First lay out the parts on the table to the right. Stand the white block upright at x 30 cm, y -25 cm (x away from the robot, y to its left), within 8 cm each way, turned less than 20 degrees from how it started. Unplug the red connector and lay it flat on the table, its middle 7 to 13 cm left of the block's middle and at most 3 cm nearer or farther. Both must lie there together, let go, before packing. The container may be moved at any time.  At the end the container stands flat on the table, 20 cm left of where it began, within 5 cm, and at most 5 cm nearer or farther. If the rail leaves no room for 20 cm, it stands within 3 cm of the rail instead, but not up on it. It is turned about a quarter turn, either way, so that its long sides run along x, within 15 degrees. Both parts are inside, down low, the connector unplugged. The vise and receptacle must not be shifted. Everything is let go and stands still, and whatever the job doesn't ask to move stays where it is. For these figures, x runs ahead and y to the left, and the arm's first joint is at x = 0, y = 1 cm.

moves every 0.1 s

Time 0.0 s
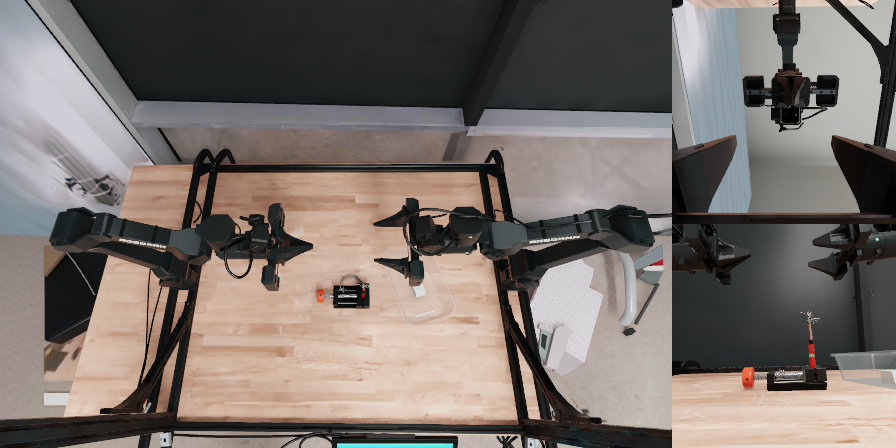C565 R517699327400509501499499400080

R507508499501499492475
R513516497502497483475
R519522496503496476485
R523525496504496472500
R524525496504496471500
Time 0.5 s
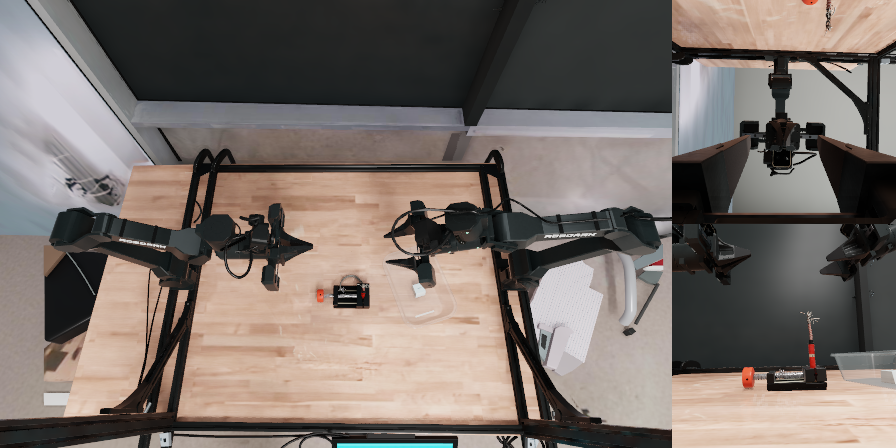C565 R526708325410543497504502400056

R524527496504495471500
R524526495503495471500
R525526495503495471500
R525526496504496471500
R525526496504496471500
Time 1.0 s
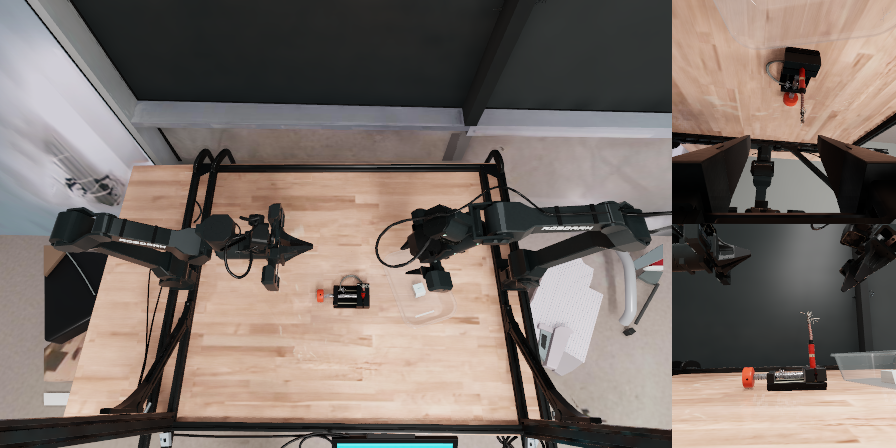C565 R538721323442581494514503401056

R525525496504495471500
R525525496504495471500
R525525496504495471500
R525526496504496471500
R521520497503497477500
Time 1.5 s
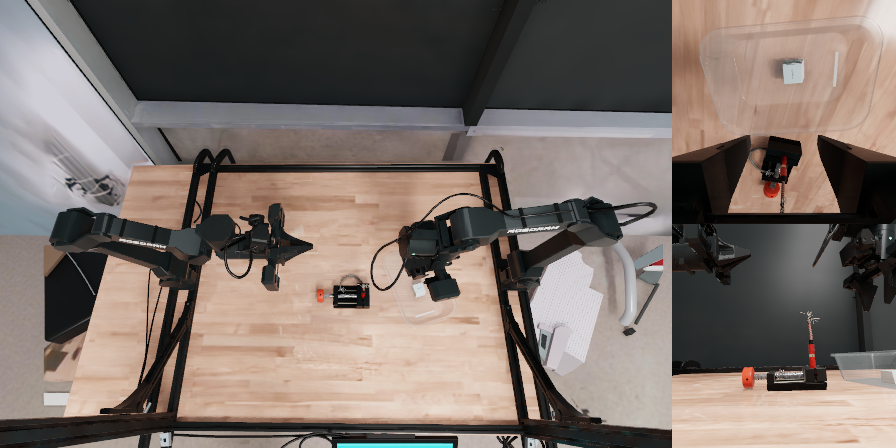C565 R551733321488599497523500403056

R516515498502497482500
R508507499501498491500
R502503500500499497500
hold
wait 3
R500510499
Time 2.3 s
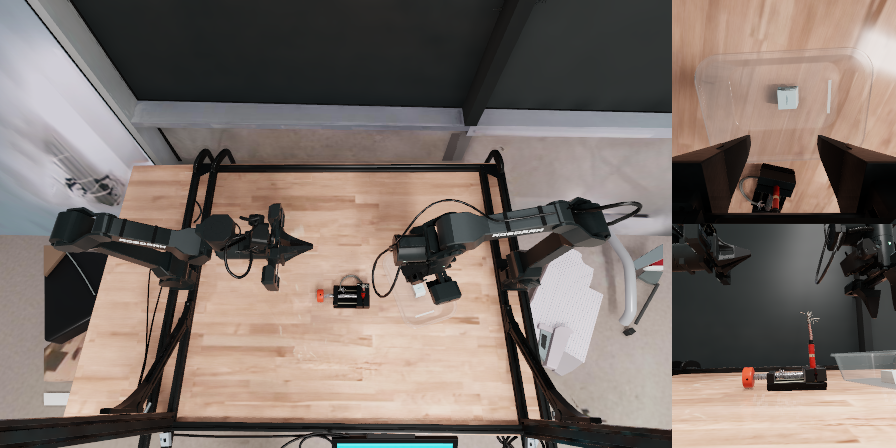C565 R554737321500600499525499403056

R500520498
R500534497500499500500
R499544496500498499500
R499547496500497499500
R499544496
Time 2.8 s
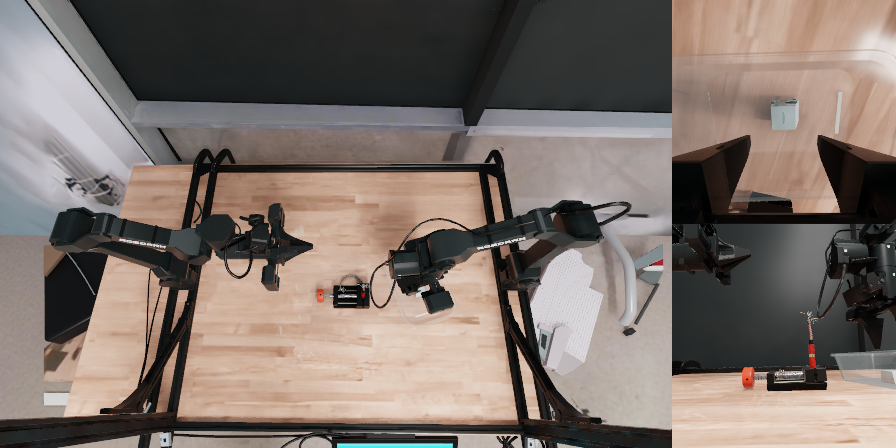C565 R554755319501600499528498404056

R500536498
R500530499
R501522500
R501517501
R500508500
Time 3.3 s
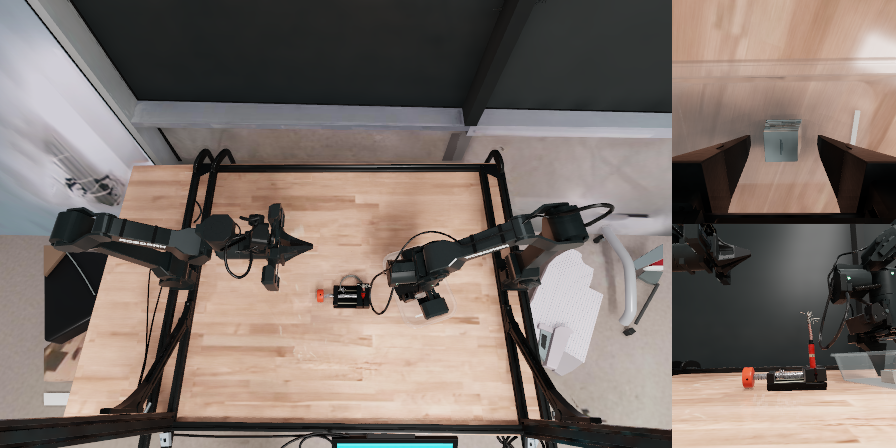C565 R554767319501600499529498404056

R500503500
hold
hold
R500500500500500500462
R500500500500500500462
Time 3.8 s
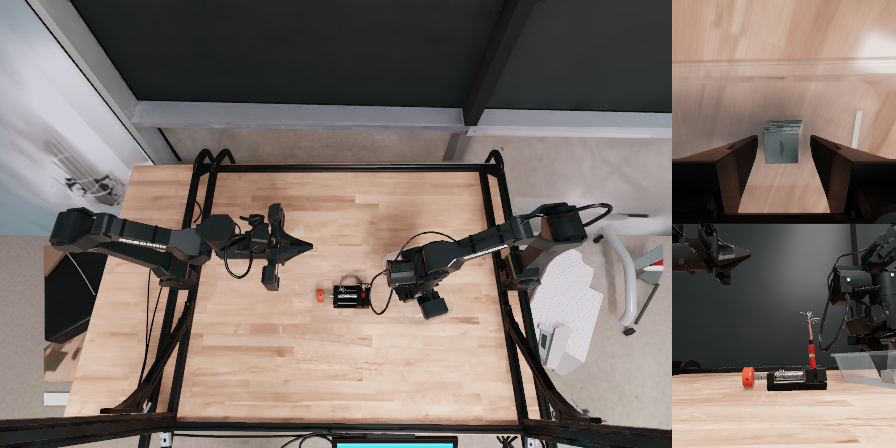C565 R554767319501600499529498404036

R500500500500499500474
R500500500500500500490
R500500500500500500490
R501500500500500500490
R500500500
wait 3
R500489500
R500478500
R500462500
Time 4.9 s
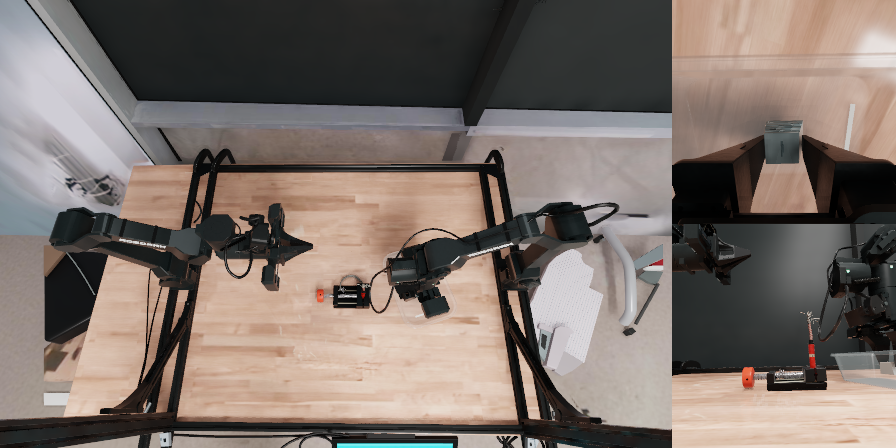C565 R553762319501600499529498404029

R499451501
R497457522
R496469542
R493486556
R492496560
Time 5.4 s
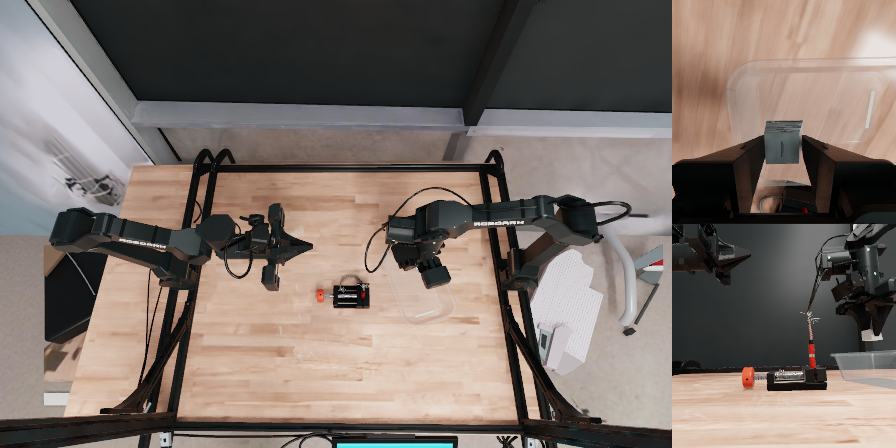C565 R551746336501600498528498404029

R493502563
R492502563501500500490
R492502562
R492501562
R491501563
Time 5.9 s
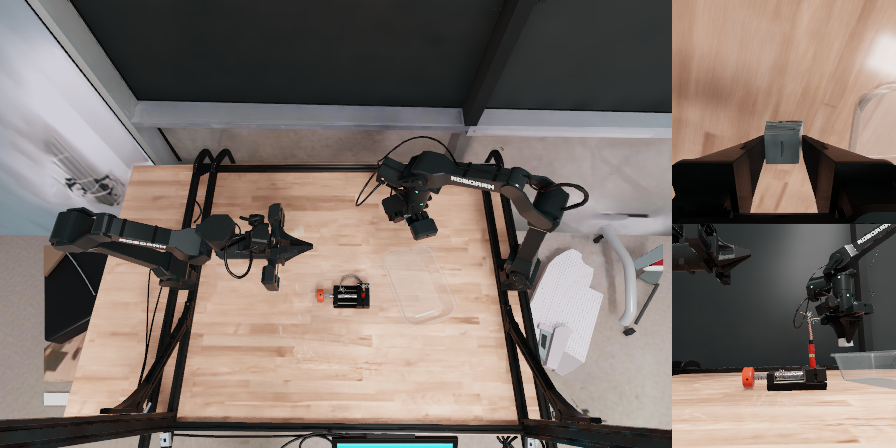C565 R547747367500600499528499404029

R492502563
R493508556
R494514549
R496526530
R498535514
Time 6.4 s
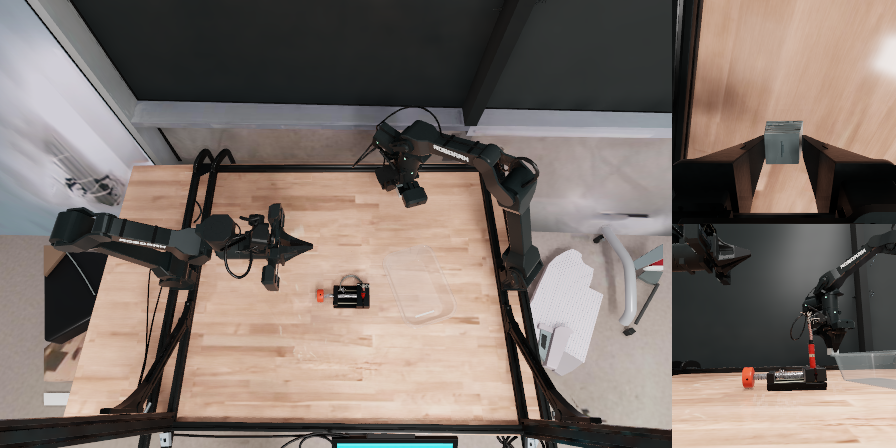C565 R545755390501600499528499404029

R500537503
R500533500
R500523500
R500516500
R500507500
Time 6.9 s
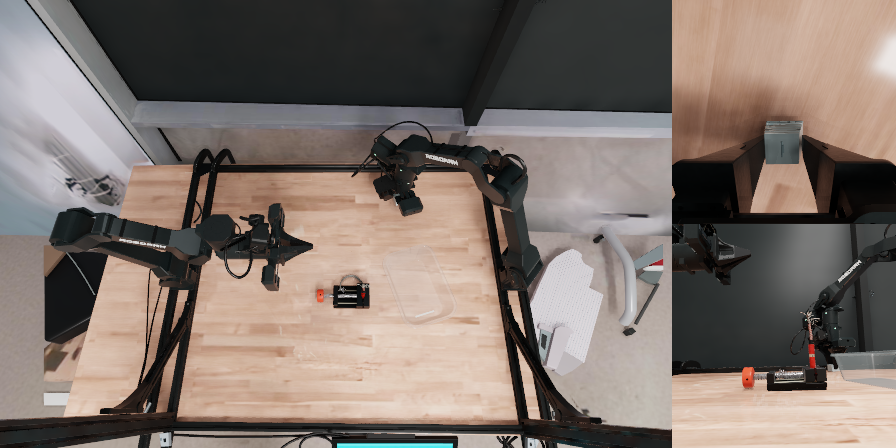C565 R544767391501600499529499404029

R500503500
R500500499501500500518
R500500499501500500518
R501501500500500500513
hold
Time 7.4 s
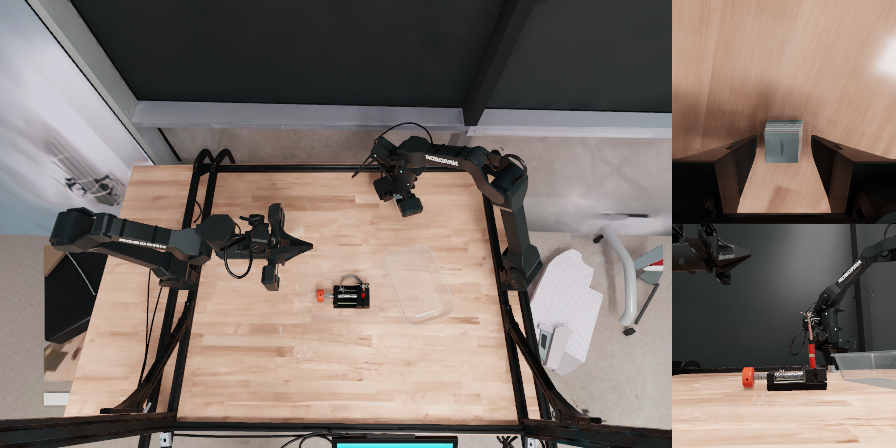C565 R544768391500600500529500404045

hold
hold
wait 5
R499488500
R500477500
R501463496
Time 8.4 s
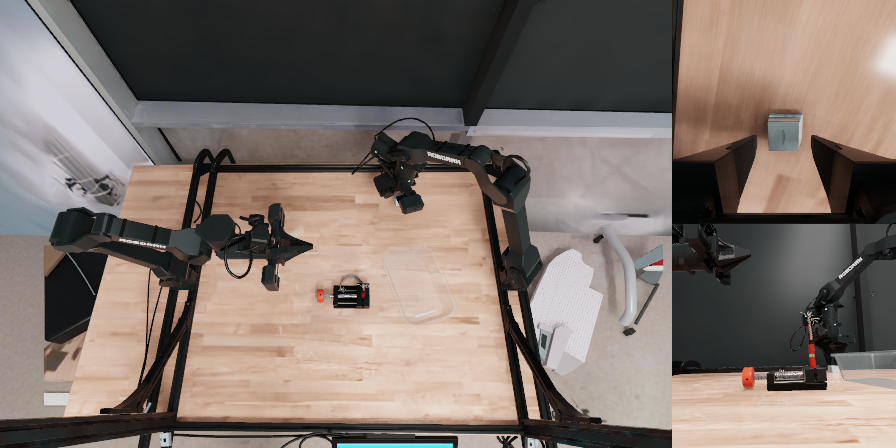C565 R545762390501600499529499404045

R503456492
R507466481498511501500
R511479472496522502500
R514492462495529502500
R517497457495530503500
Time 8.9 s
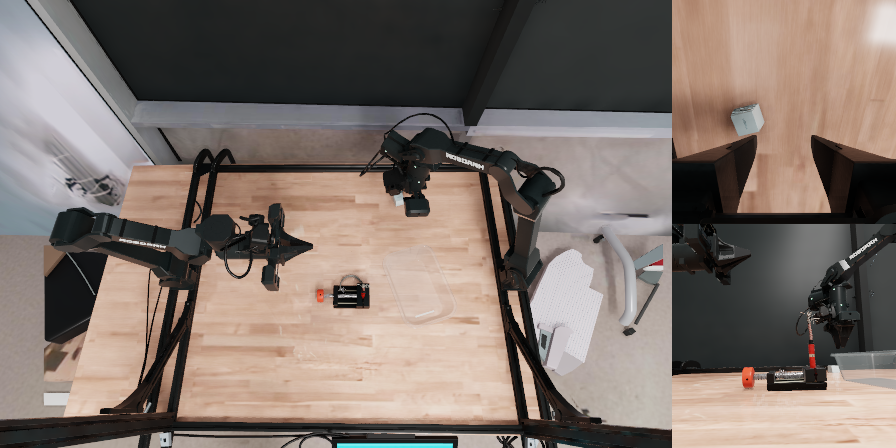C565 R549749378498600495500495400045

R518501455495531503500
R518501455495531503500
R518500456495531503500
R518500455494531503500
R518501455494530503500
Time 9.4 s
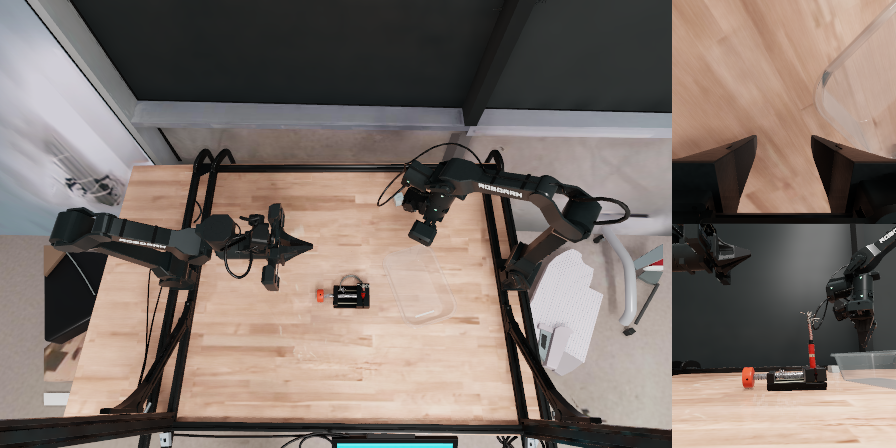C565 R558749355489599490448485416045

R518501455495530503500
R518500455495531503500
R518500456495531503500
R517501457495530503500
R516501459495528503500
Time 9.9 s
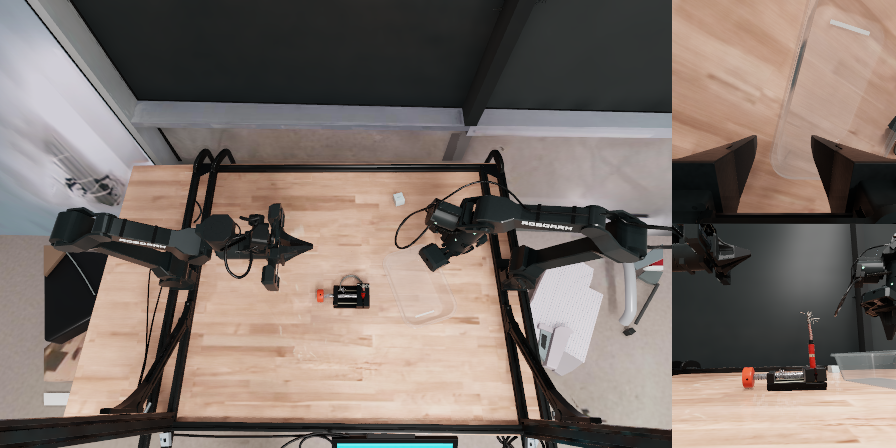C565 R566749333479597490414476454045

R513500470496521502500
R509500480497515501500
R504500491499507501500
R501500497
hold
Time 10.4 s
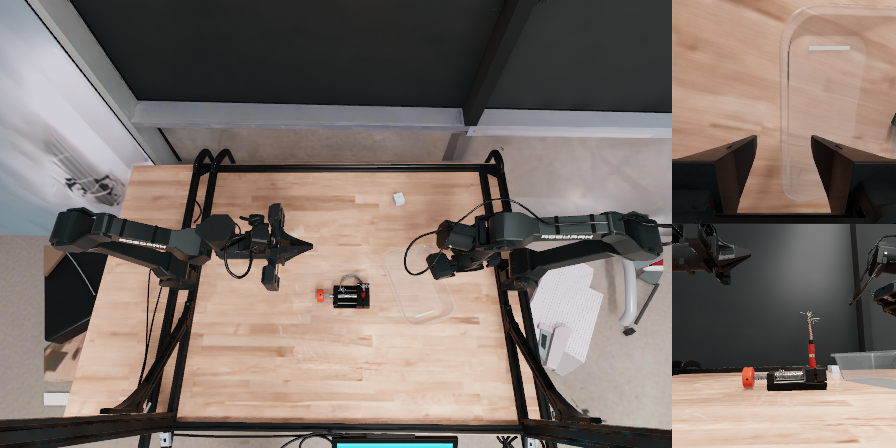C565 R569749325476597491408474471045

hold
hold
R499507500
R497515499
R496520498
R495520497
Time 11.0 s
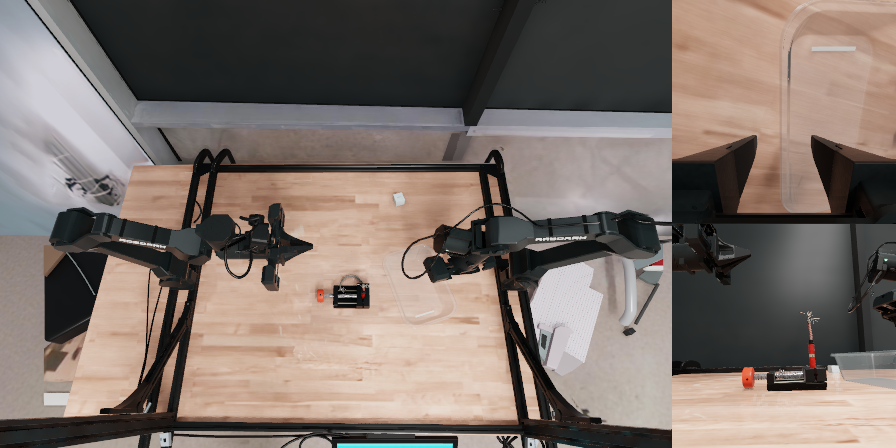C565 R568755325475596491408474471045

R496518498
R496516499
R498509500500501500460
R500504500500501499460
R501501500500500499467
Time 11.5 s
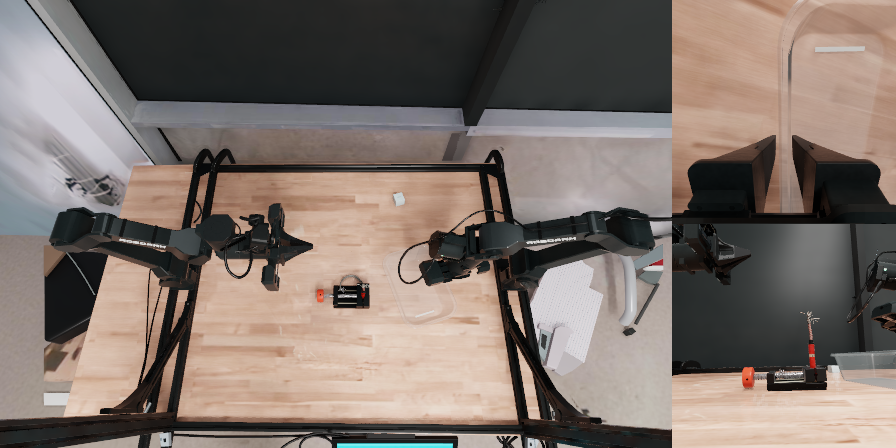C565 R567760325475597491408474471010

R500500500500500500487
R500500500500500500493
R501501500500500500493
R500500500500500500493
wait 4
R500493497500496500492
R498486494500493500492
R496487485500484500492
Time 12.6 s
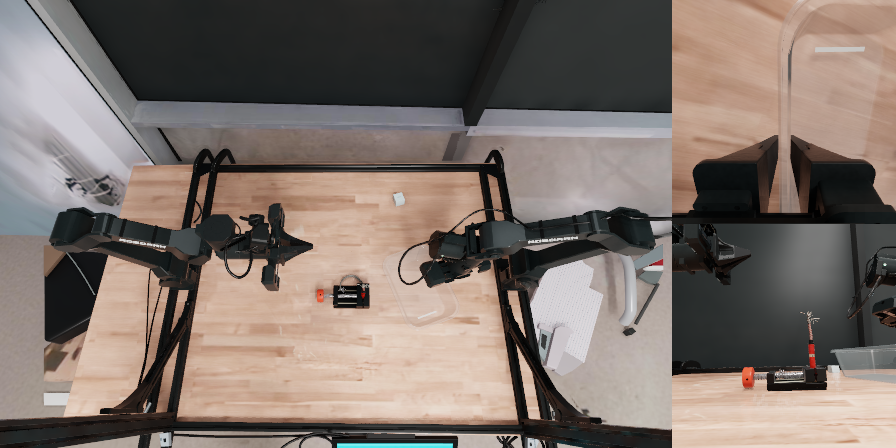C565 R567757323477597490410475465008

R494491480500478500492
R493496477500474500492
R491497476500474501492
R491499475500475500492
R490499475500475500492
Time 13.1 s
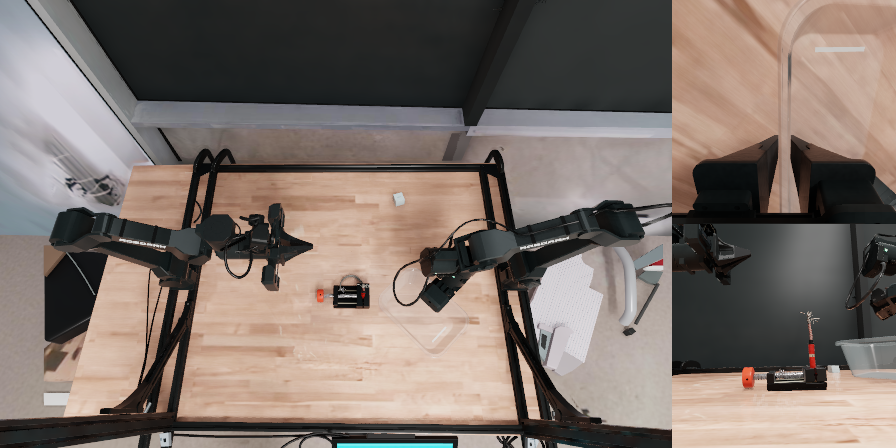C565 R563755311483597481433475430008

R488500474500475500492
R488500472500474500492
R487500471500474500492
R487499471500475500492
R486501469500475500492
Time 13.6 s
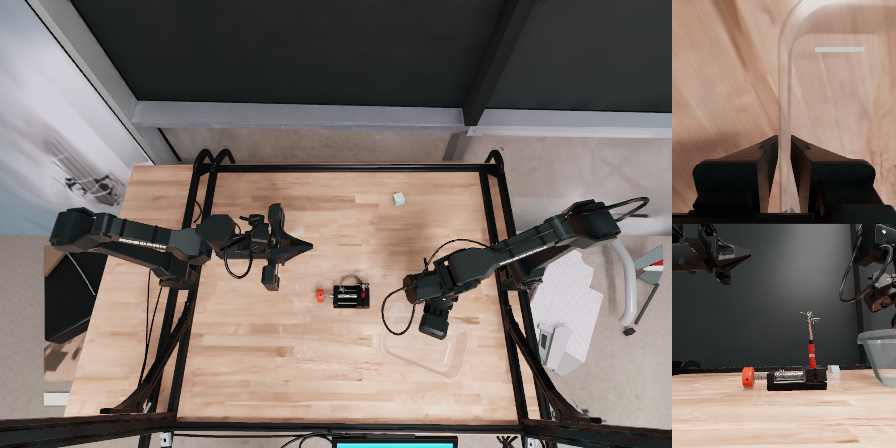C565 R557755297493597476470475408008

R486502468499474500492
R488505471499477500492
R489507475500480501492
R494511485500489500492
R497512493500496500492
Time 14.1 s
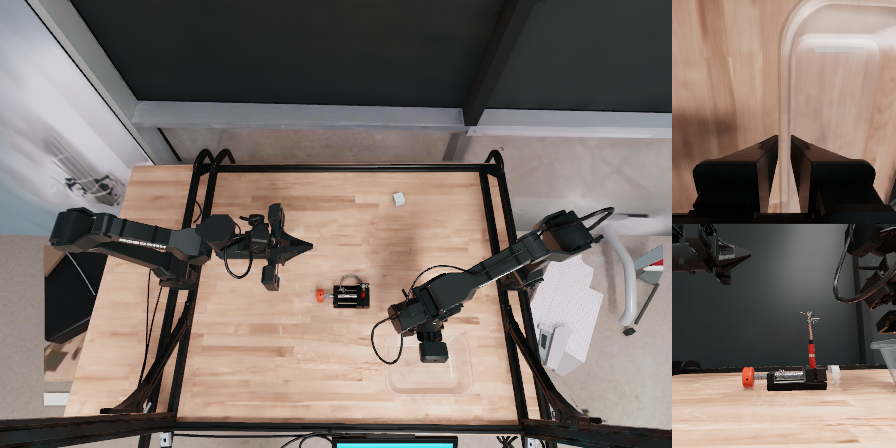C565 R552759286501597474501474403008

R499508499
R500503500
R501501500500500500527
R501501500500501500527
R500500500500500500522
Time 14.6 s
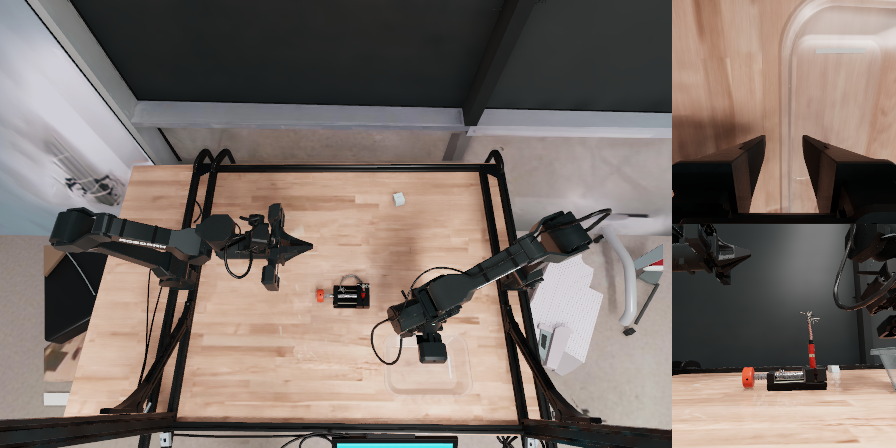C565 R552760285501597474500474403032

R500500500500500500505
hold
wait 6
R500489503
R500477506
R495470510501501502500
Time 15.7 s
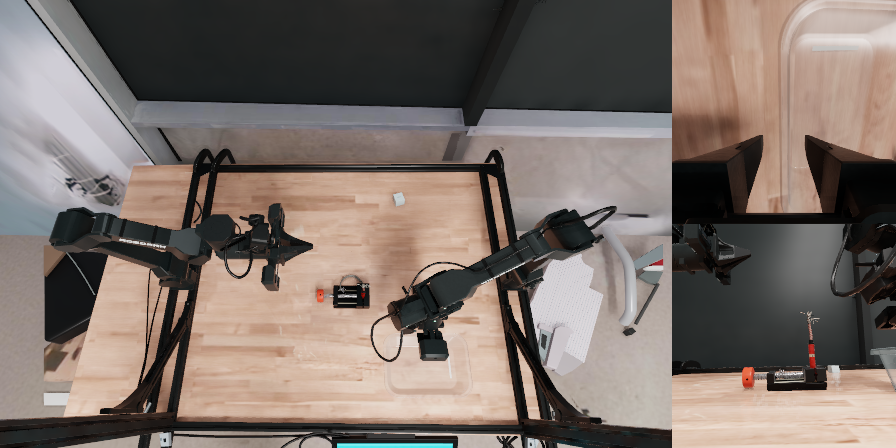C565 R552755287500597474500474403034

R493471512502503504500
R484481515506508514500
R478491517511512522500
R474498518513515525500
R473497518512515525500
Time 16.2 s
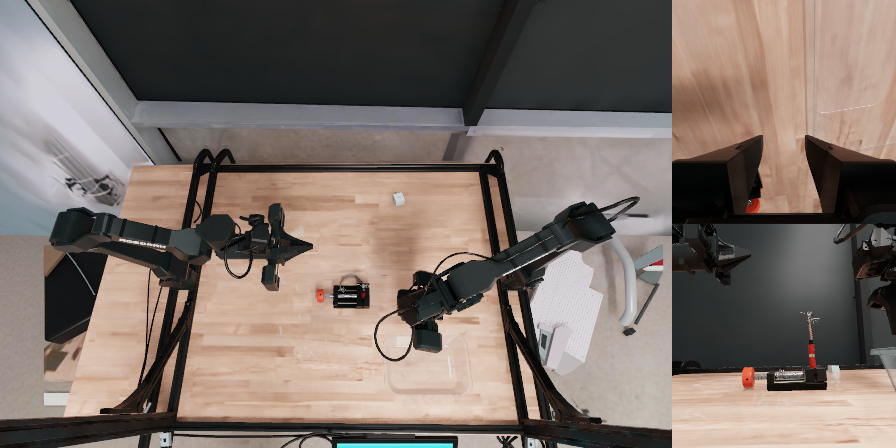C565 R543748295469595491489487401034

R473498519512515525500
R473497520512515525500
R473498519512515525500
R473497519512515525500
R474499519512514524500
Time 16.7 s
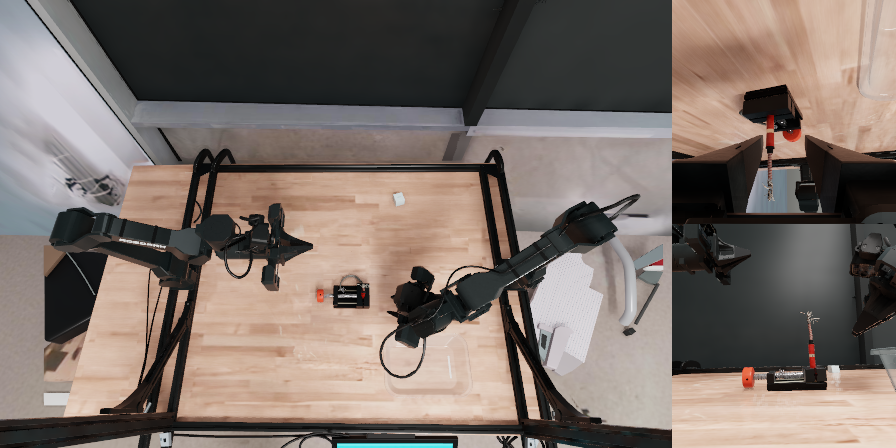C565 R529747305434571522467499406034

R474501518512514525500
R477504516511513523500
R480505513510512520500
R489504507506507511500
R496501503502503504500
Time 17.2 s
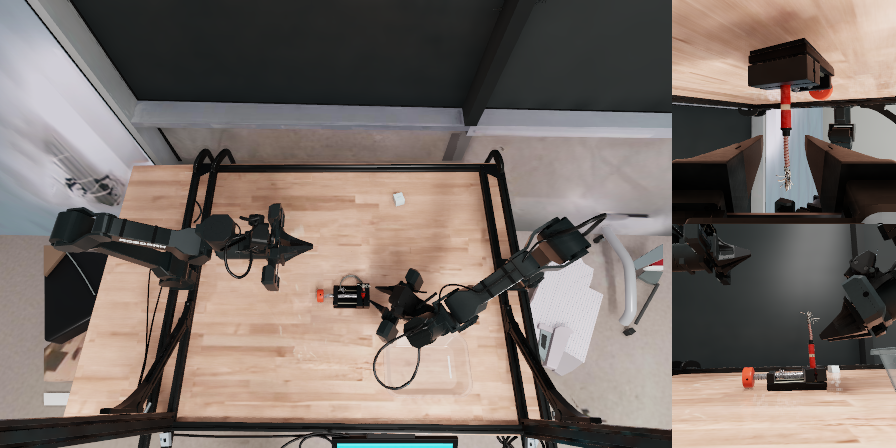C565 R519749311421543545451500413034

hold
hold
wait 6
R495503502
R489507506
R487507507
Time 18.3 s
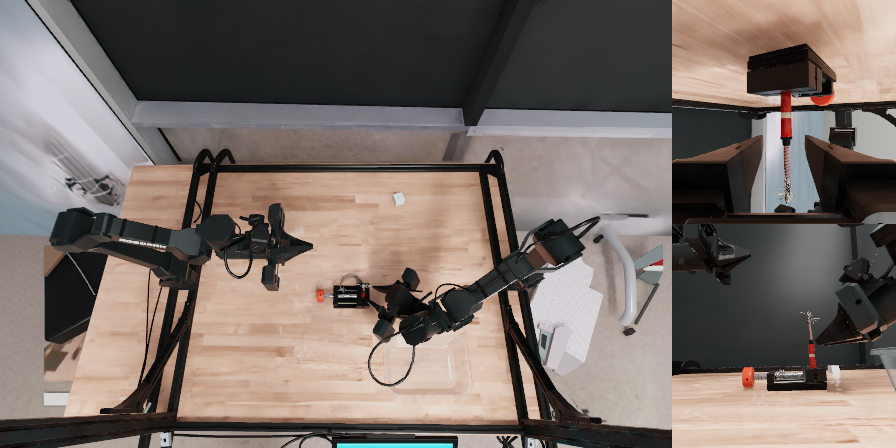C565 R517751313422543545450500413034

R487506506
R489505505
R490505505
R495504504500500500465
R499501501500499500465
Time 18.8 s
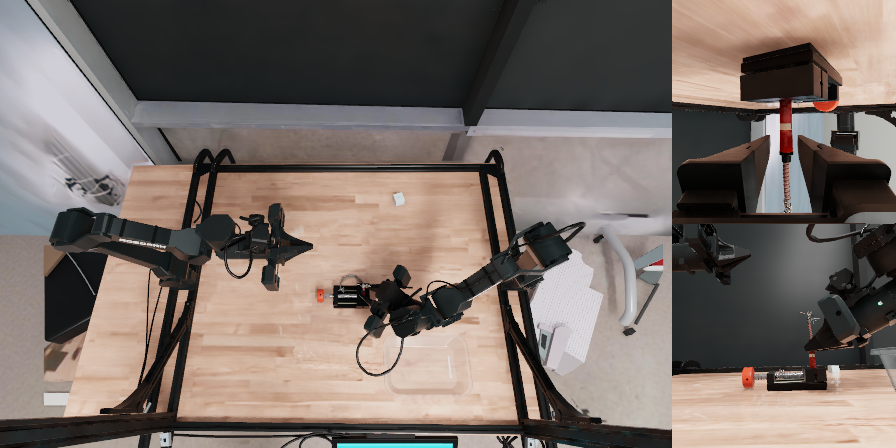C565 R512753315422543545451500413016

R500500500500500500478
R500501500500500499490
R501501500500500499490
R501500500500500500490
hold
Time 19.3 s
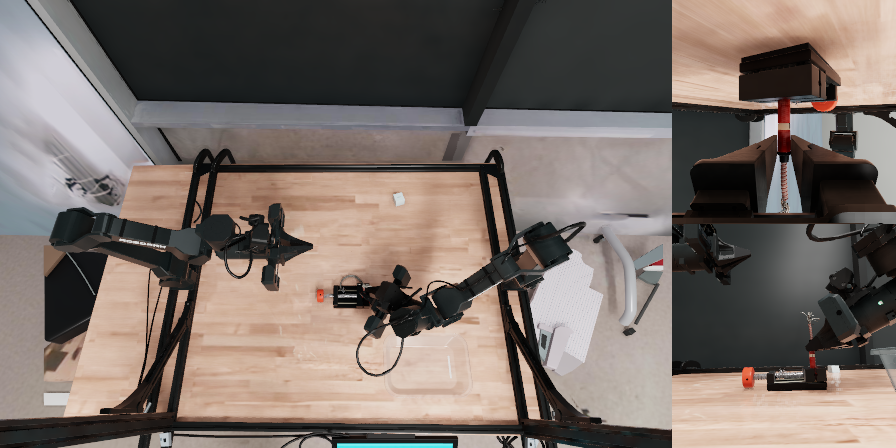C565 R512753315422543544451500413010

hold
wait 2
R502501504
R504500508
R504475506
R502451503
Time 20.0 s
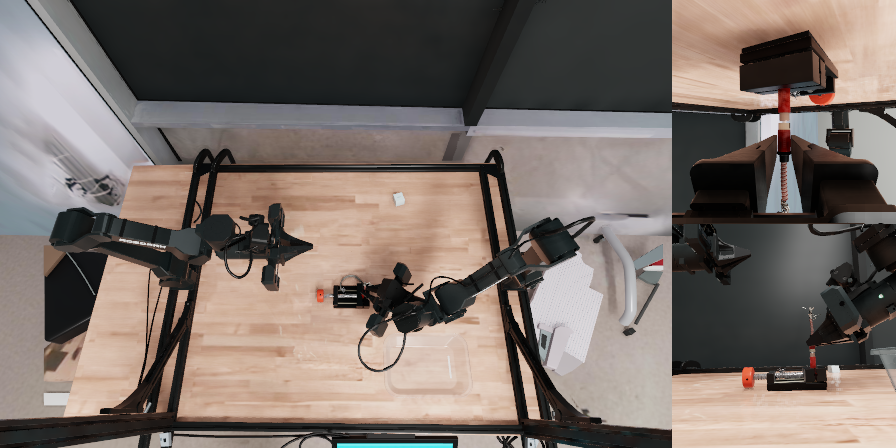C565 R513747316421544543452499412010

R501461502
R500486502
hold
hold
hold
R506500509498497493490
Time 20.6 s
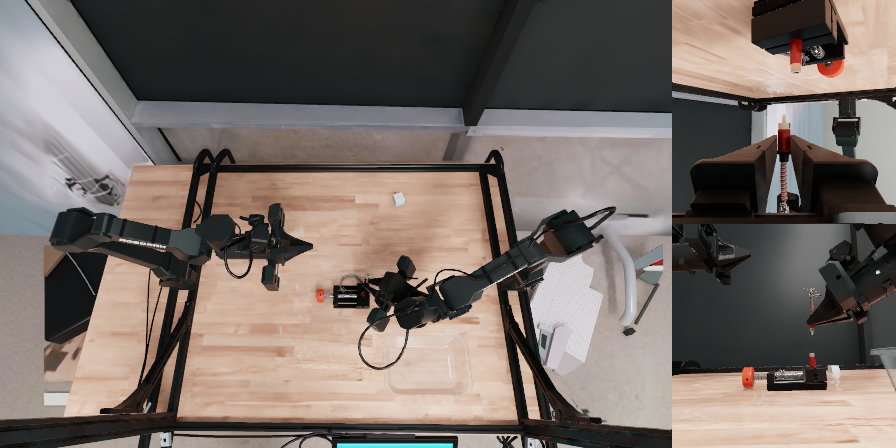C565 R514740317422544544451500413010

R512501517496495485490
R519503527494493477490
R522504531493492473490
R523505533493491473490
R524508532493491472490
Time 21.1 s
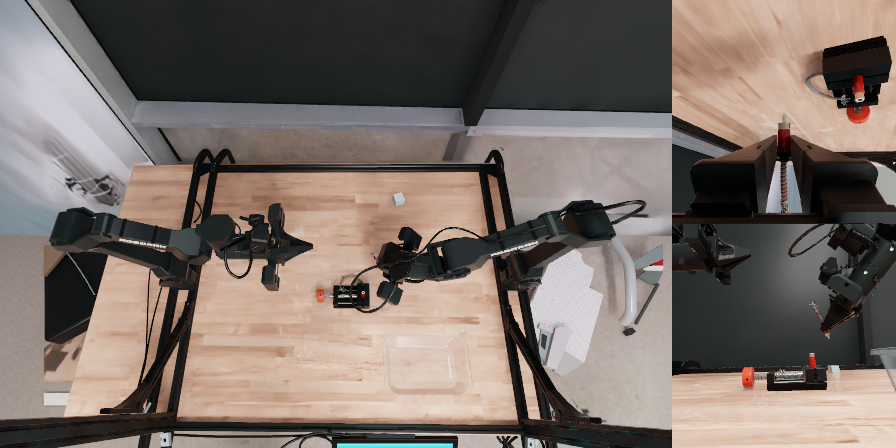C565 R524743331443577529464508407010

R524510532492492472490
R523512532492492473490
R523514531492491473490
R523514532493491472490
R523514532493491472490
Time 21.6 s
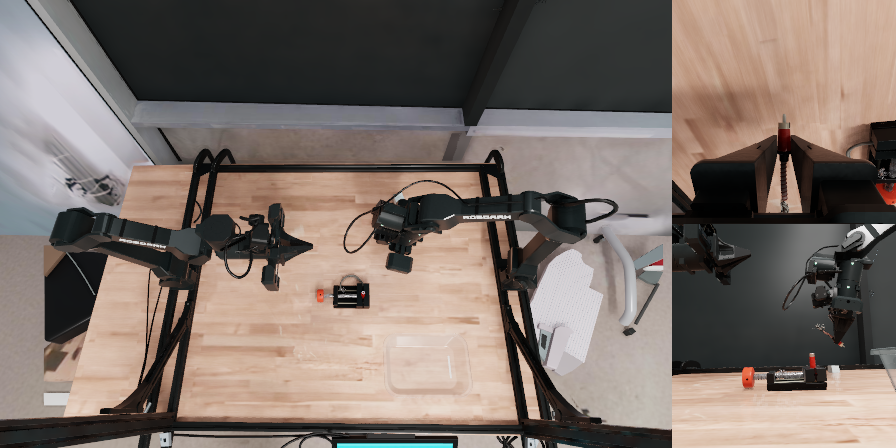C565 R536749348484598511482509402010

R524515532493491472490
R524515532492492472490
R523514532492492472490
R519519526494493477490
R516524522495494481490
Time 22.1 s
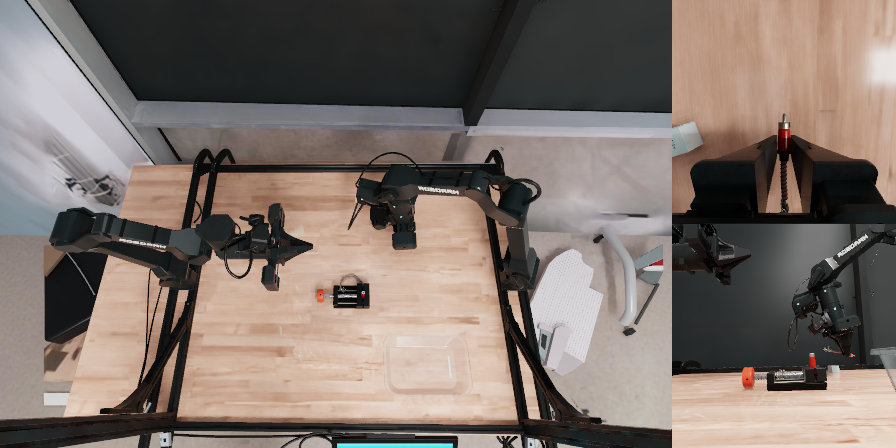C565 R547758362527596500498500400010

R508529512497497490490
R502530505499499497490
R500524500
R499516500
R500507500
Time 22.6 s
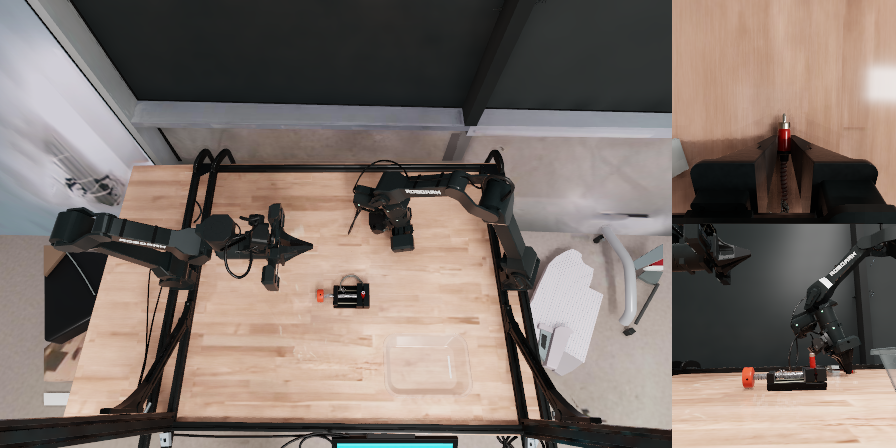C565 R549769365533594499500499400010

R500502500
R499500500500500501518
R500501500500500500518
R499500500500499500515
hold
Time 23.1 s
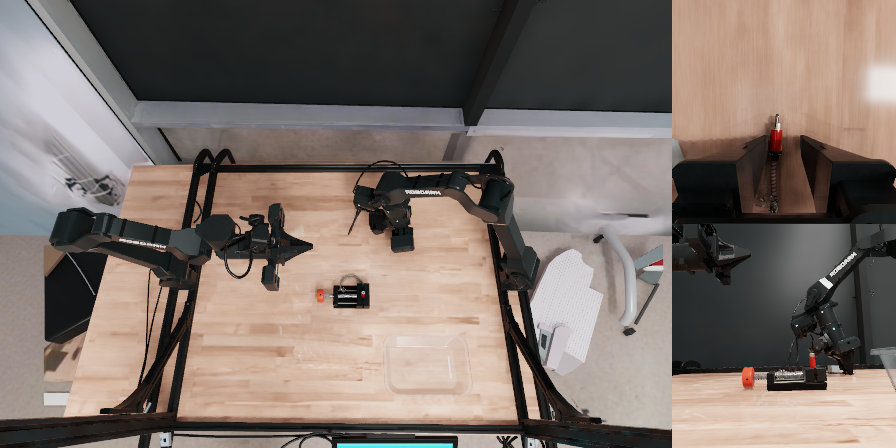C565 R549769364533594499500499400027

hold
hold
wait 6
R500491499
R500482499
R499475508500498503528
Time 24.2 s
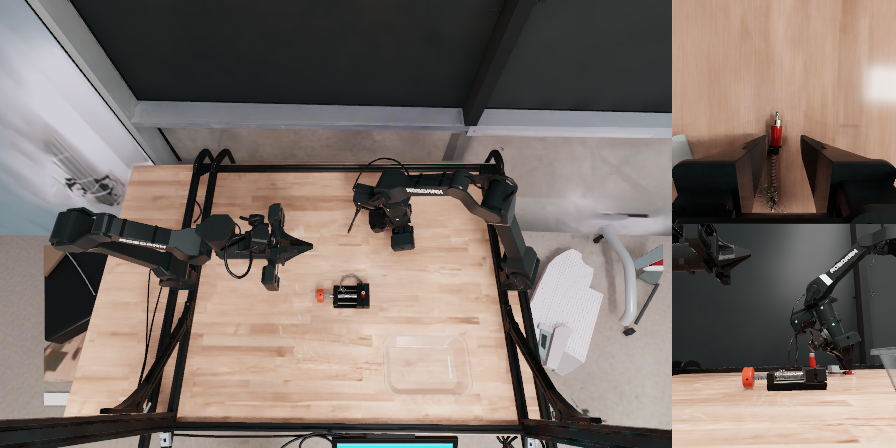C565 R549765365532595499501499400032

R497472518499495506528
R493484535498490513517
R491498547498486517500
R491504548499486517500
R492503542499487515500
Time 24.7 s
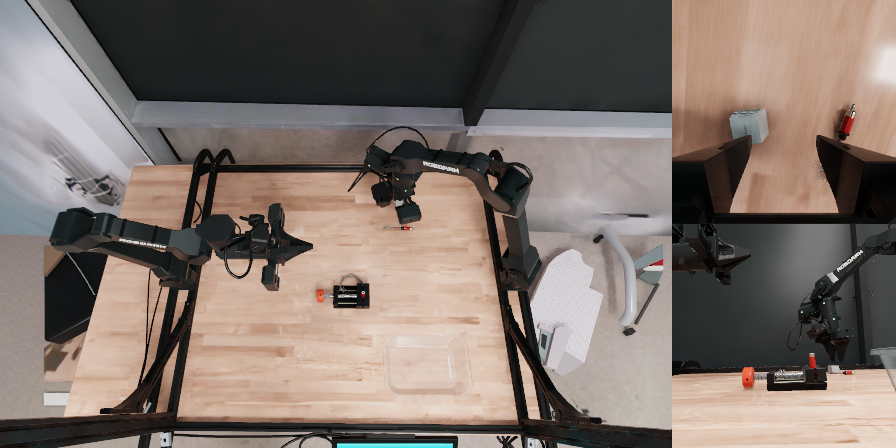C565 R545760384510600501520499402054

R494502530499490511500
R496502521499493508500
R497500510499497504500
R499500503
hold
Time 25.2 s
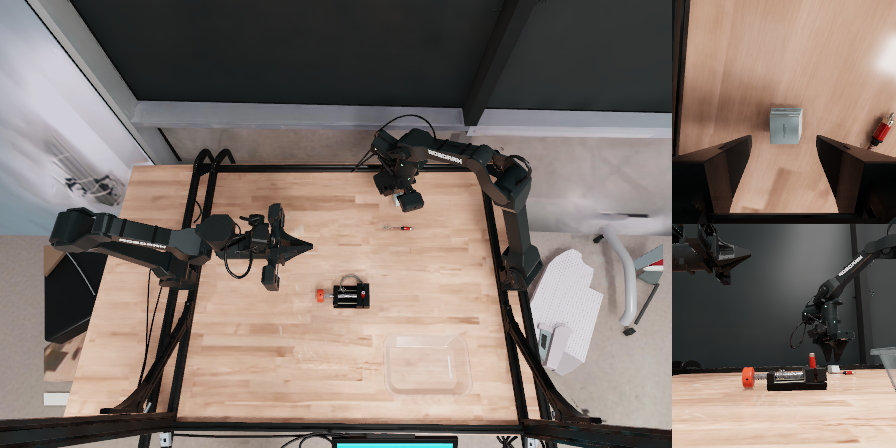C565 R544761391500600499528499404054

hold
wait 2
R500508501
R500516500
R500518500
R501515500
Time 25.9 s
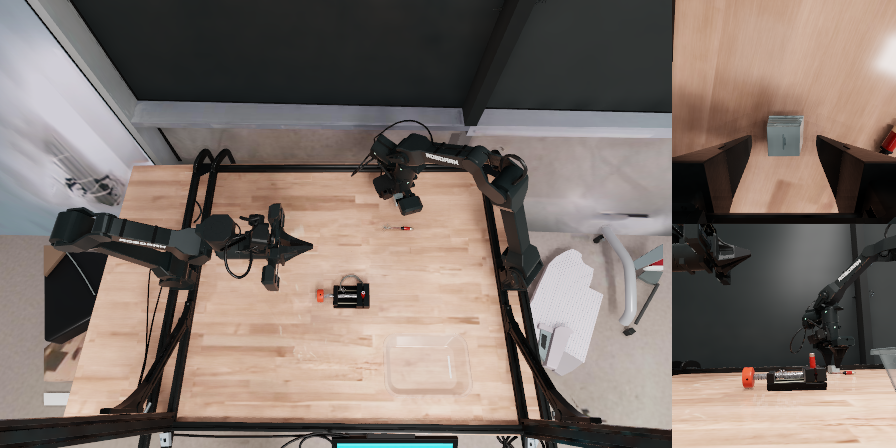C565 R544766391500600499528499404054

R501508500500500499464
R500502500501500500464
R500500500500500500475
R500500500500500500490
R500499501500500500490
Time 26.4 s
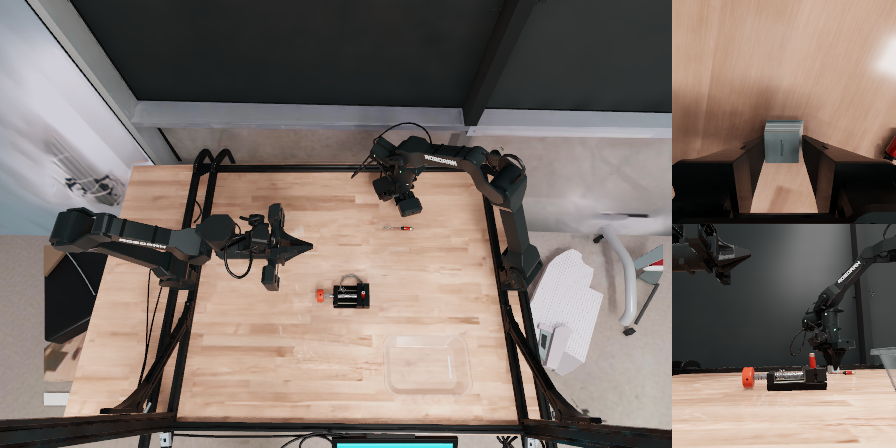C565 R544768391501600499528499404029

R500500500500500500490
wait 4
R500487501
R500475501
R502460491
R503452480
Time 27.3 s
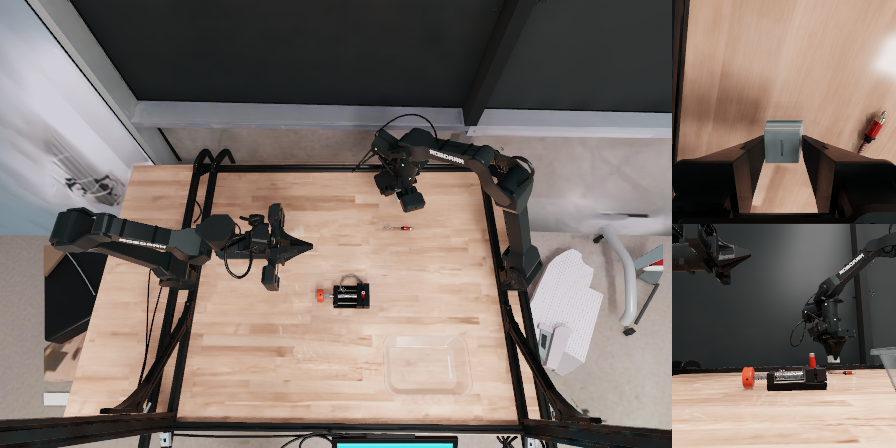C565 R544757389501600500528499404029

R506466458500502500490
R509484442500504500490
R511496433500505500490
R511496432500504500490
R512497432500504500490
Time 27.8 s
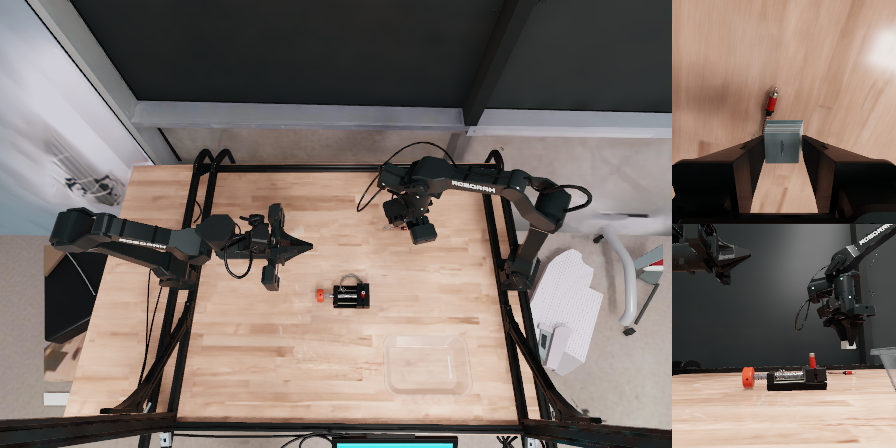C565 R549749359501600500522499403029

R512497433499504500490
R512497433499504500490
R512497433500504500490
R512497432500504500490
R512497432500504500490
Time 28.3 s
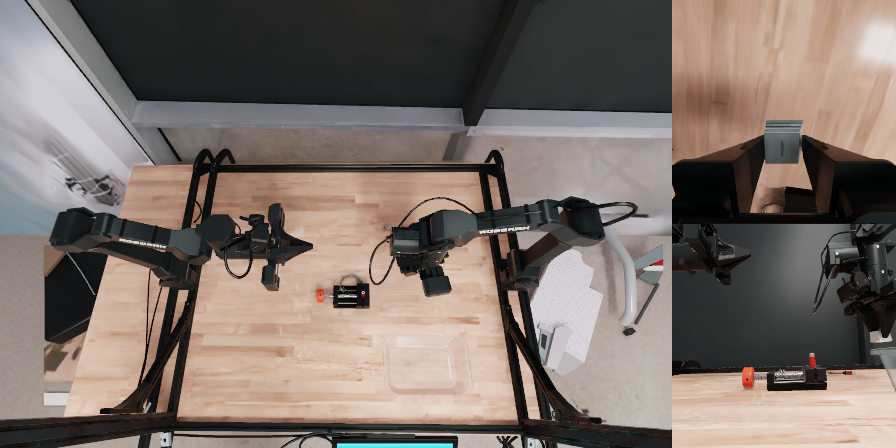C565 R555747325501600500516499401029

R512497433500504500490
R511497433499504500490
R511496433499504500490
R512496433499504500490
R512497432500504500490
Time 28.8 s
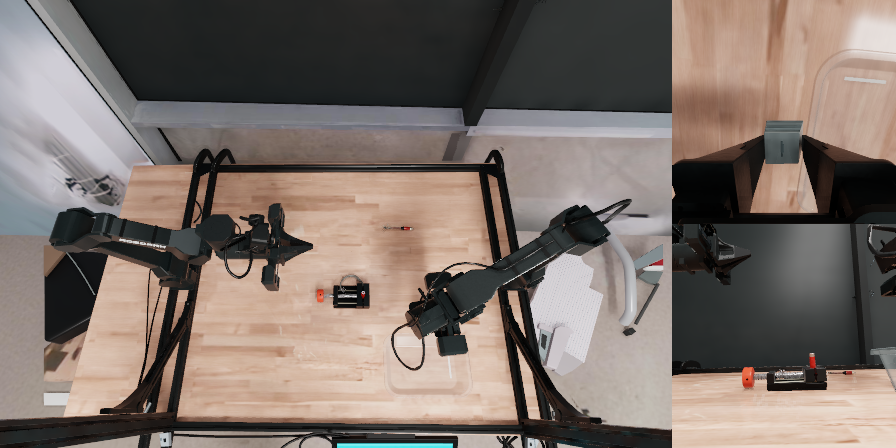C565 R560746291501600499509499400029

R511497433500505500490
R510505441500504500490
R509514449500503500490
R505529470
R502539488
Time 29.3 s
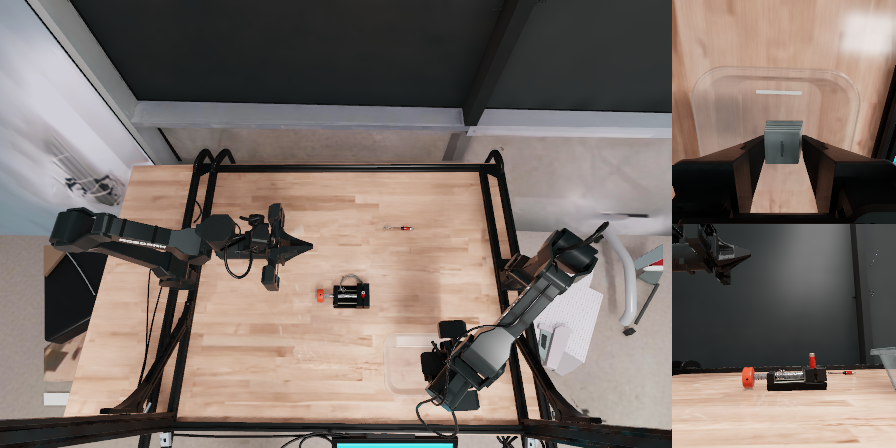C565 R565753267501600499504499400029

R500541499
R500537499
R500526500
R500517500
R500508500
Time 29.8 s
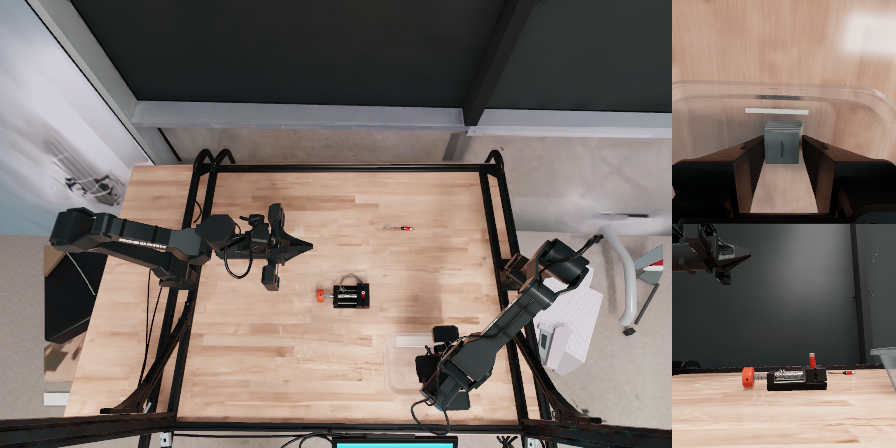C565 R565767267501600499504499400029

R500503500
R500500500500500500516
R500499500499501500516
R500500500500500500512
hold
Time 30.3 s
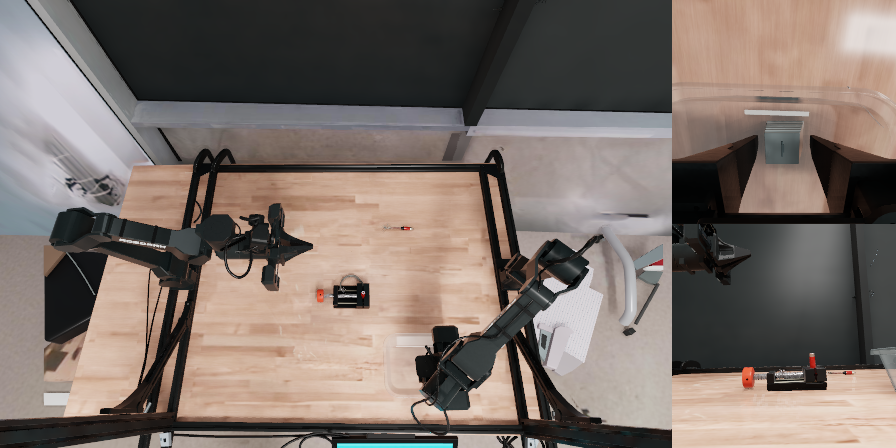C565 R565767267501600499504499400043

hold
hold
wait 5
R500489500
R500478500
R499460504
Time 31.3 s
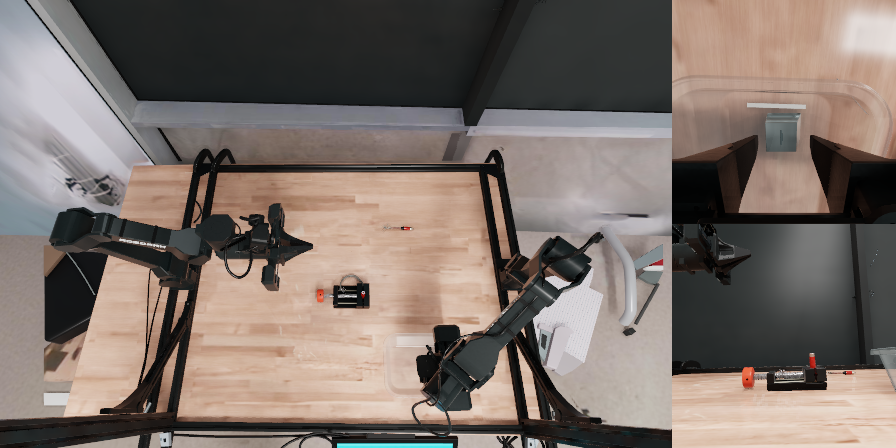C565 R564762267501600499504499400043

R499448508
R495460530
R492478551500501500500
R489495562
R489500563500502500500
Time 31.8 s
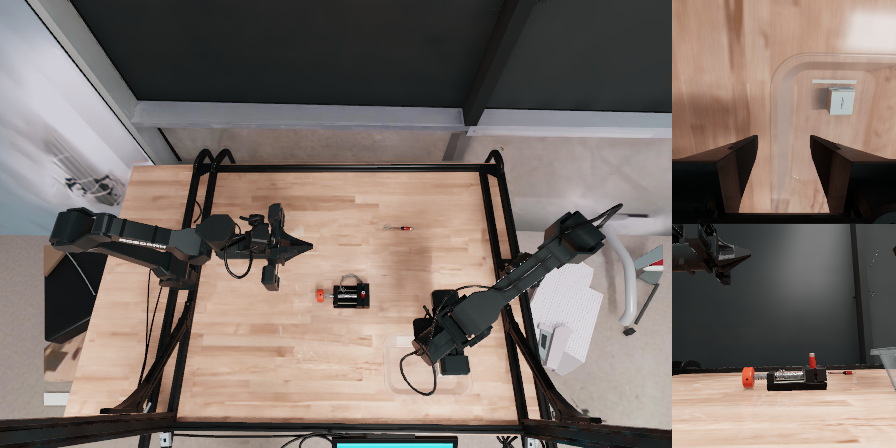C565 R561748287502600499502499400043

R490504564
R489503564
R490504565500501501500
R490504564
R490504564501501500500
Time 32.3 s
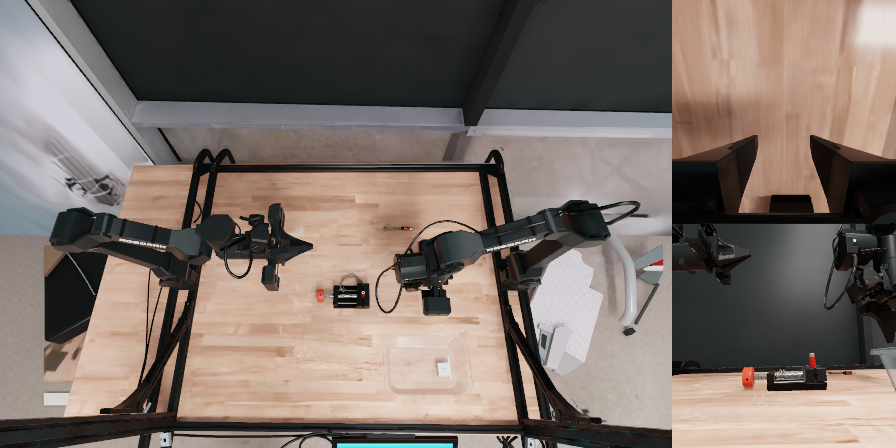C565 R556750320501600499500499400043

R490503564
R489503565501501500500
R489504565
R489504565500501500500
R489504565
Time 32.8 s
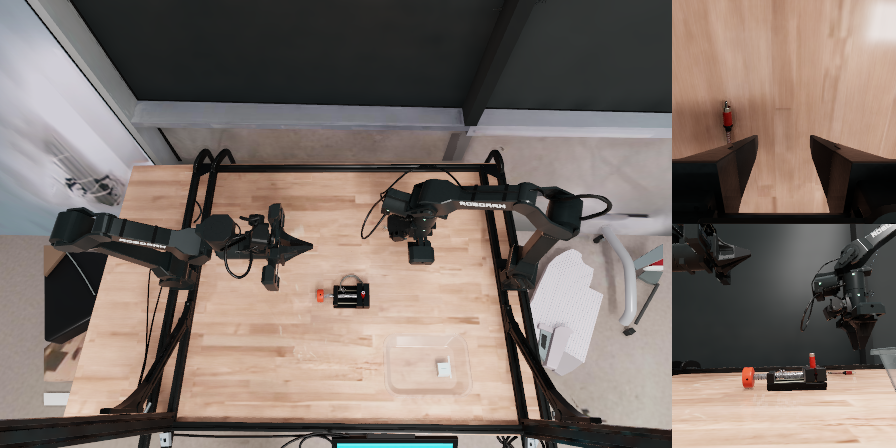C565 R550752352501600499498499400043

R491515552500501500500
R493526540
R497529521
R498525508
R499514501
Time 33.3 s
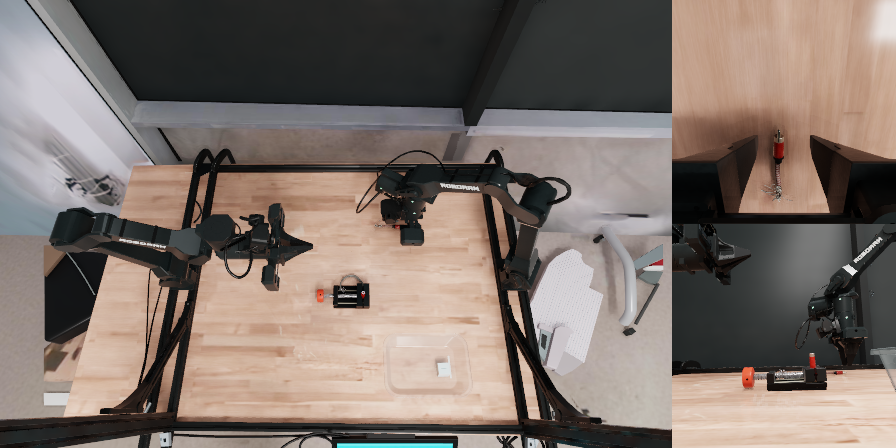C565 R548764366501600499498499400043

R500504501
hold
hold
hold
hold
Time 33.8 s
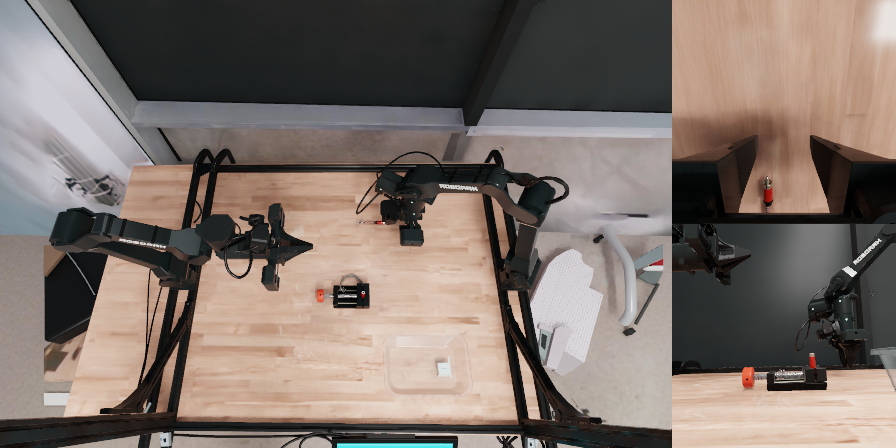C565 R548764366501600499497499400043

hold
R490499502
R481497504
R468495507
R460494509
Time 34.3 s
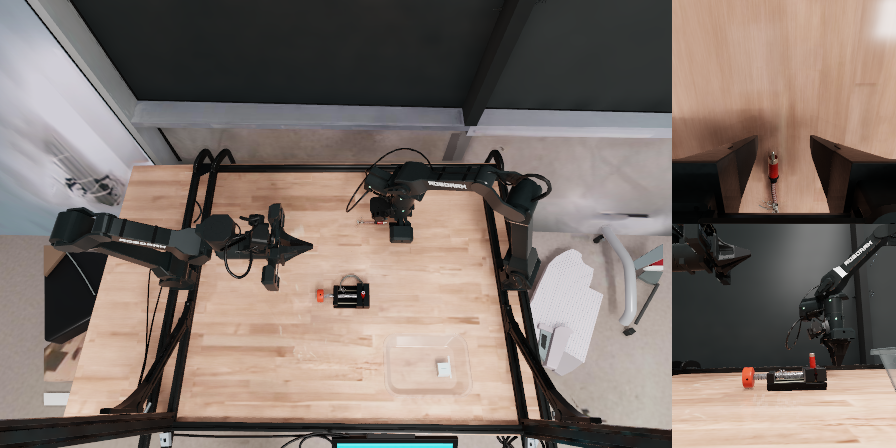C565 R539763368501600499498499400043

R461498509501501501500
R466502509
R481511505
R494517502
R500517500
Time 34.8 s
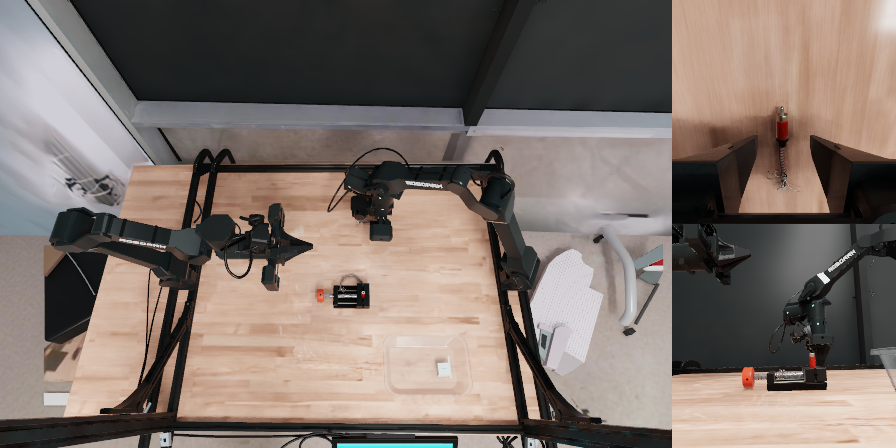C565 R528767371500600500497500400043

R501514500
R500507500500500500460
R500503500500500500460
R500500500500500500470
R500500500500500499490
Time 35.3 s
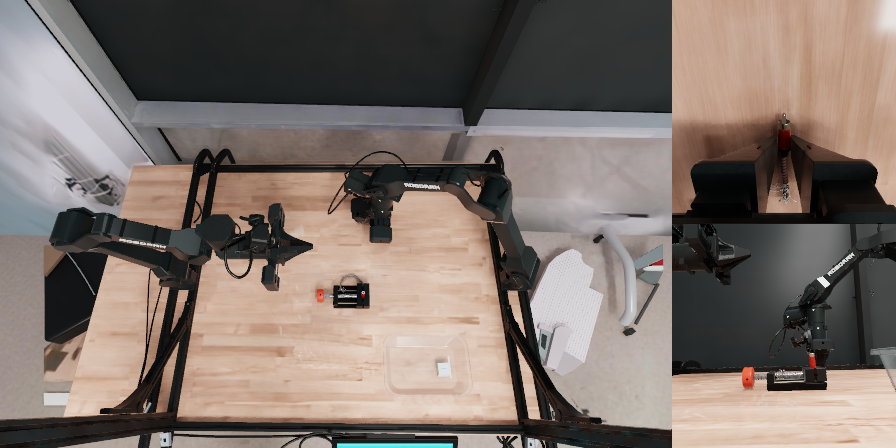C565 R528769371500600499497499400010

R500500501500500500491
R501501500500500500491
R500501500500500500491
hold
hold
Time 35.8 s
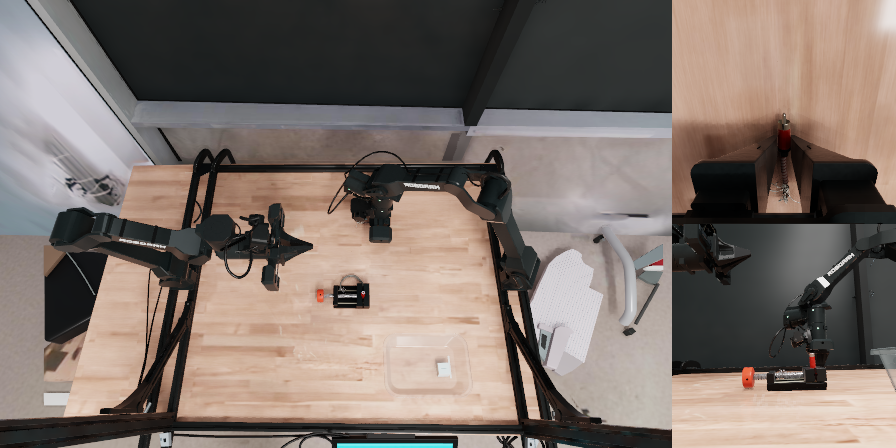C565 R528770371500600499497499400010

hold
hold
R501489500
R500477500
R501462492
R503454484
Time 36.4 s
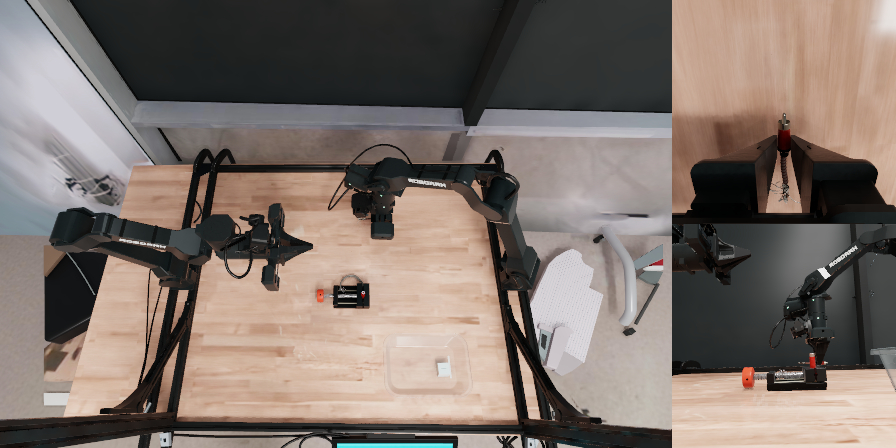C565 R529759369501600499497499400010

R508466462500499500491
R512483446500498500491
R515494437
R515494438499498500491
R514494438
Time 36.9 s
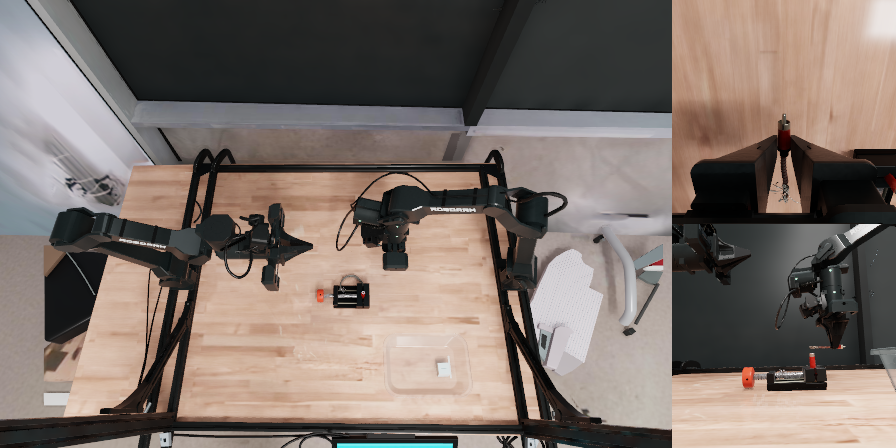C565 R535751342501600500500500400010

R515495438
R514495437500499501491
R515496437
R515495437499498500491
R515495437
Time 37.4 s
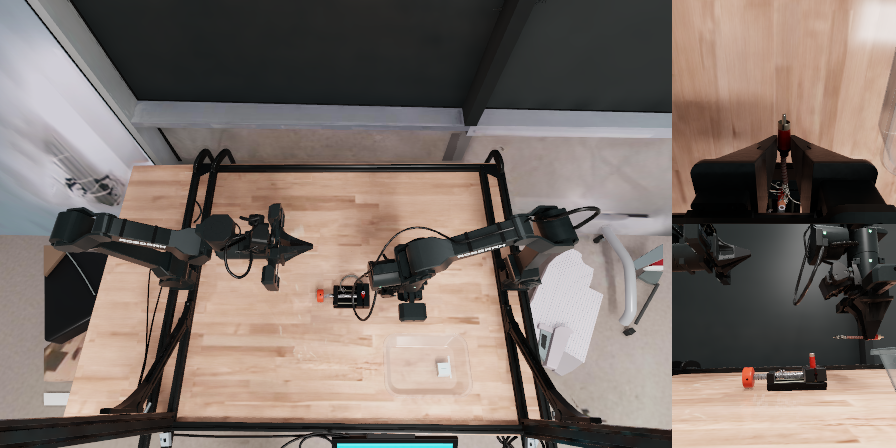C565 R542749310501600499502499400010

R515495437500498500491
R514495437
R514495438500499500491
R515496438499499500491
R512507450
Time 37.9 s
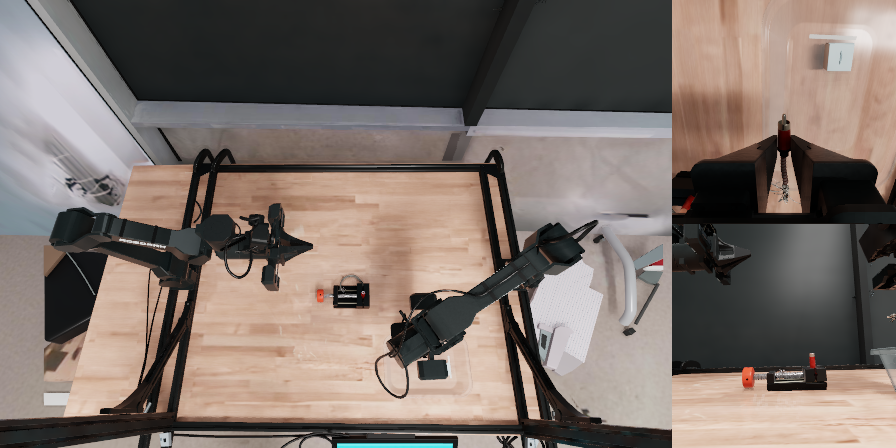C565 R550747279501600499505499400010

R509519460499499500491
R504532480
R502539492
R501538499
R500533500
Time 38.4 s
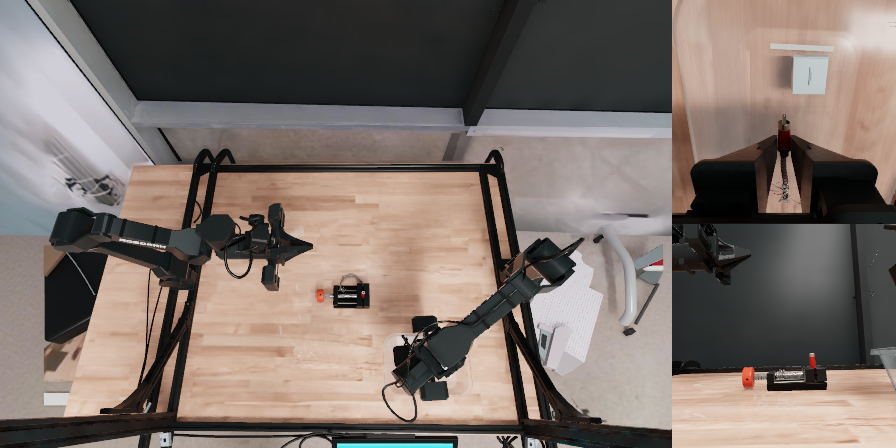C565 R552763272501600499505499400010

R500523500
R500516500
R499507499
R501503499
R500500500500500500519
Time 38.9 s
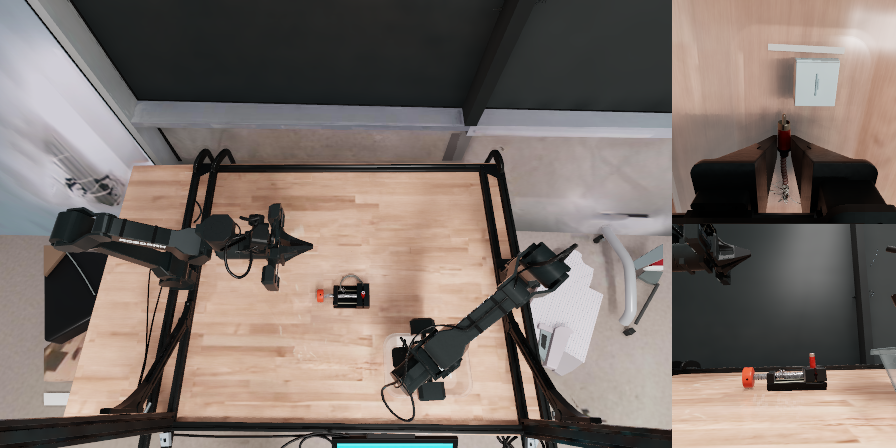C565 R552769272501600499505499400011

R501500500500500500519
R500499499500500500515
hold
hold
hold
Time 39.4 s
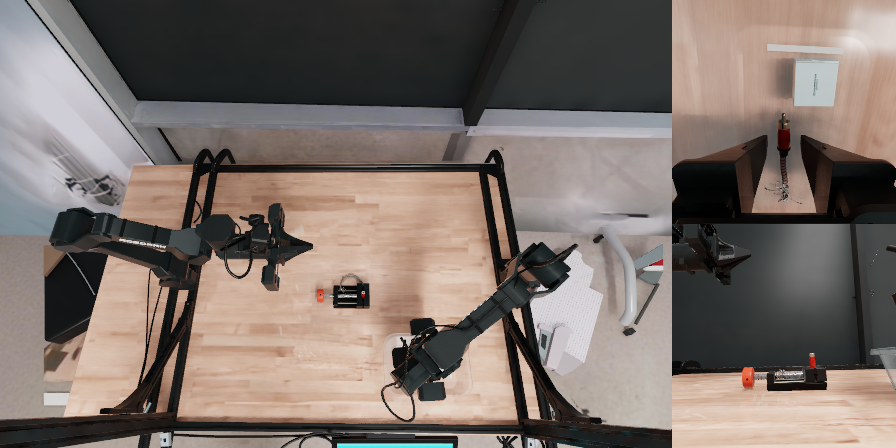C565 R552769272501600499505499400027

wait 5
R500490500
R500480500
R500463501
R499452502
R497449516
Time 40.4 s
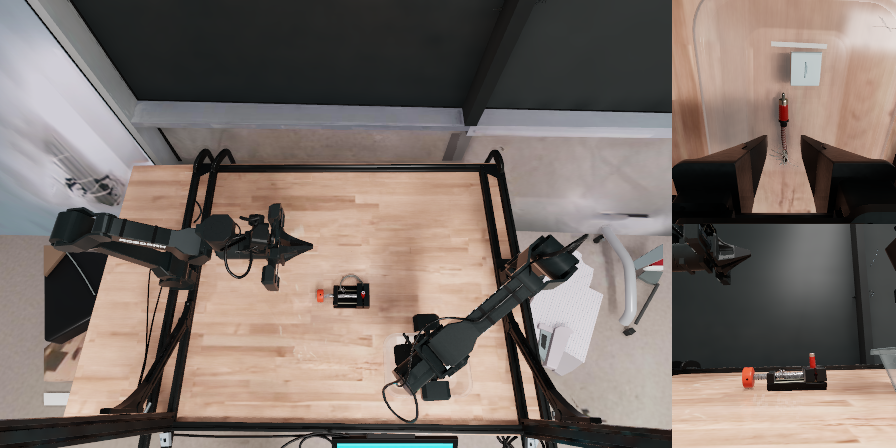C565 R551754273501600499505499400027

R497452531
R496463539
R495473541
R496483531
R497488521
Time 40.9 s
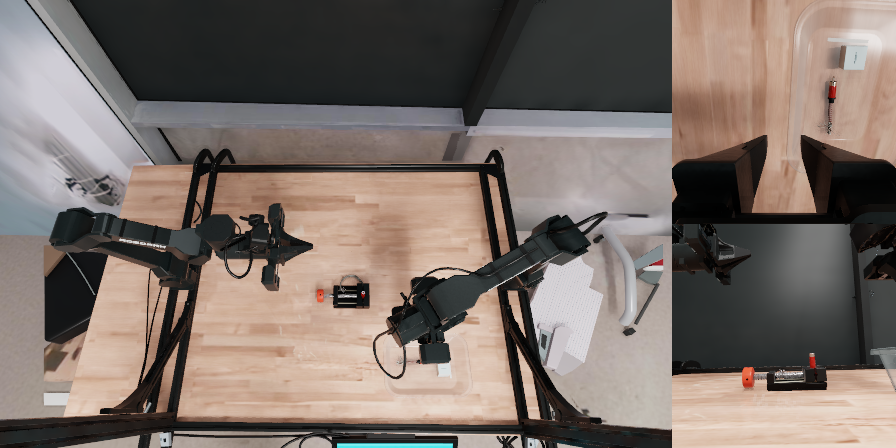C565 R549739290501600499505499400027

R499493509
R500497503
hold
hold
hold
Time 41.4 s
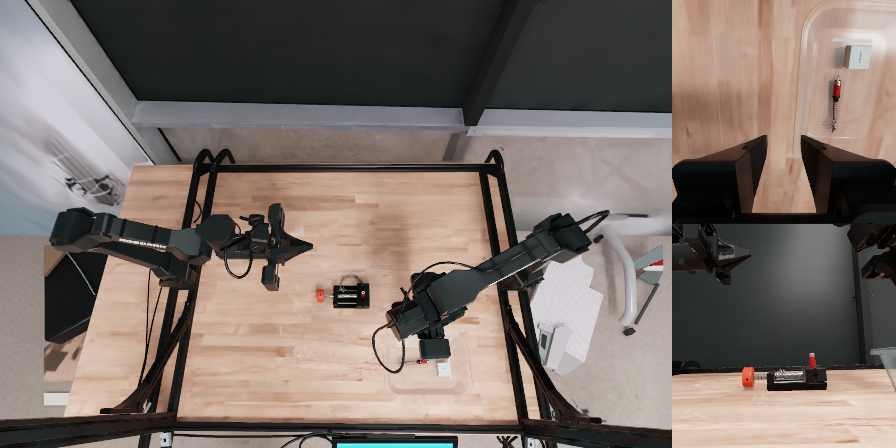C565 R549738291501600499505499400027

hold
hold
hold
hold
hold
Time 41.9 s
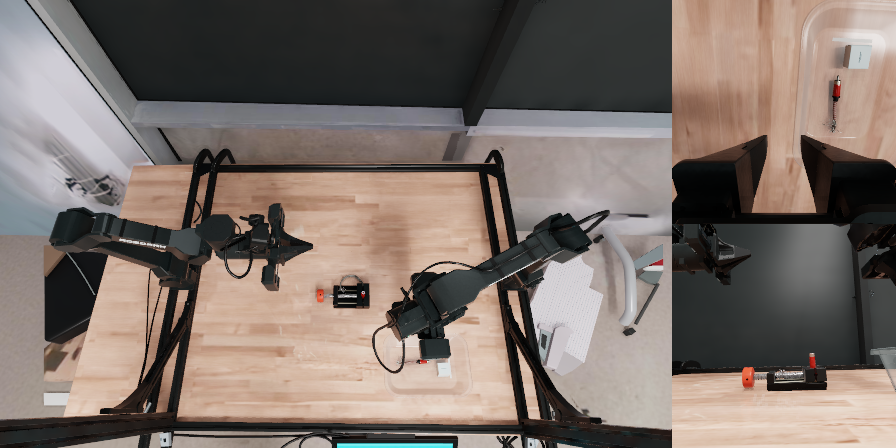C565 R549737291501600499505499400027

hold
hold
hold
hold
hold
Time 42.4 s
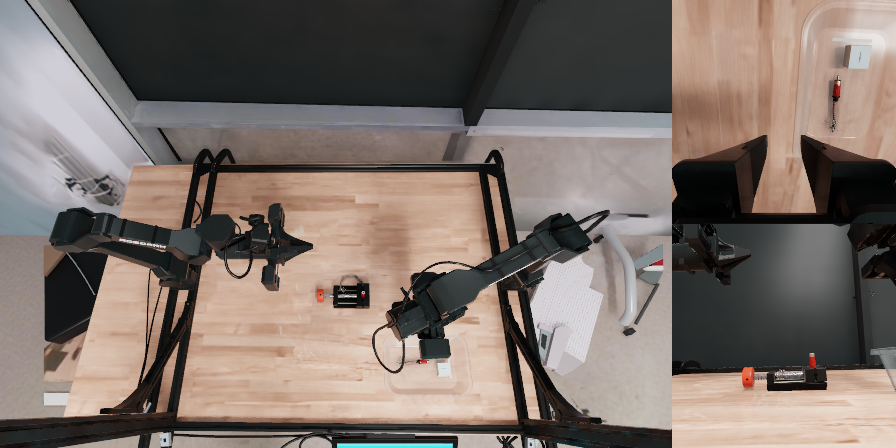C565 R549737291501600499505499400027

done
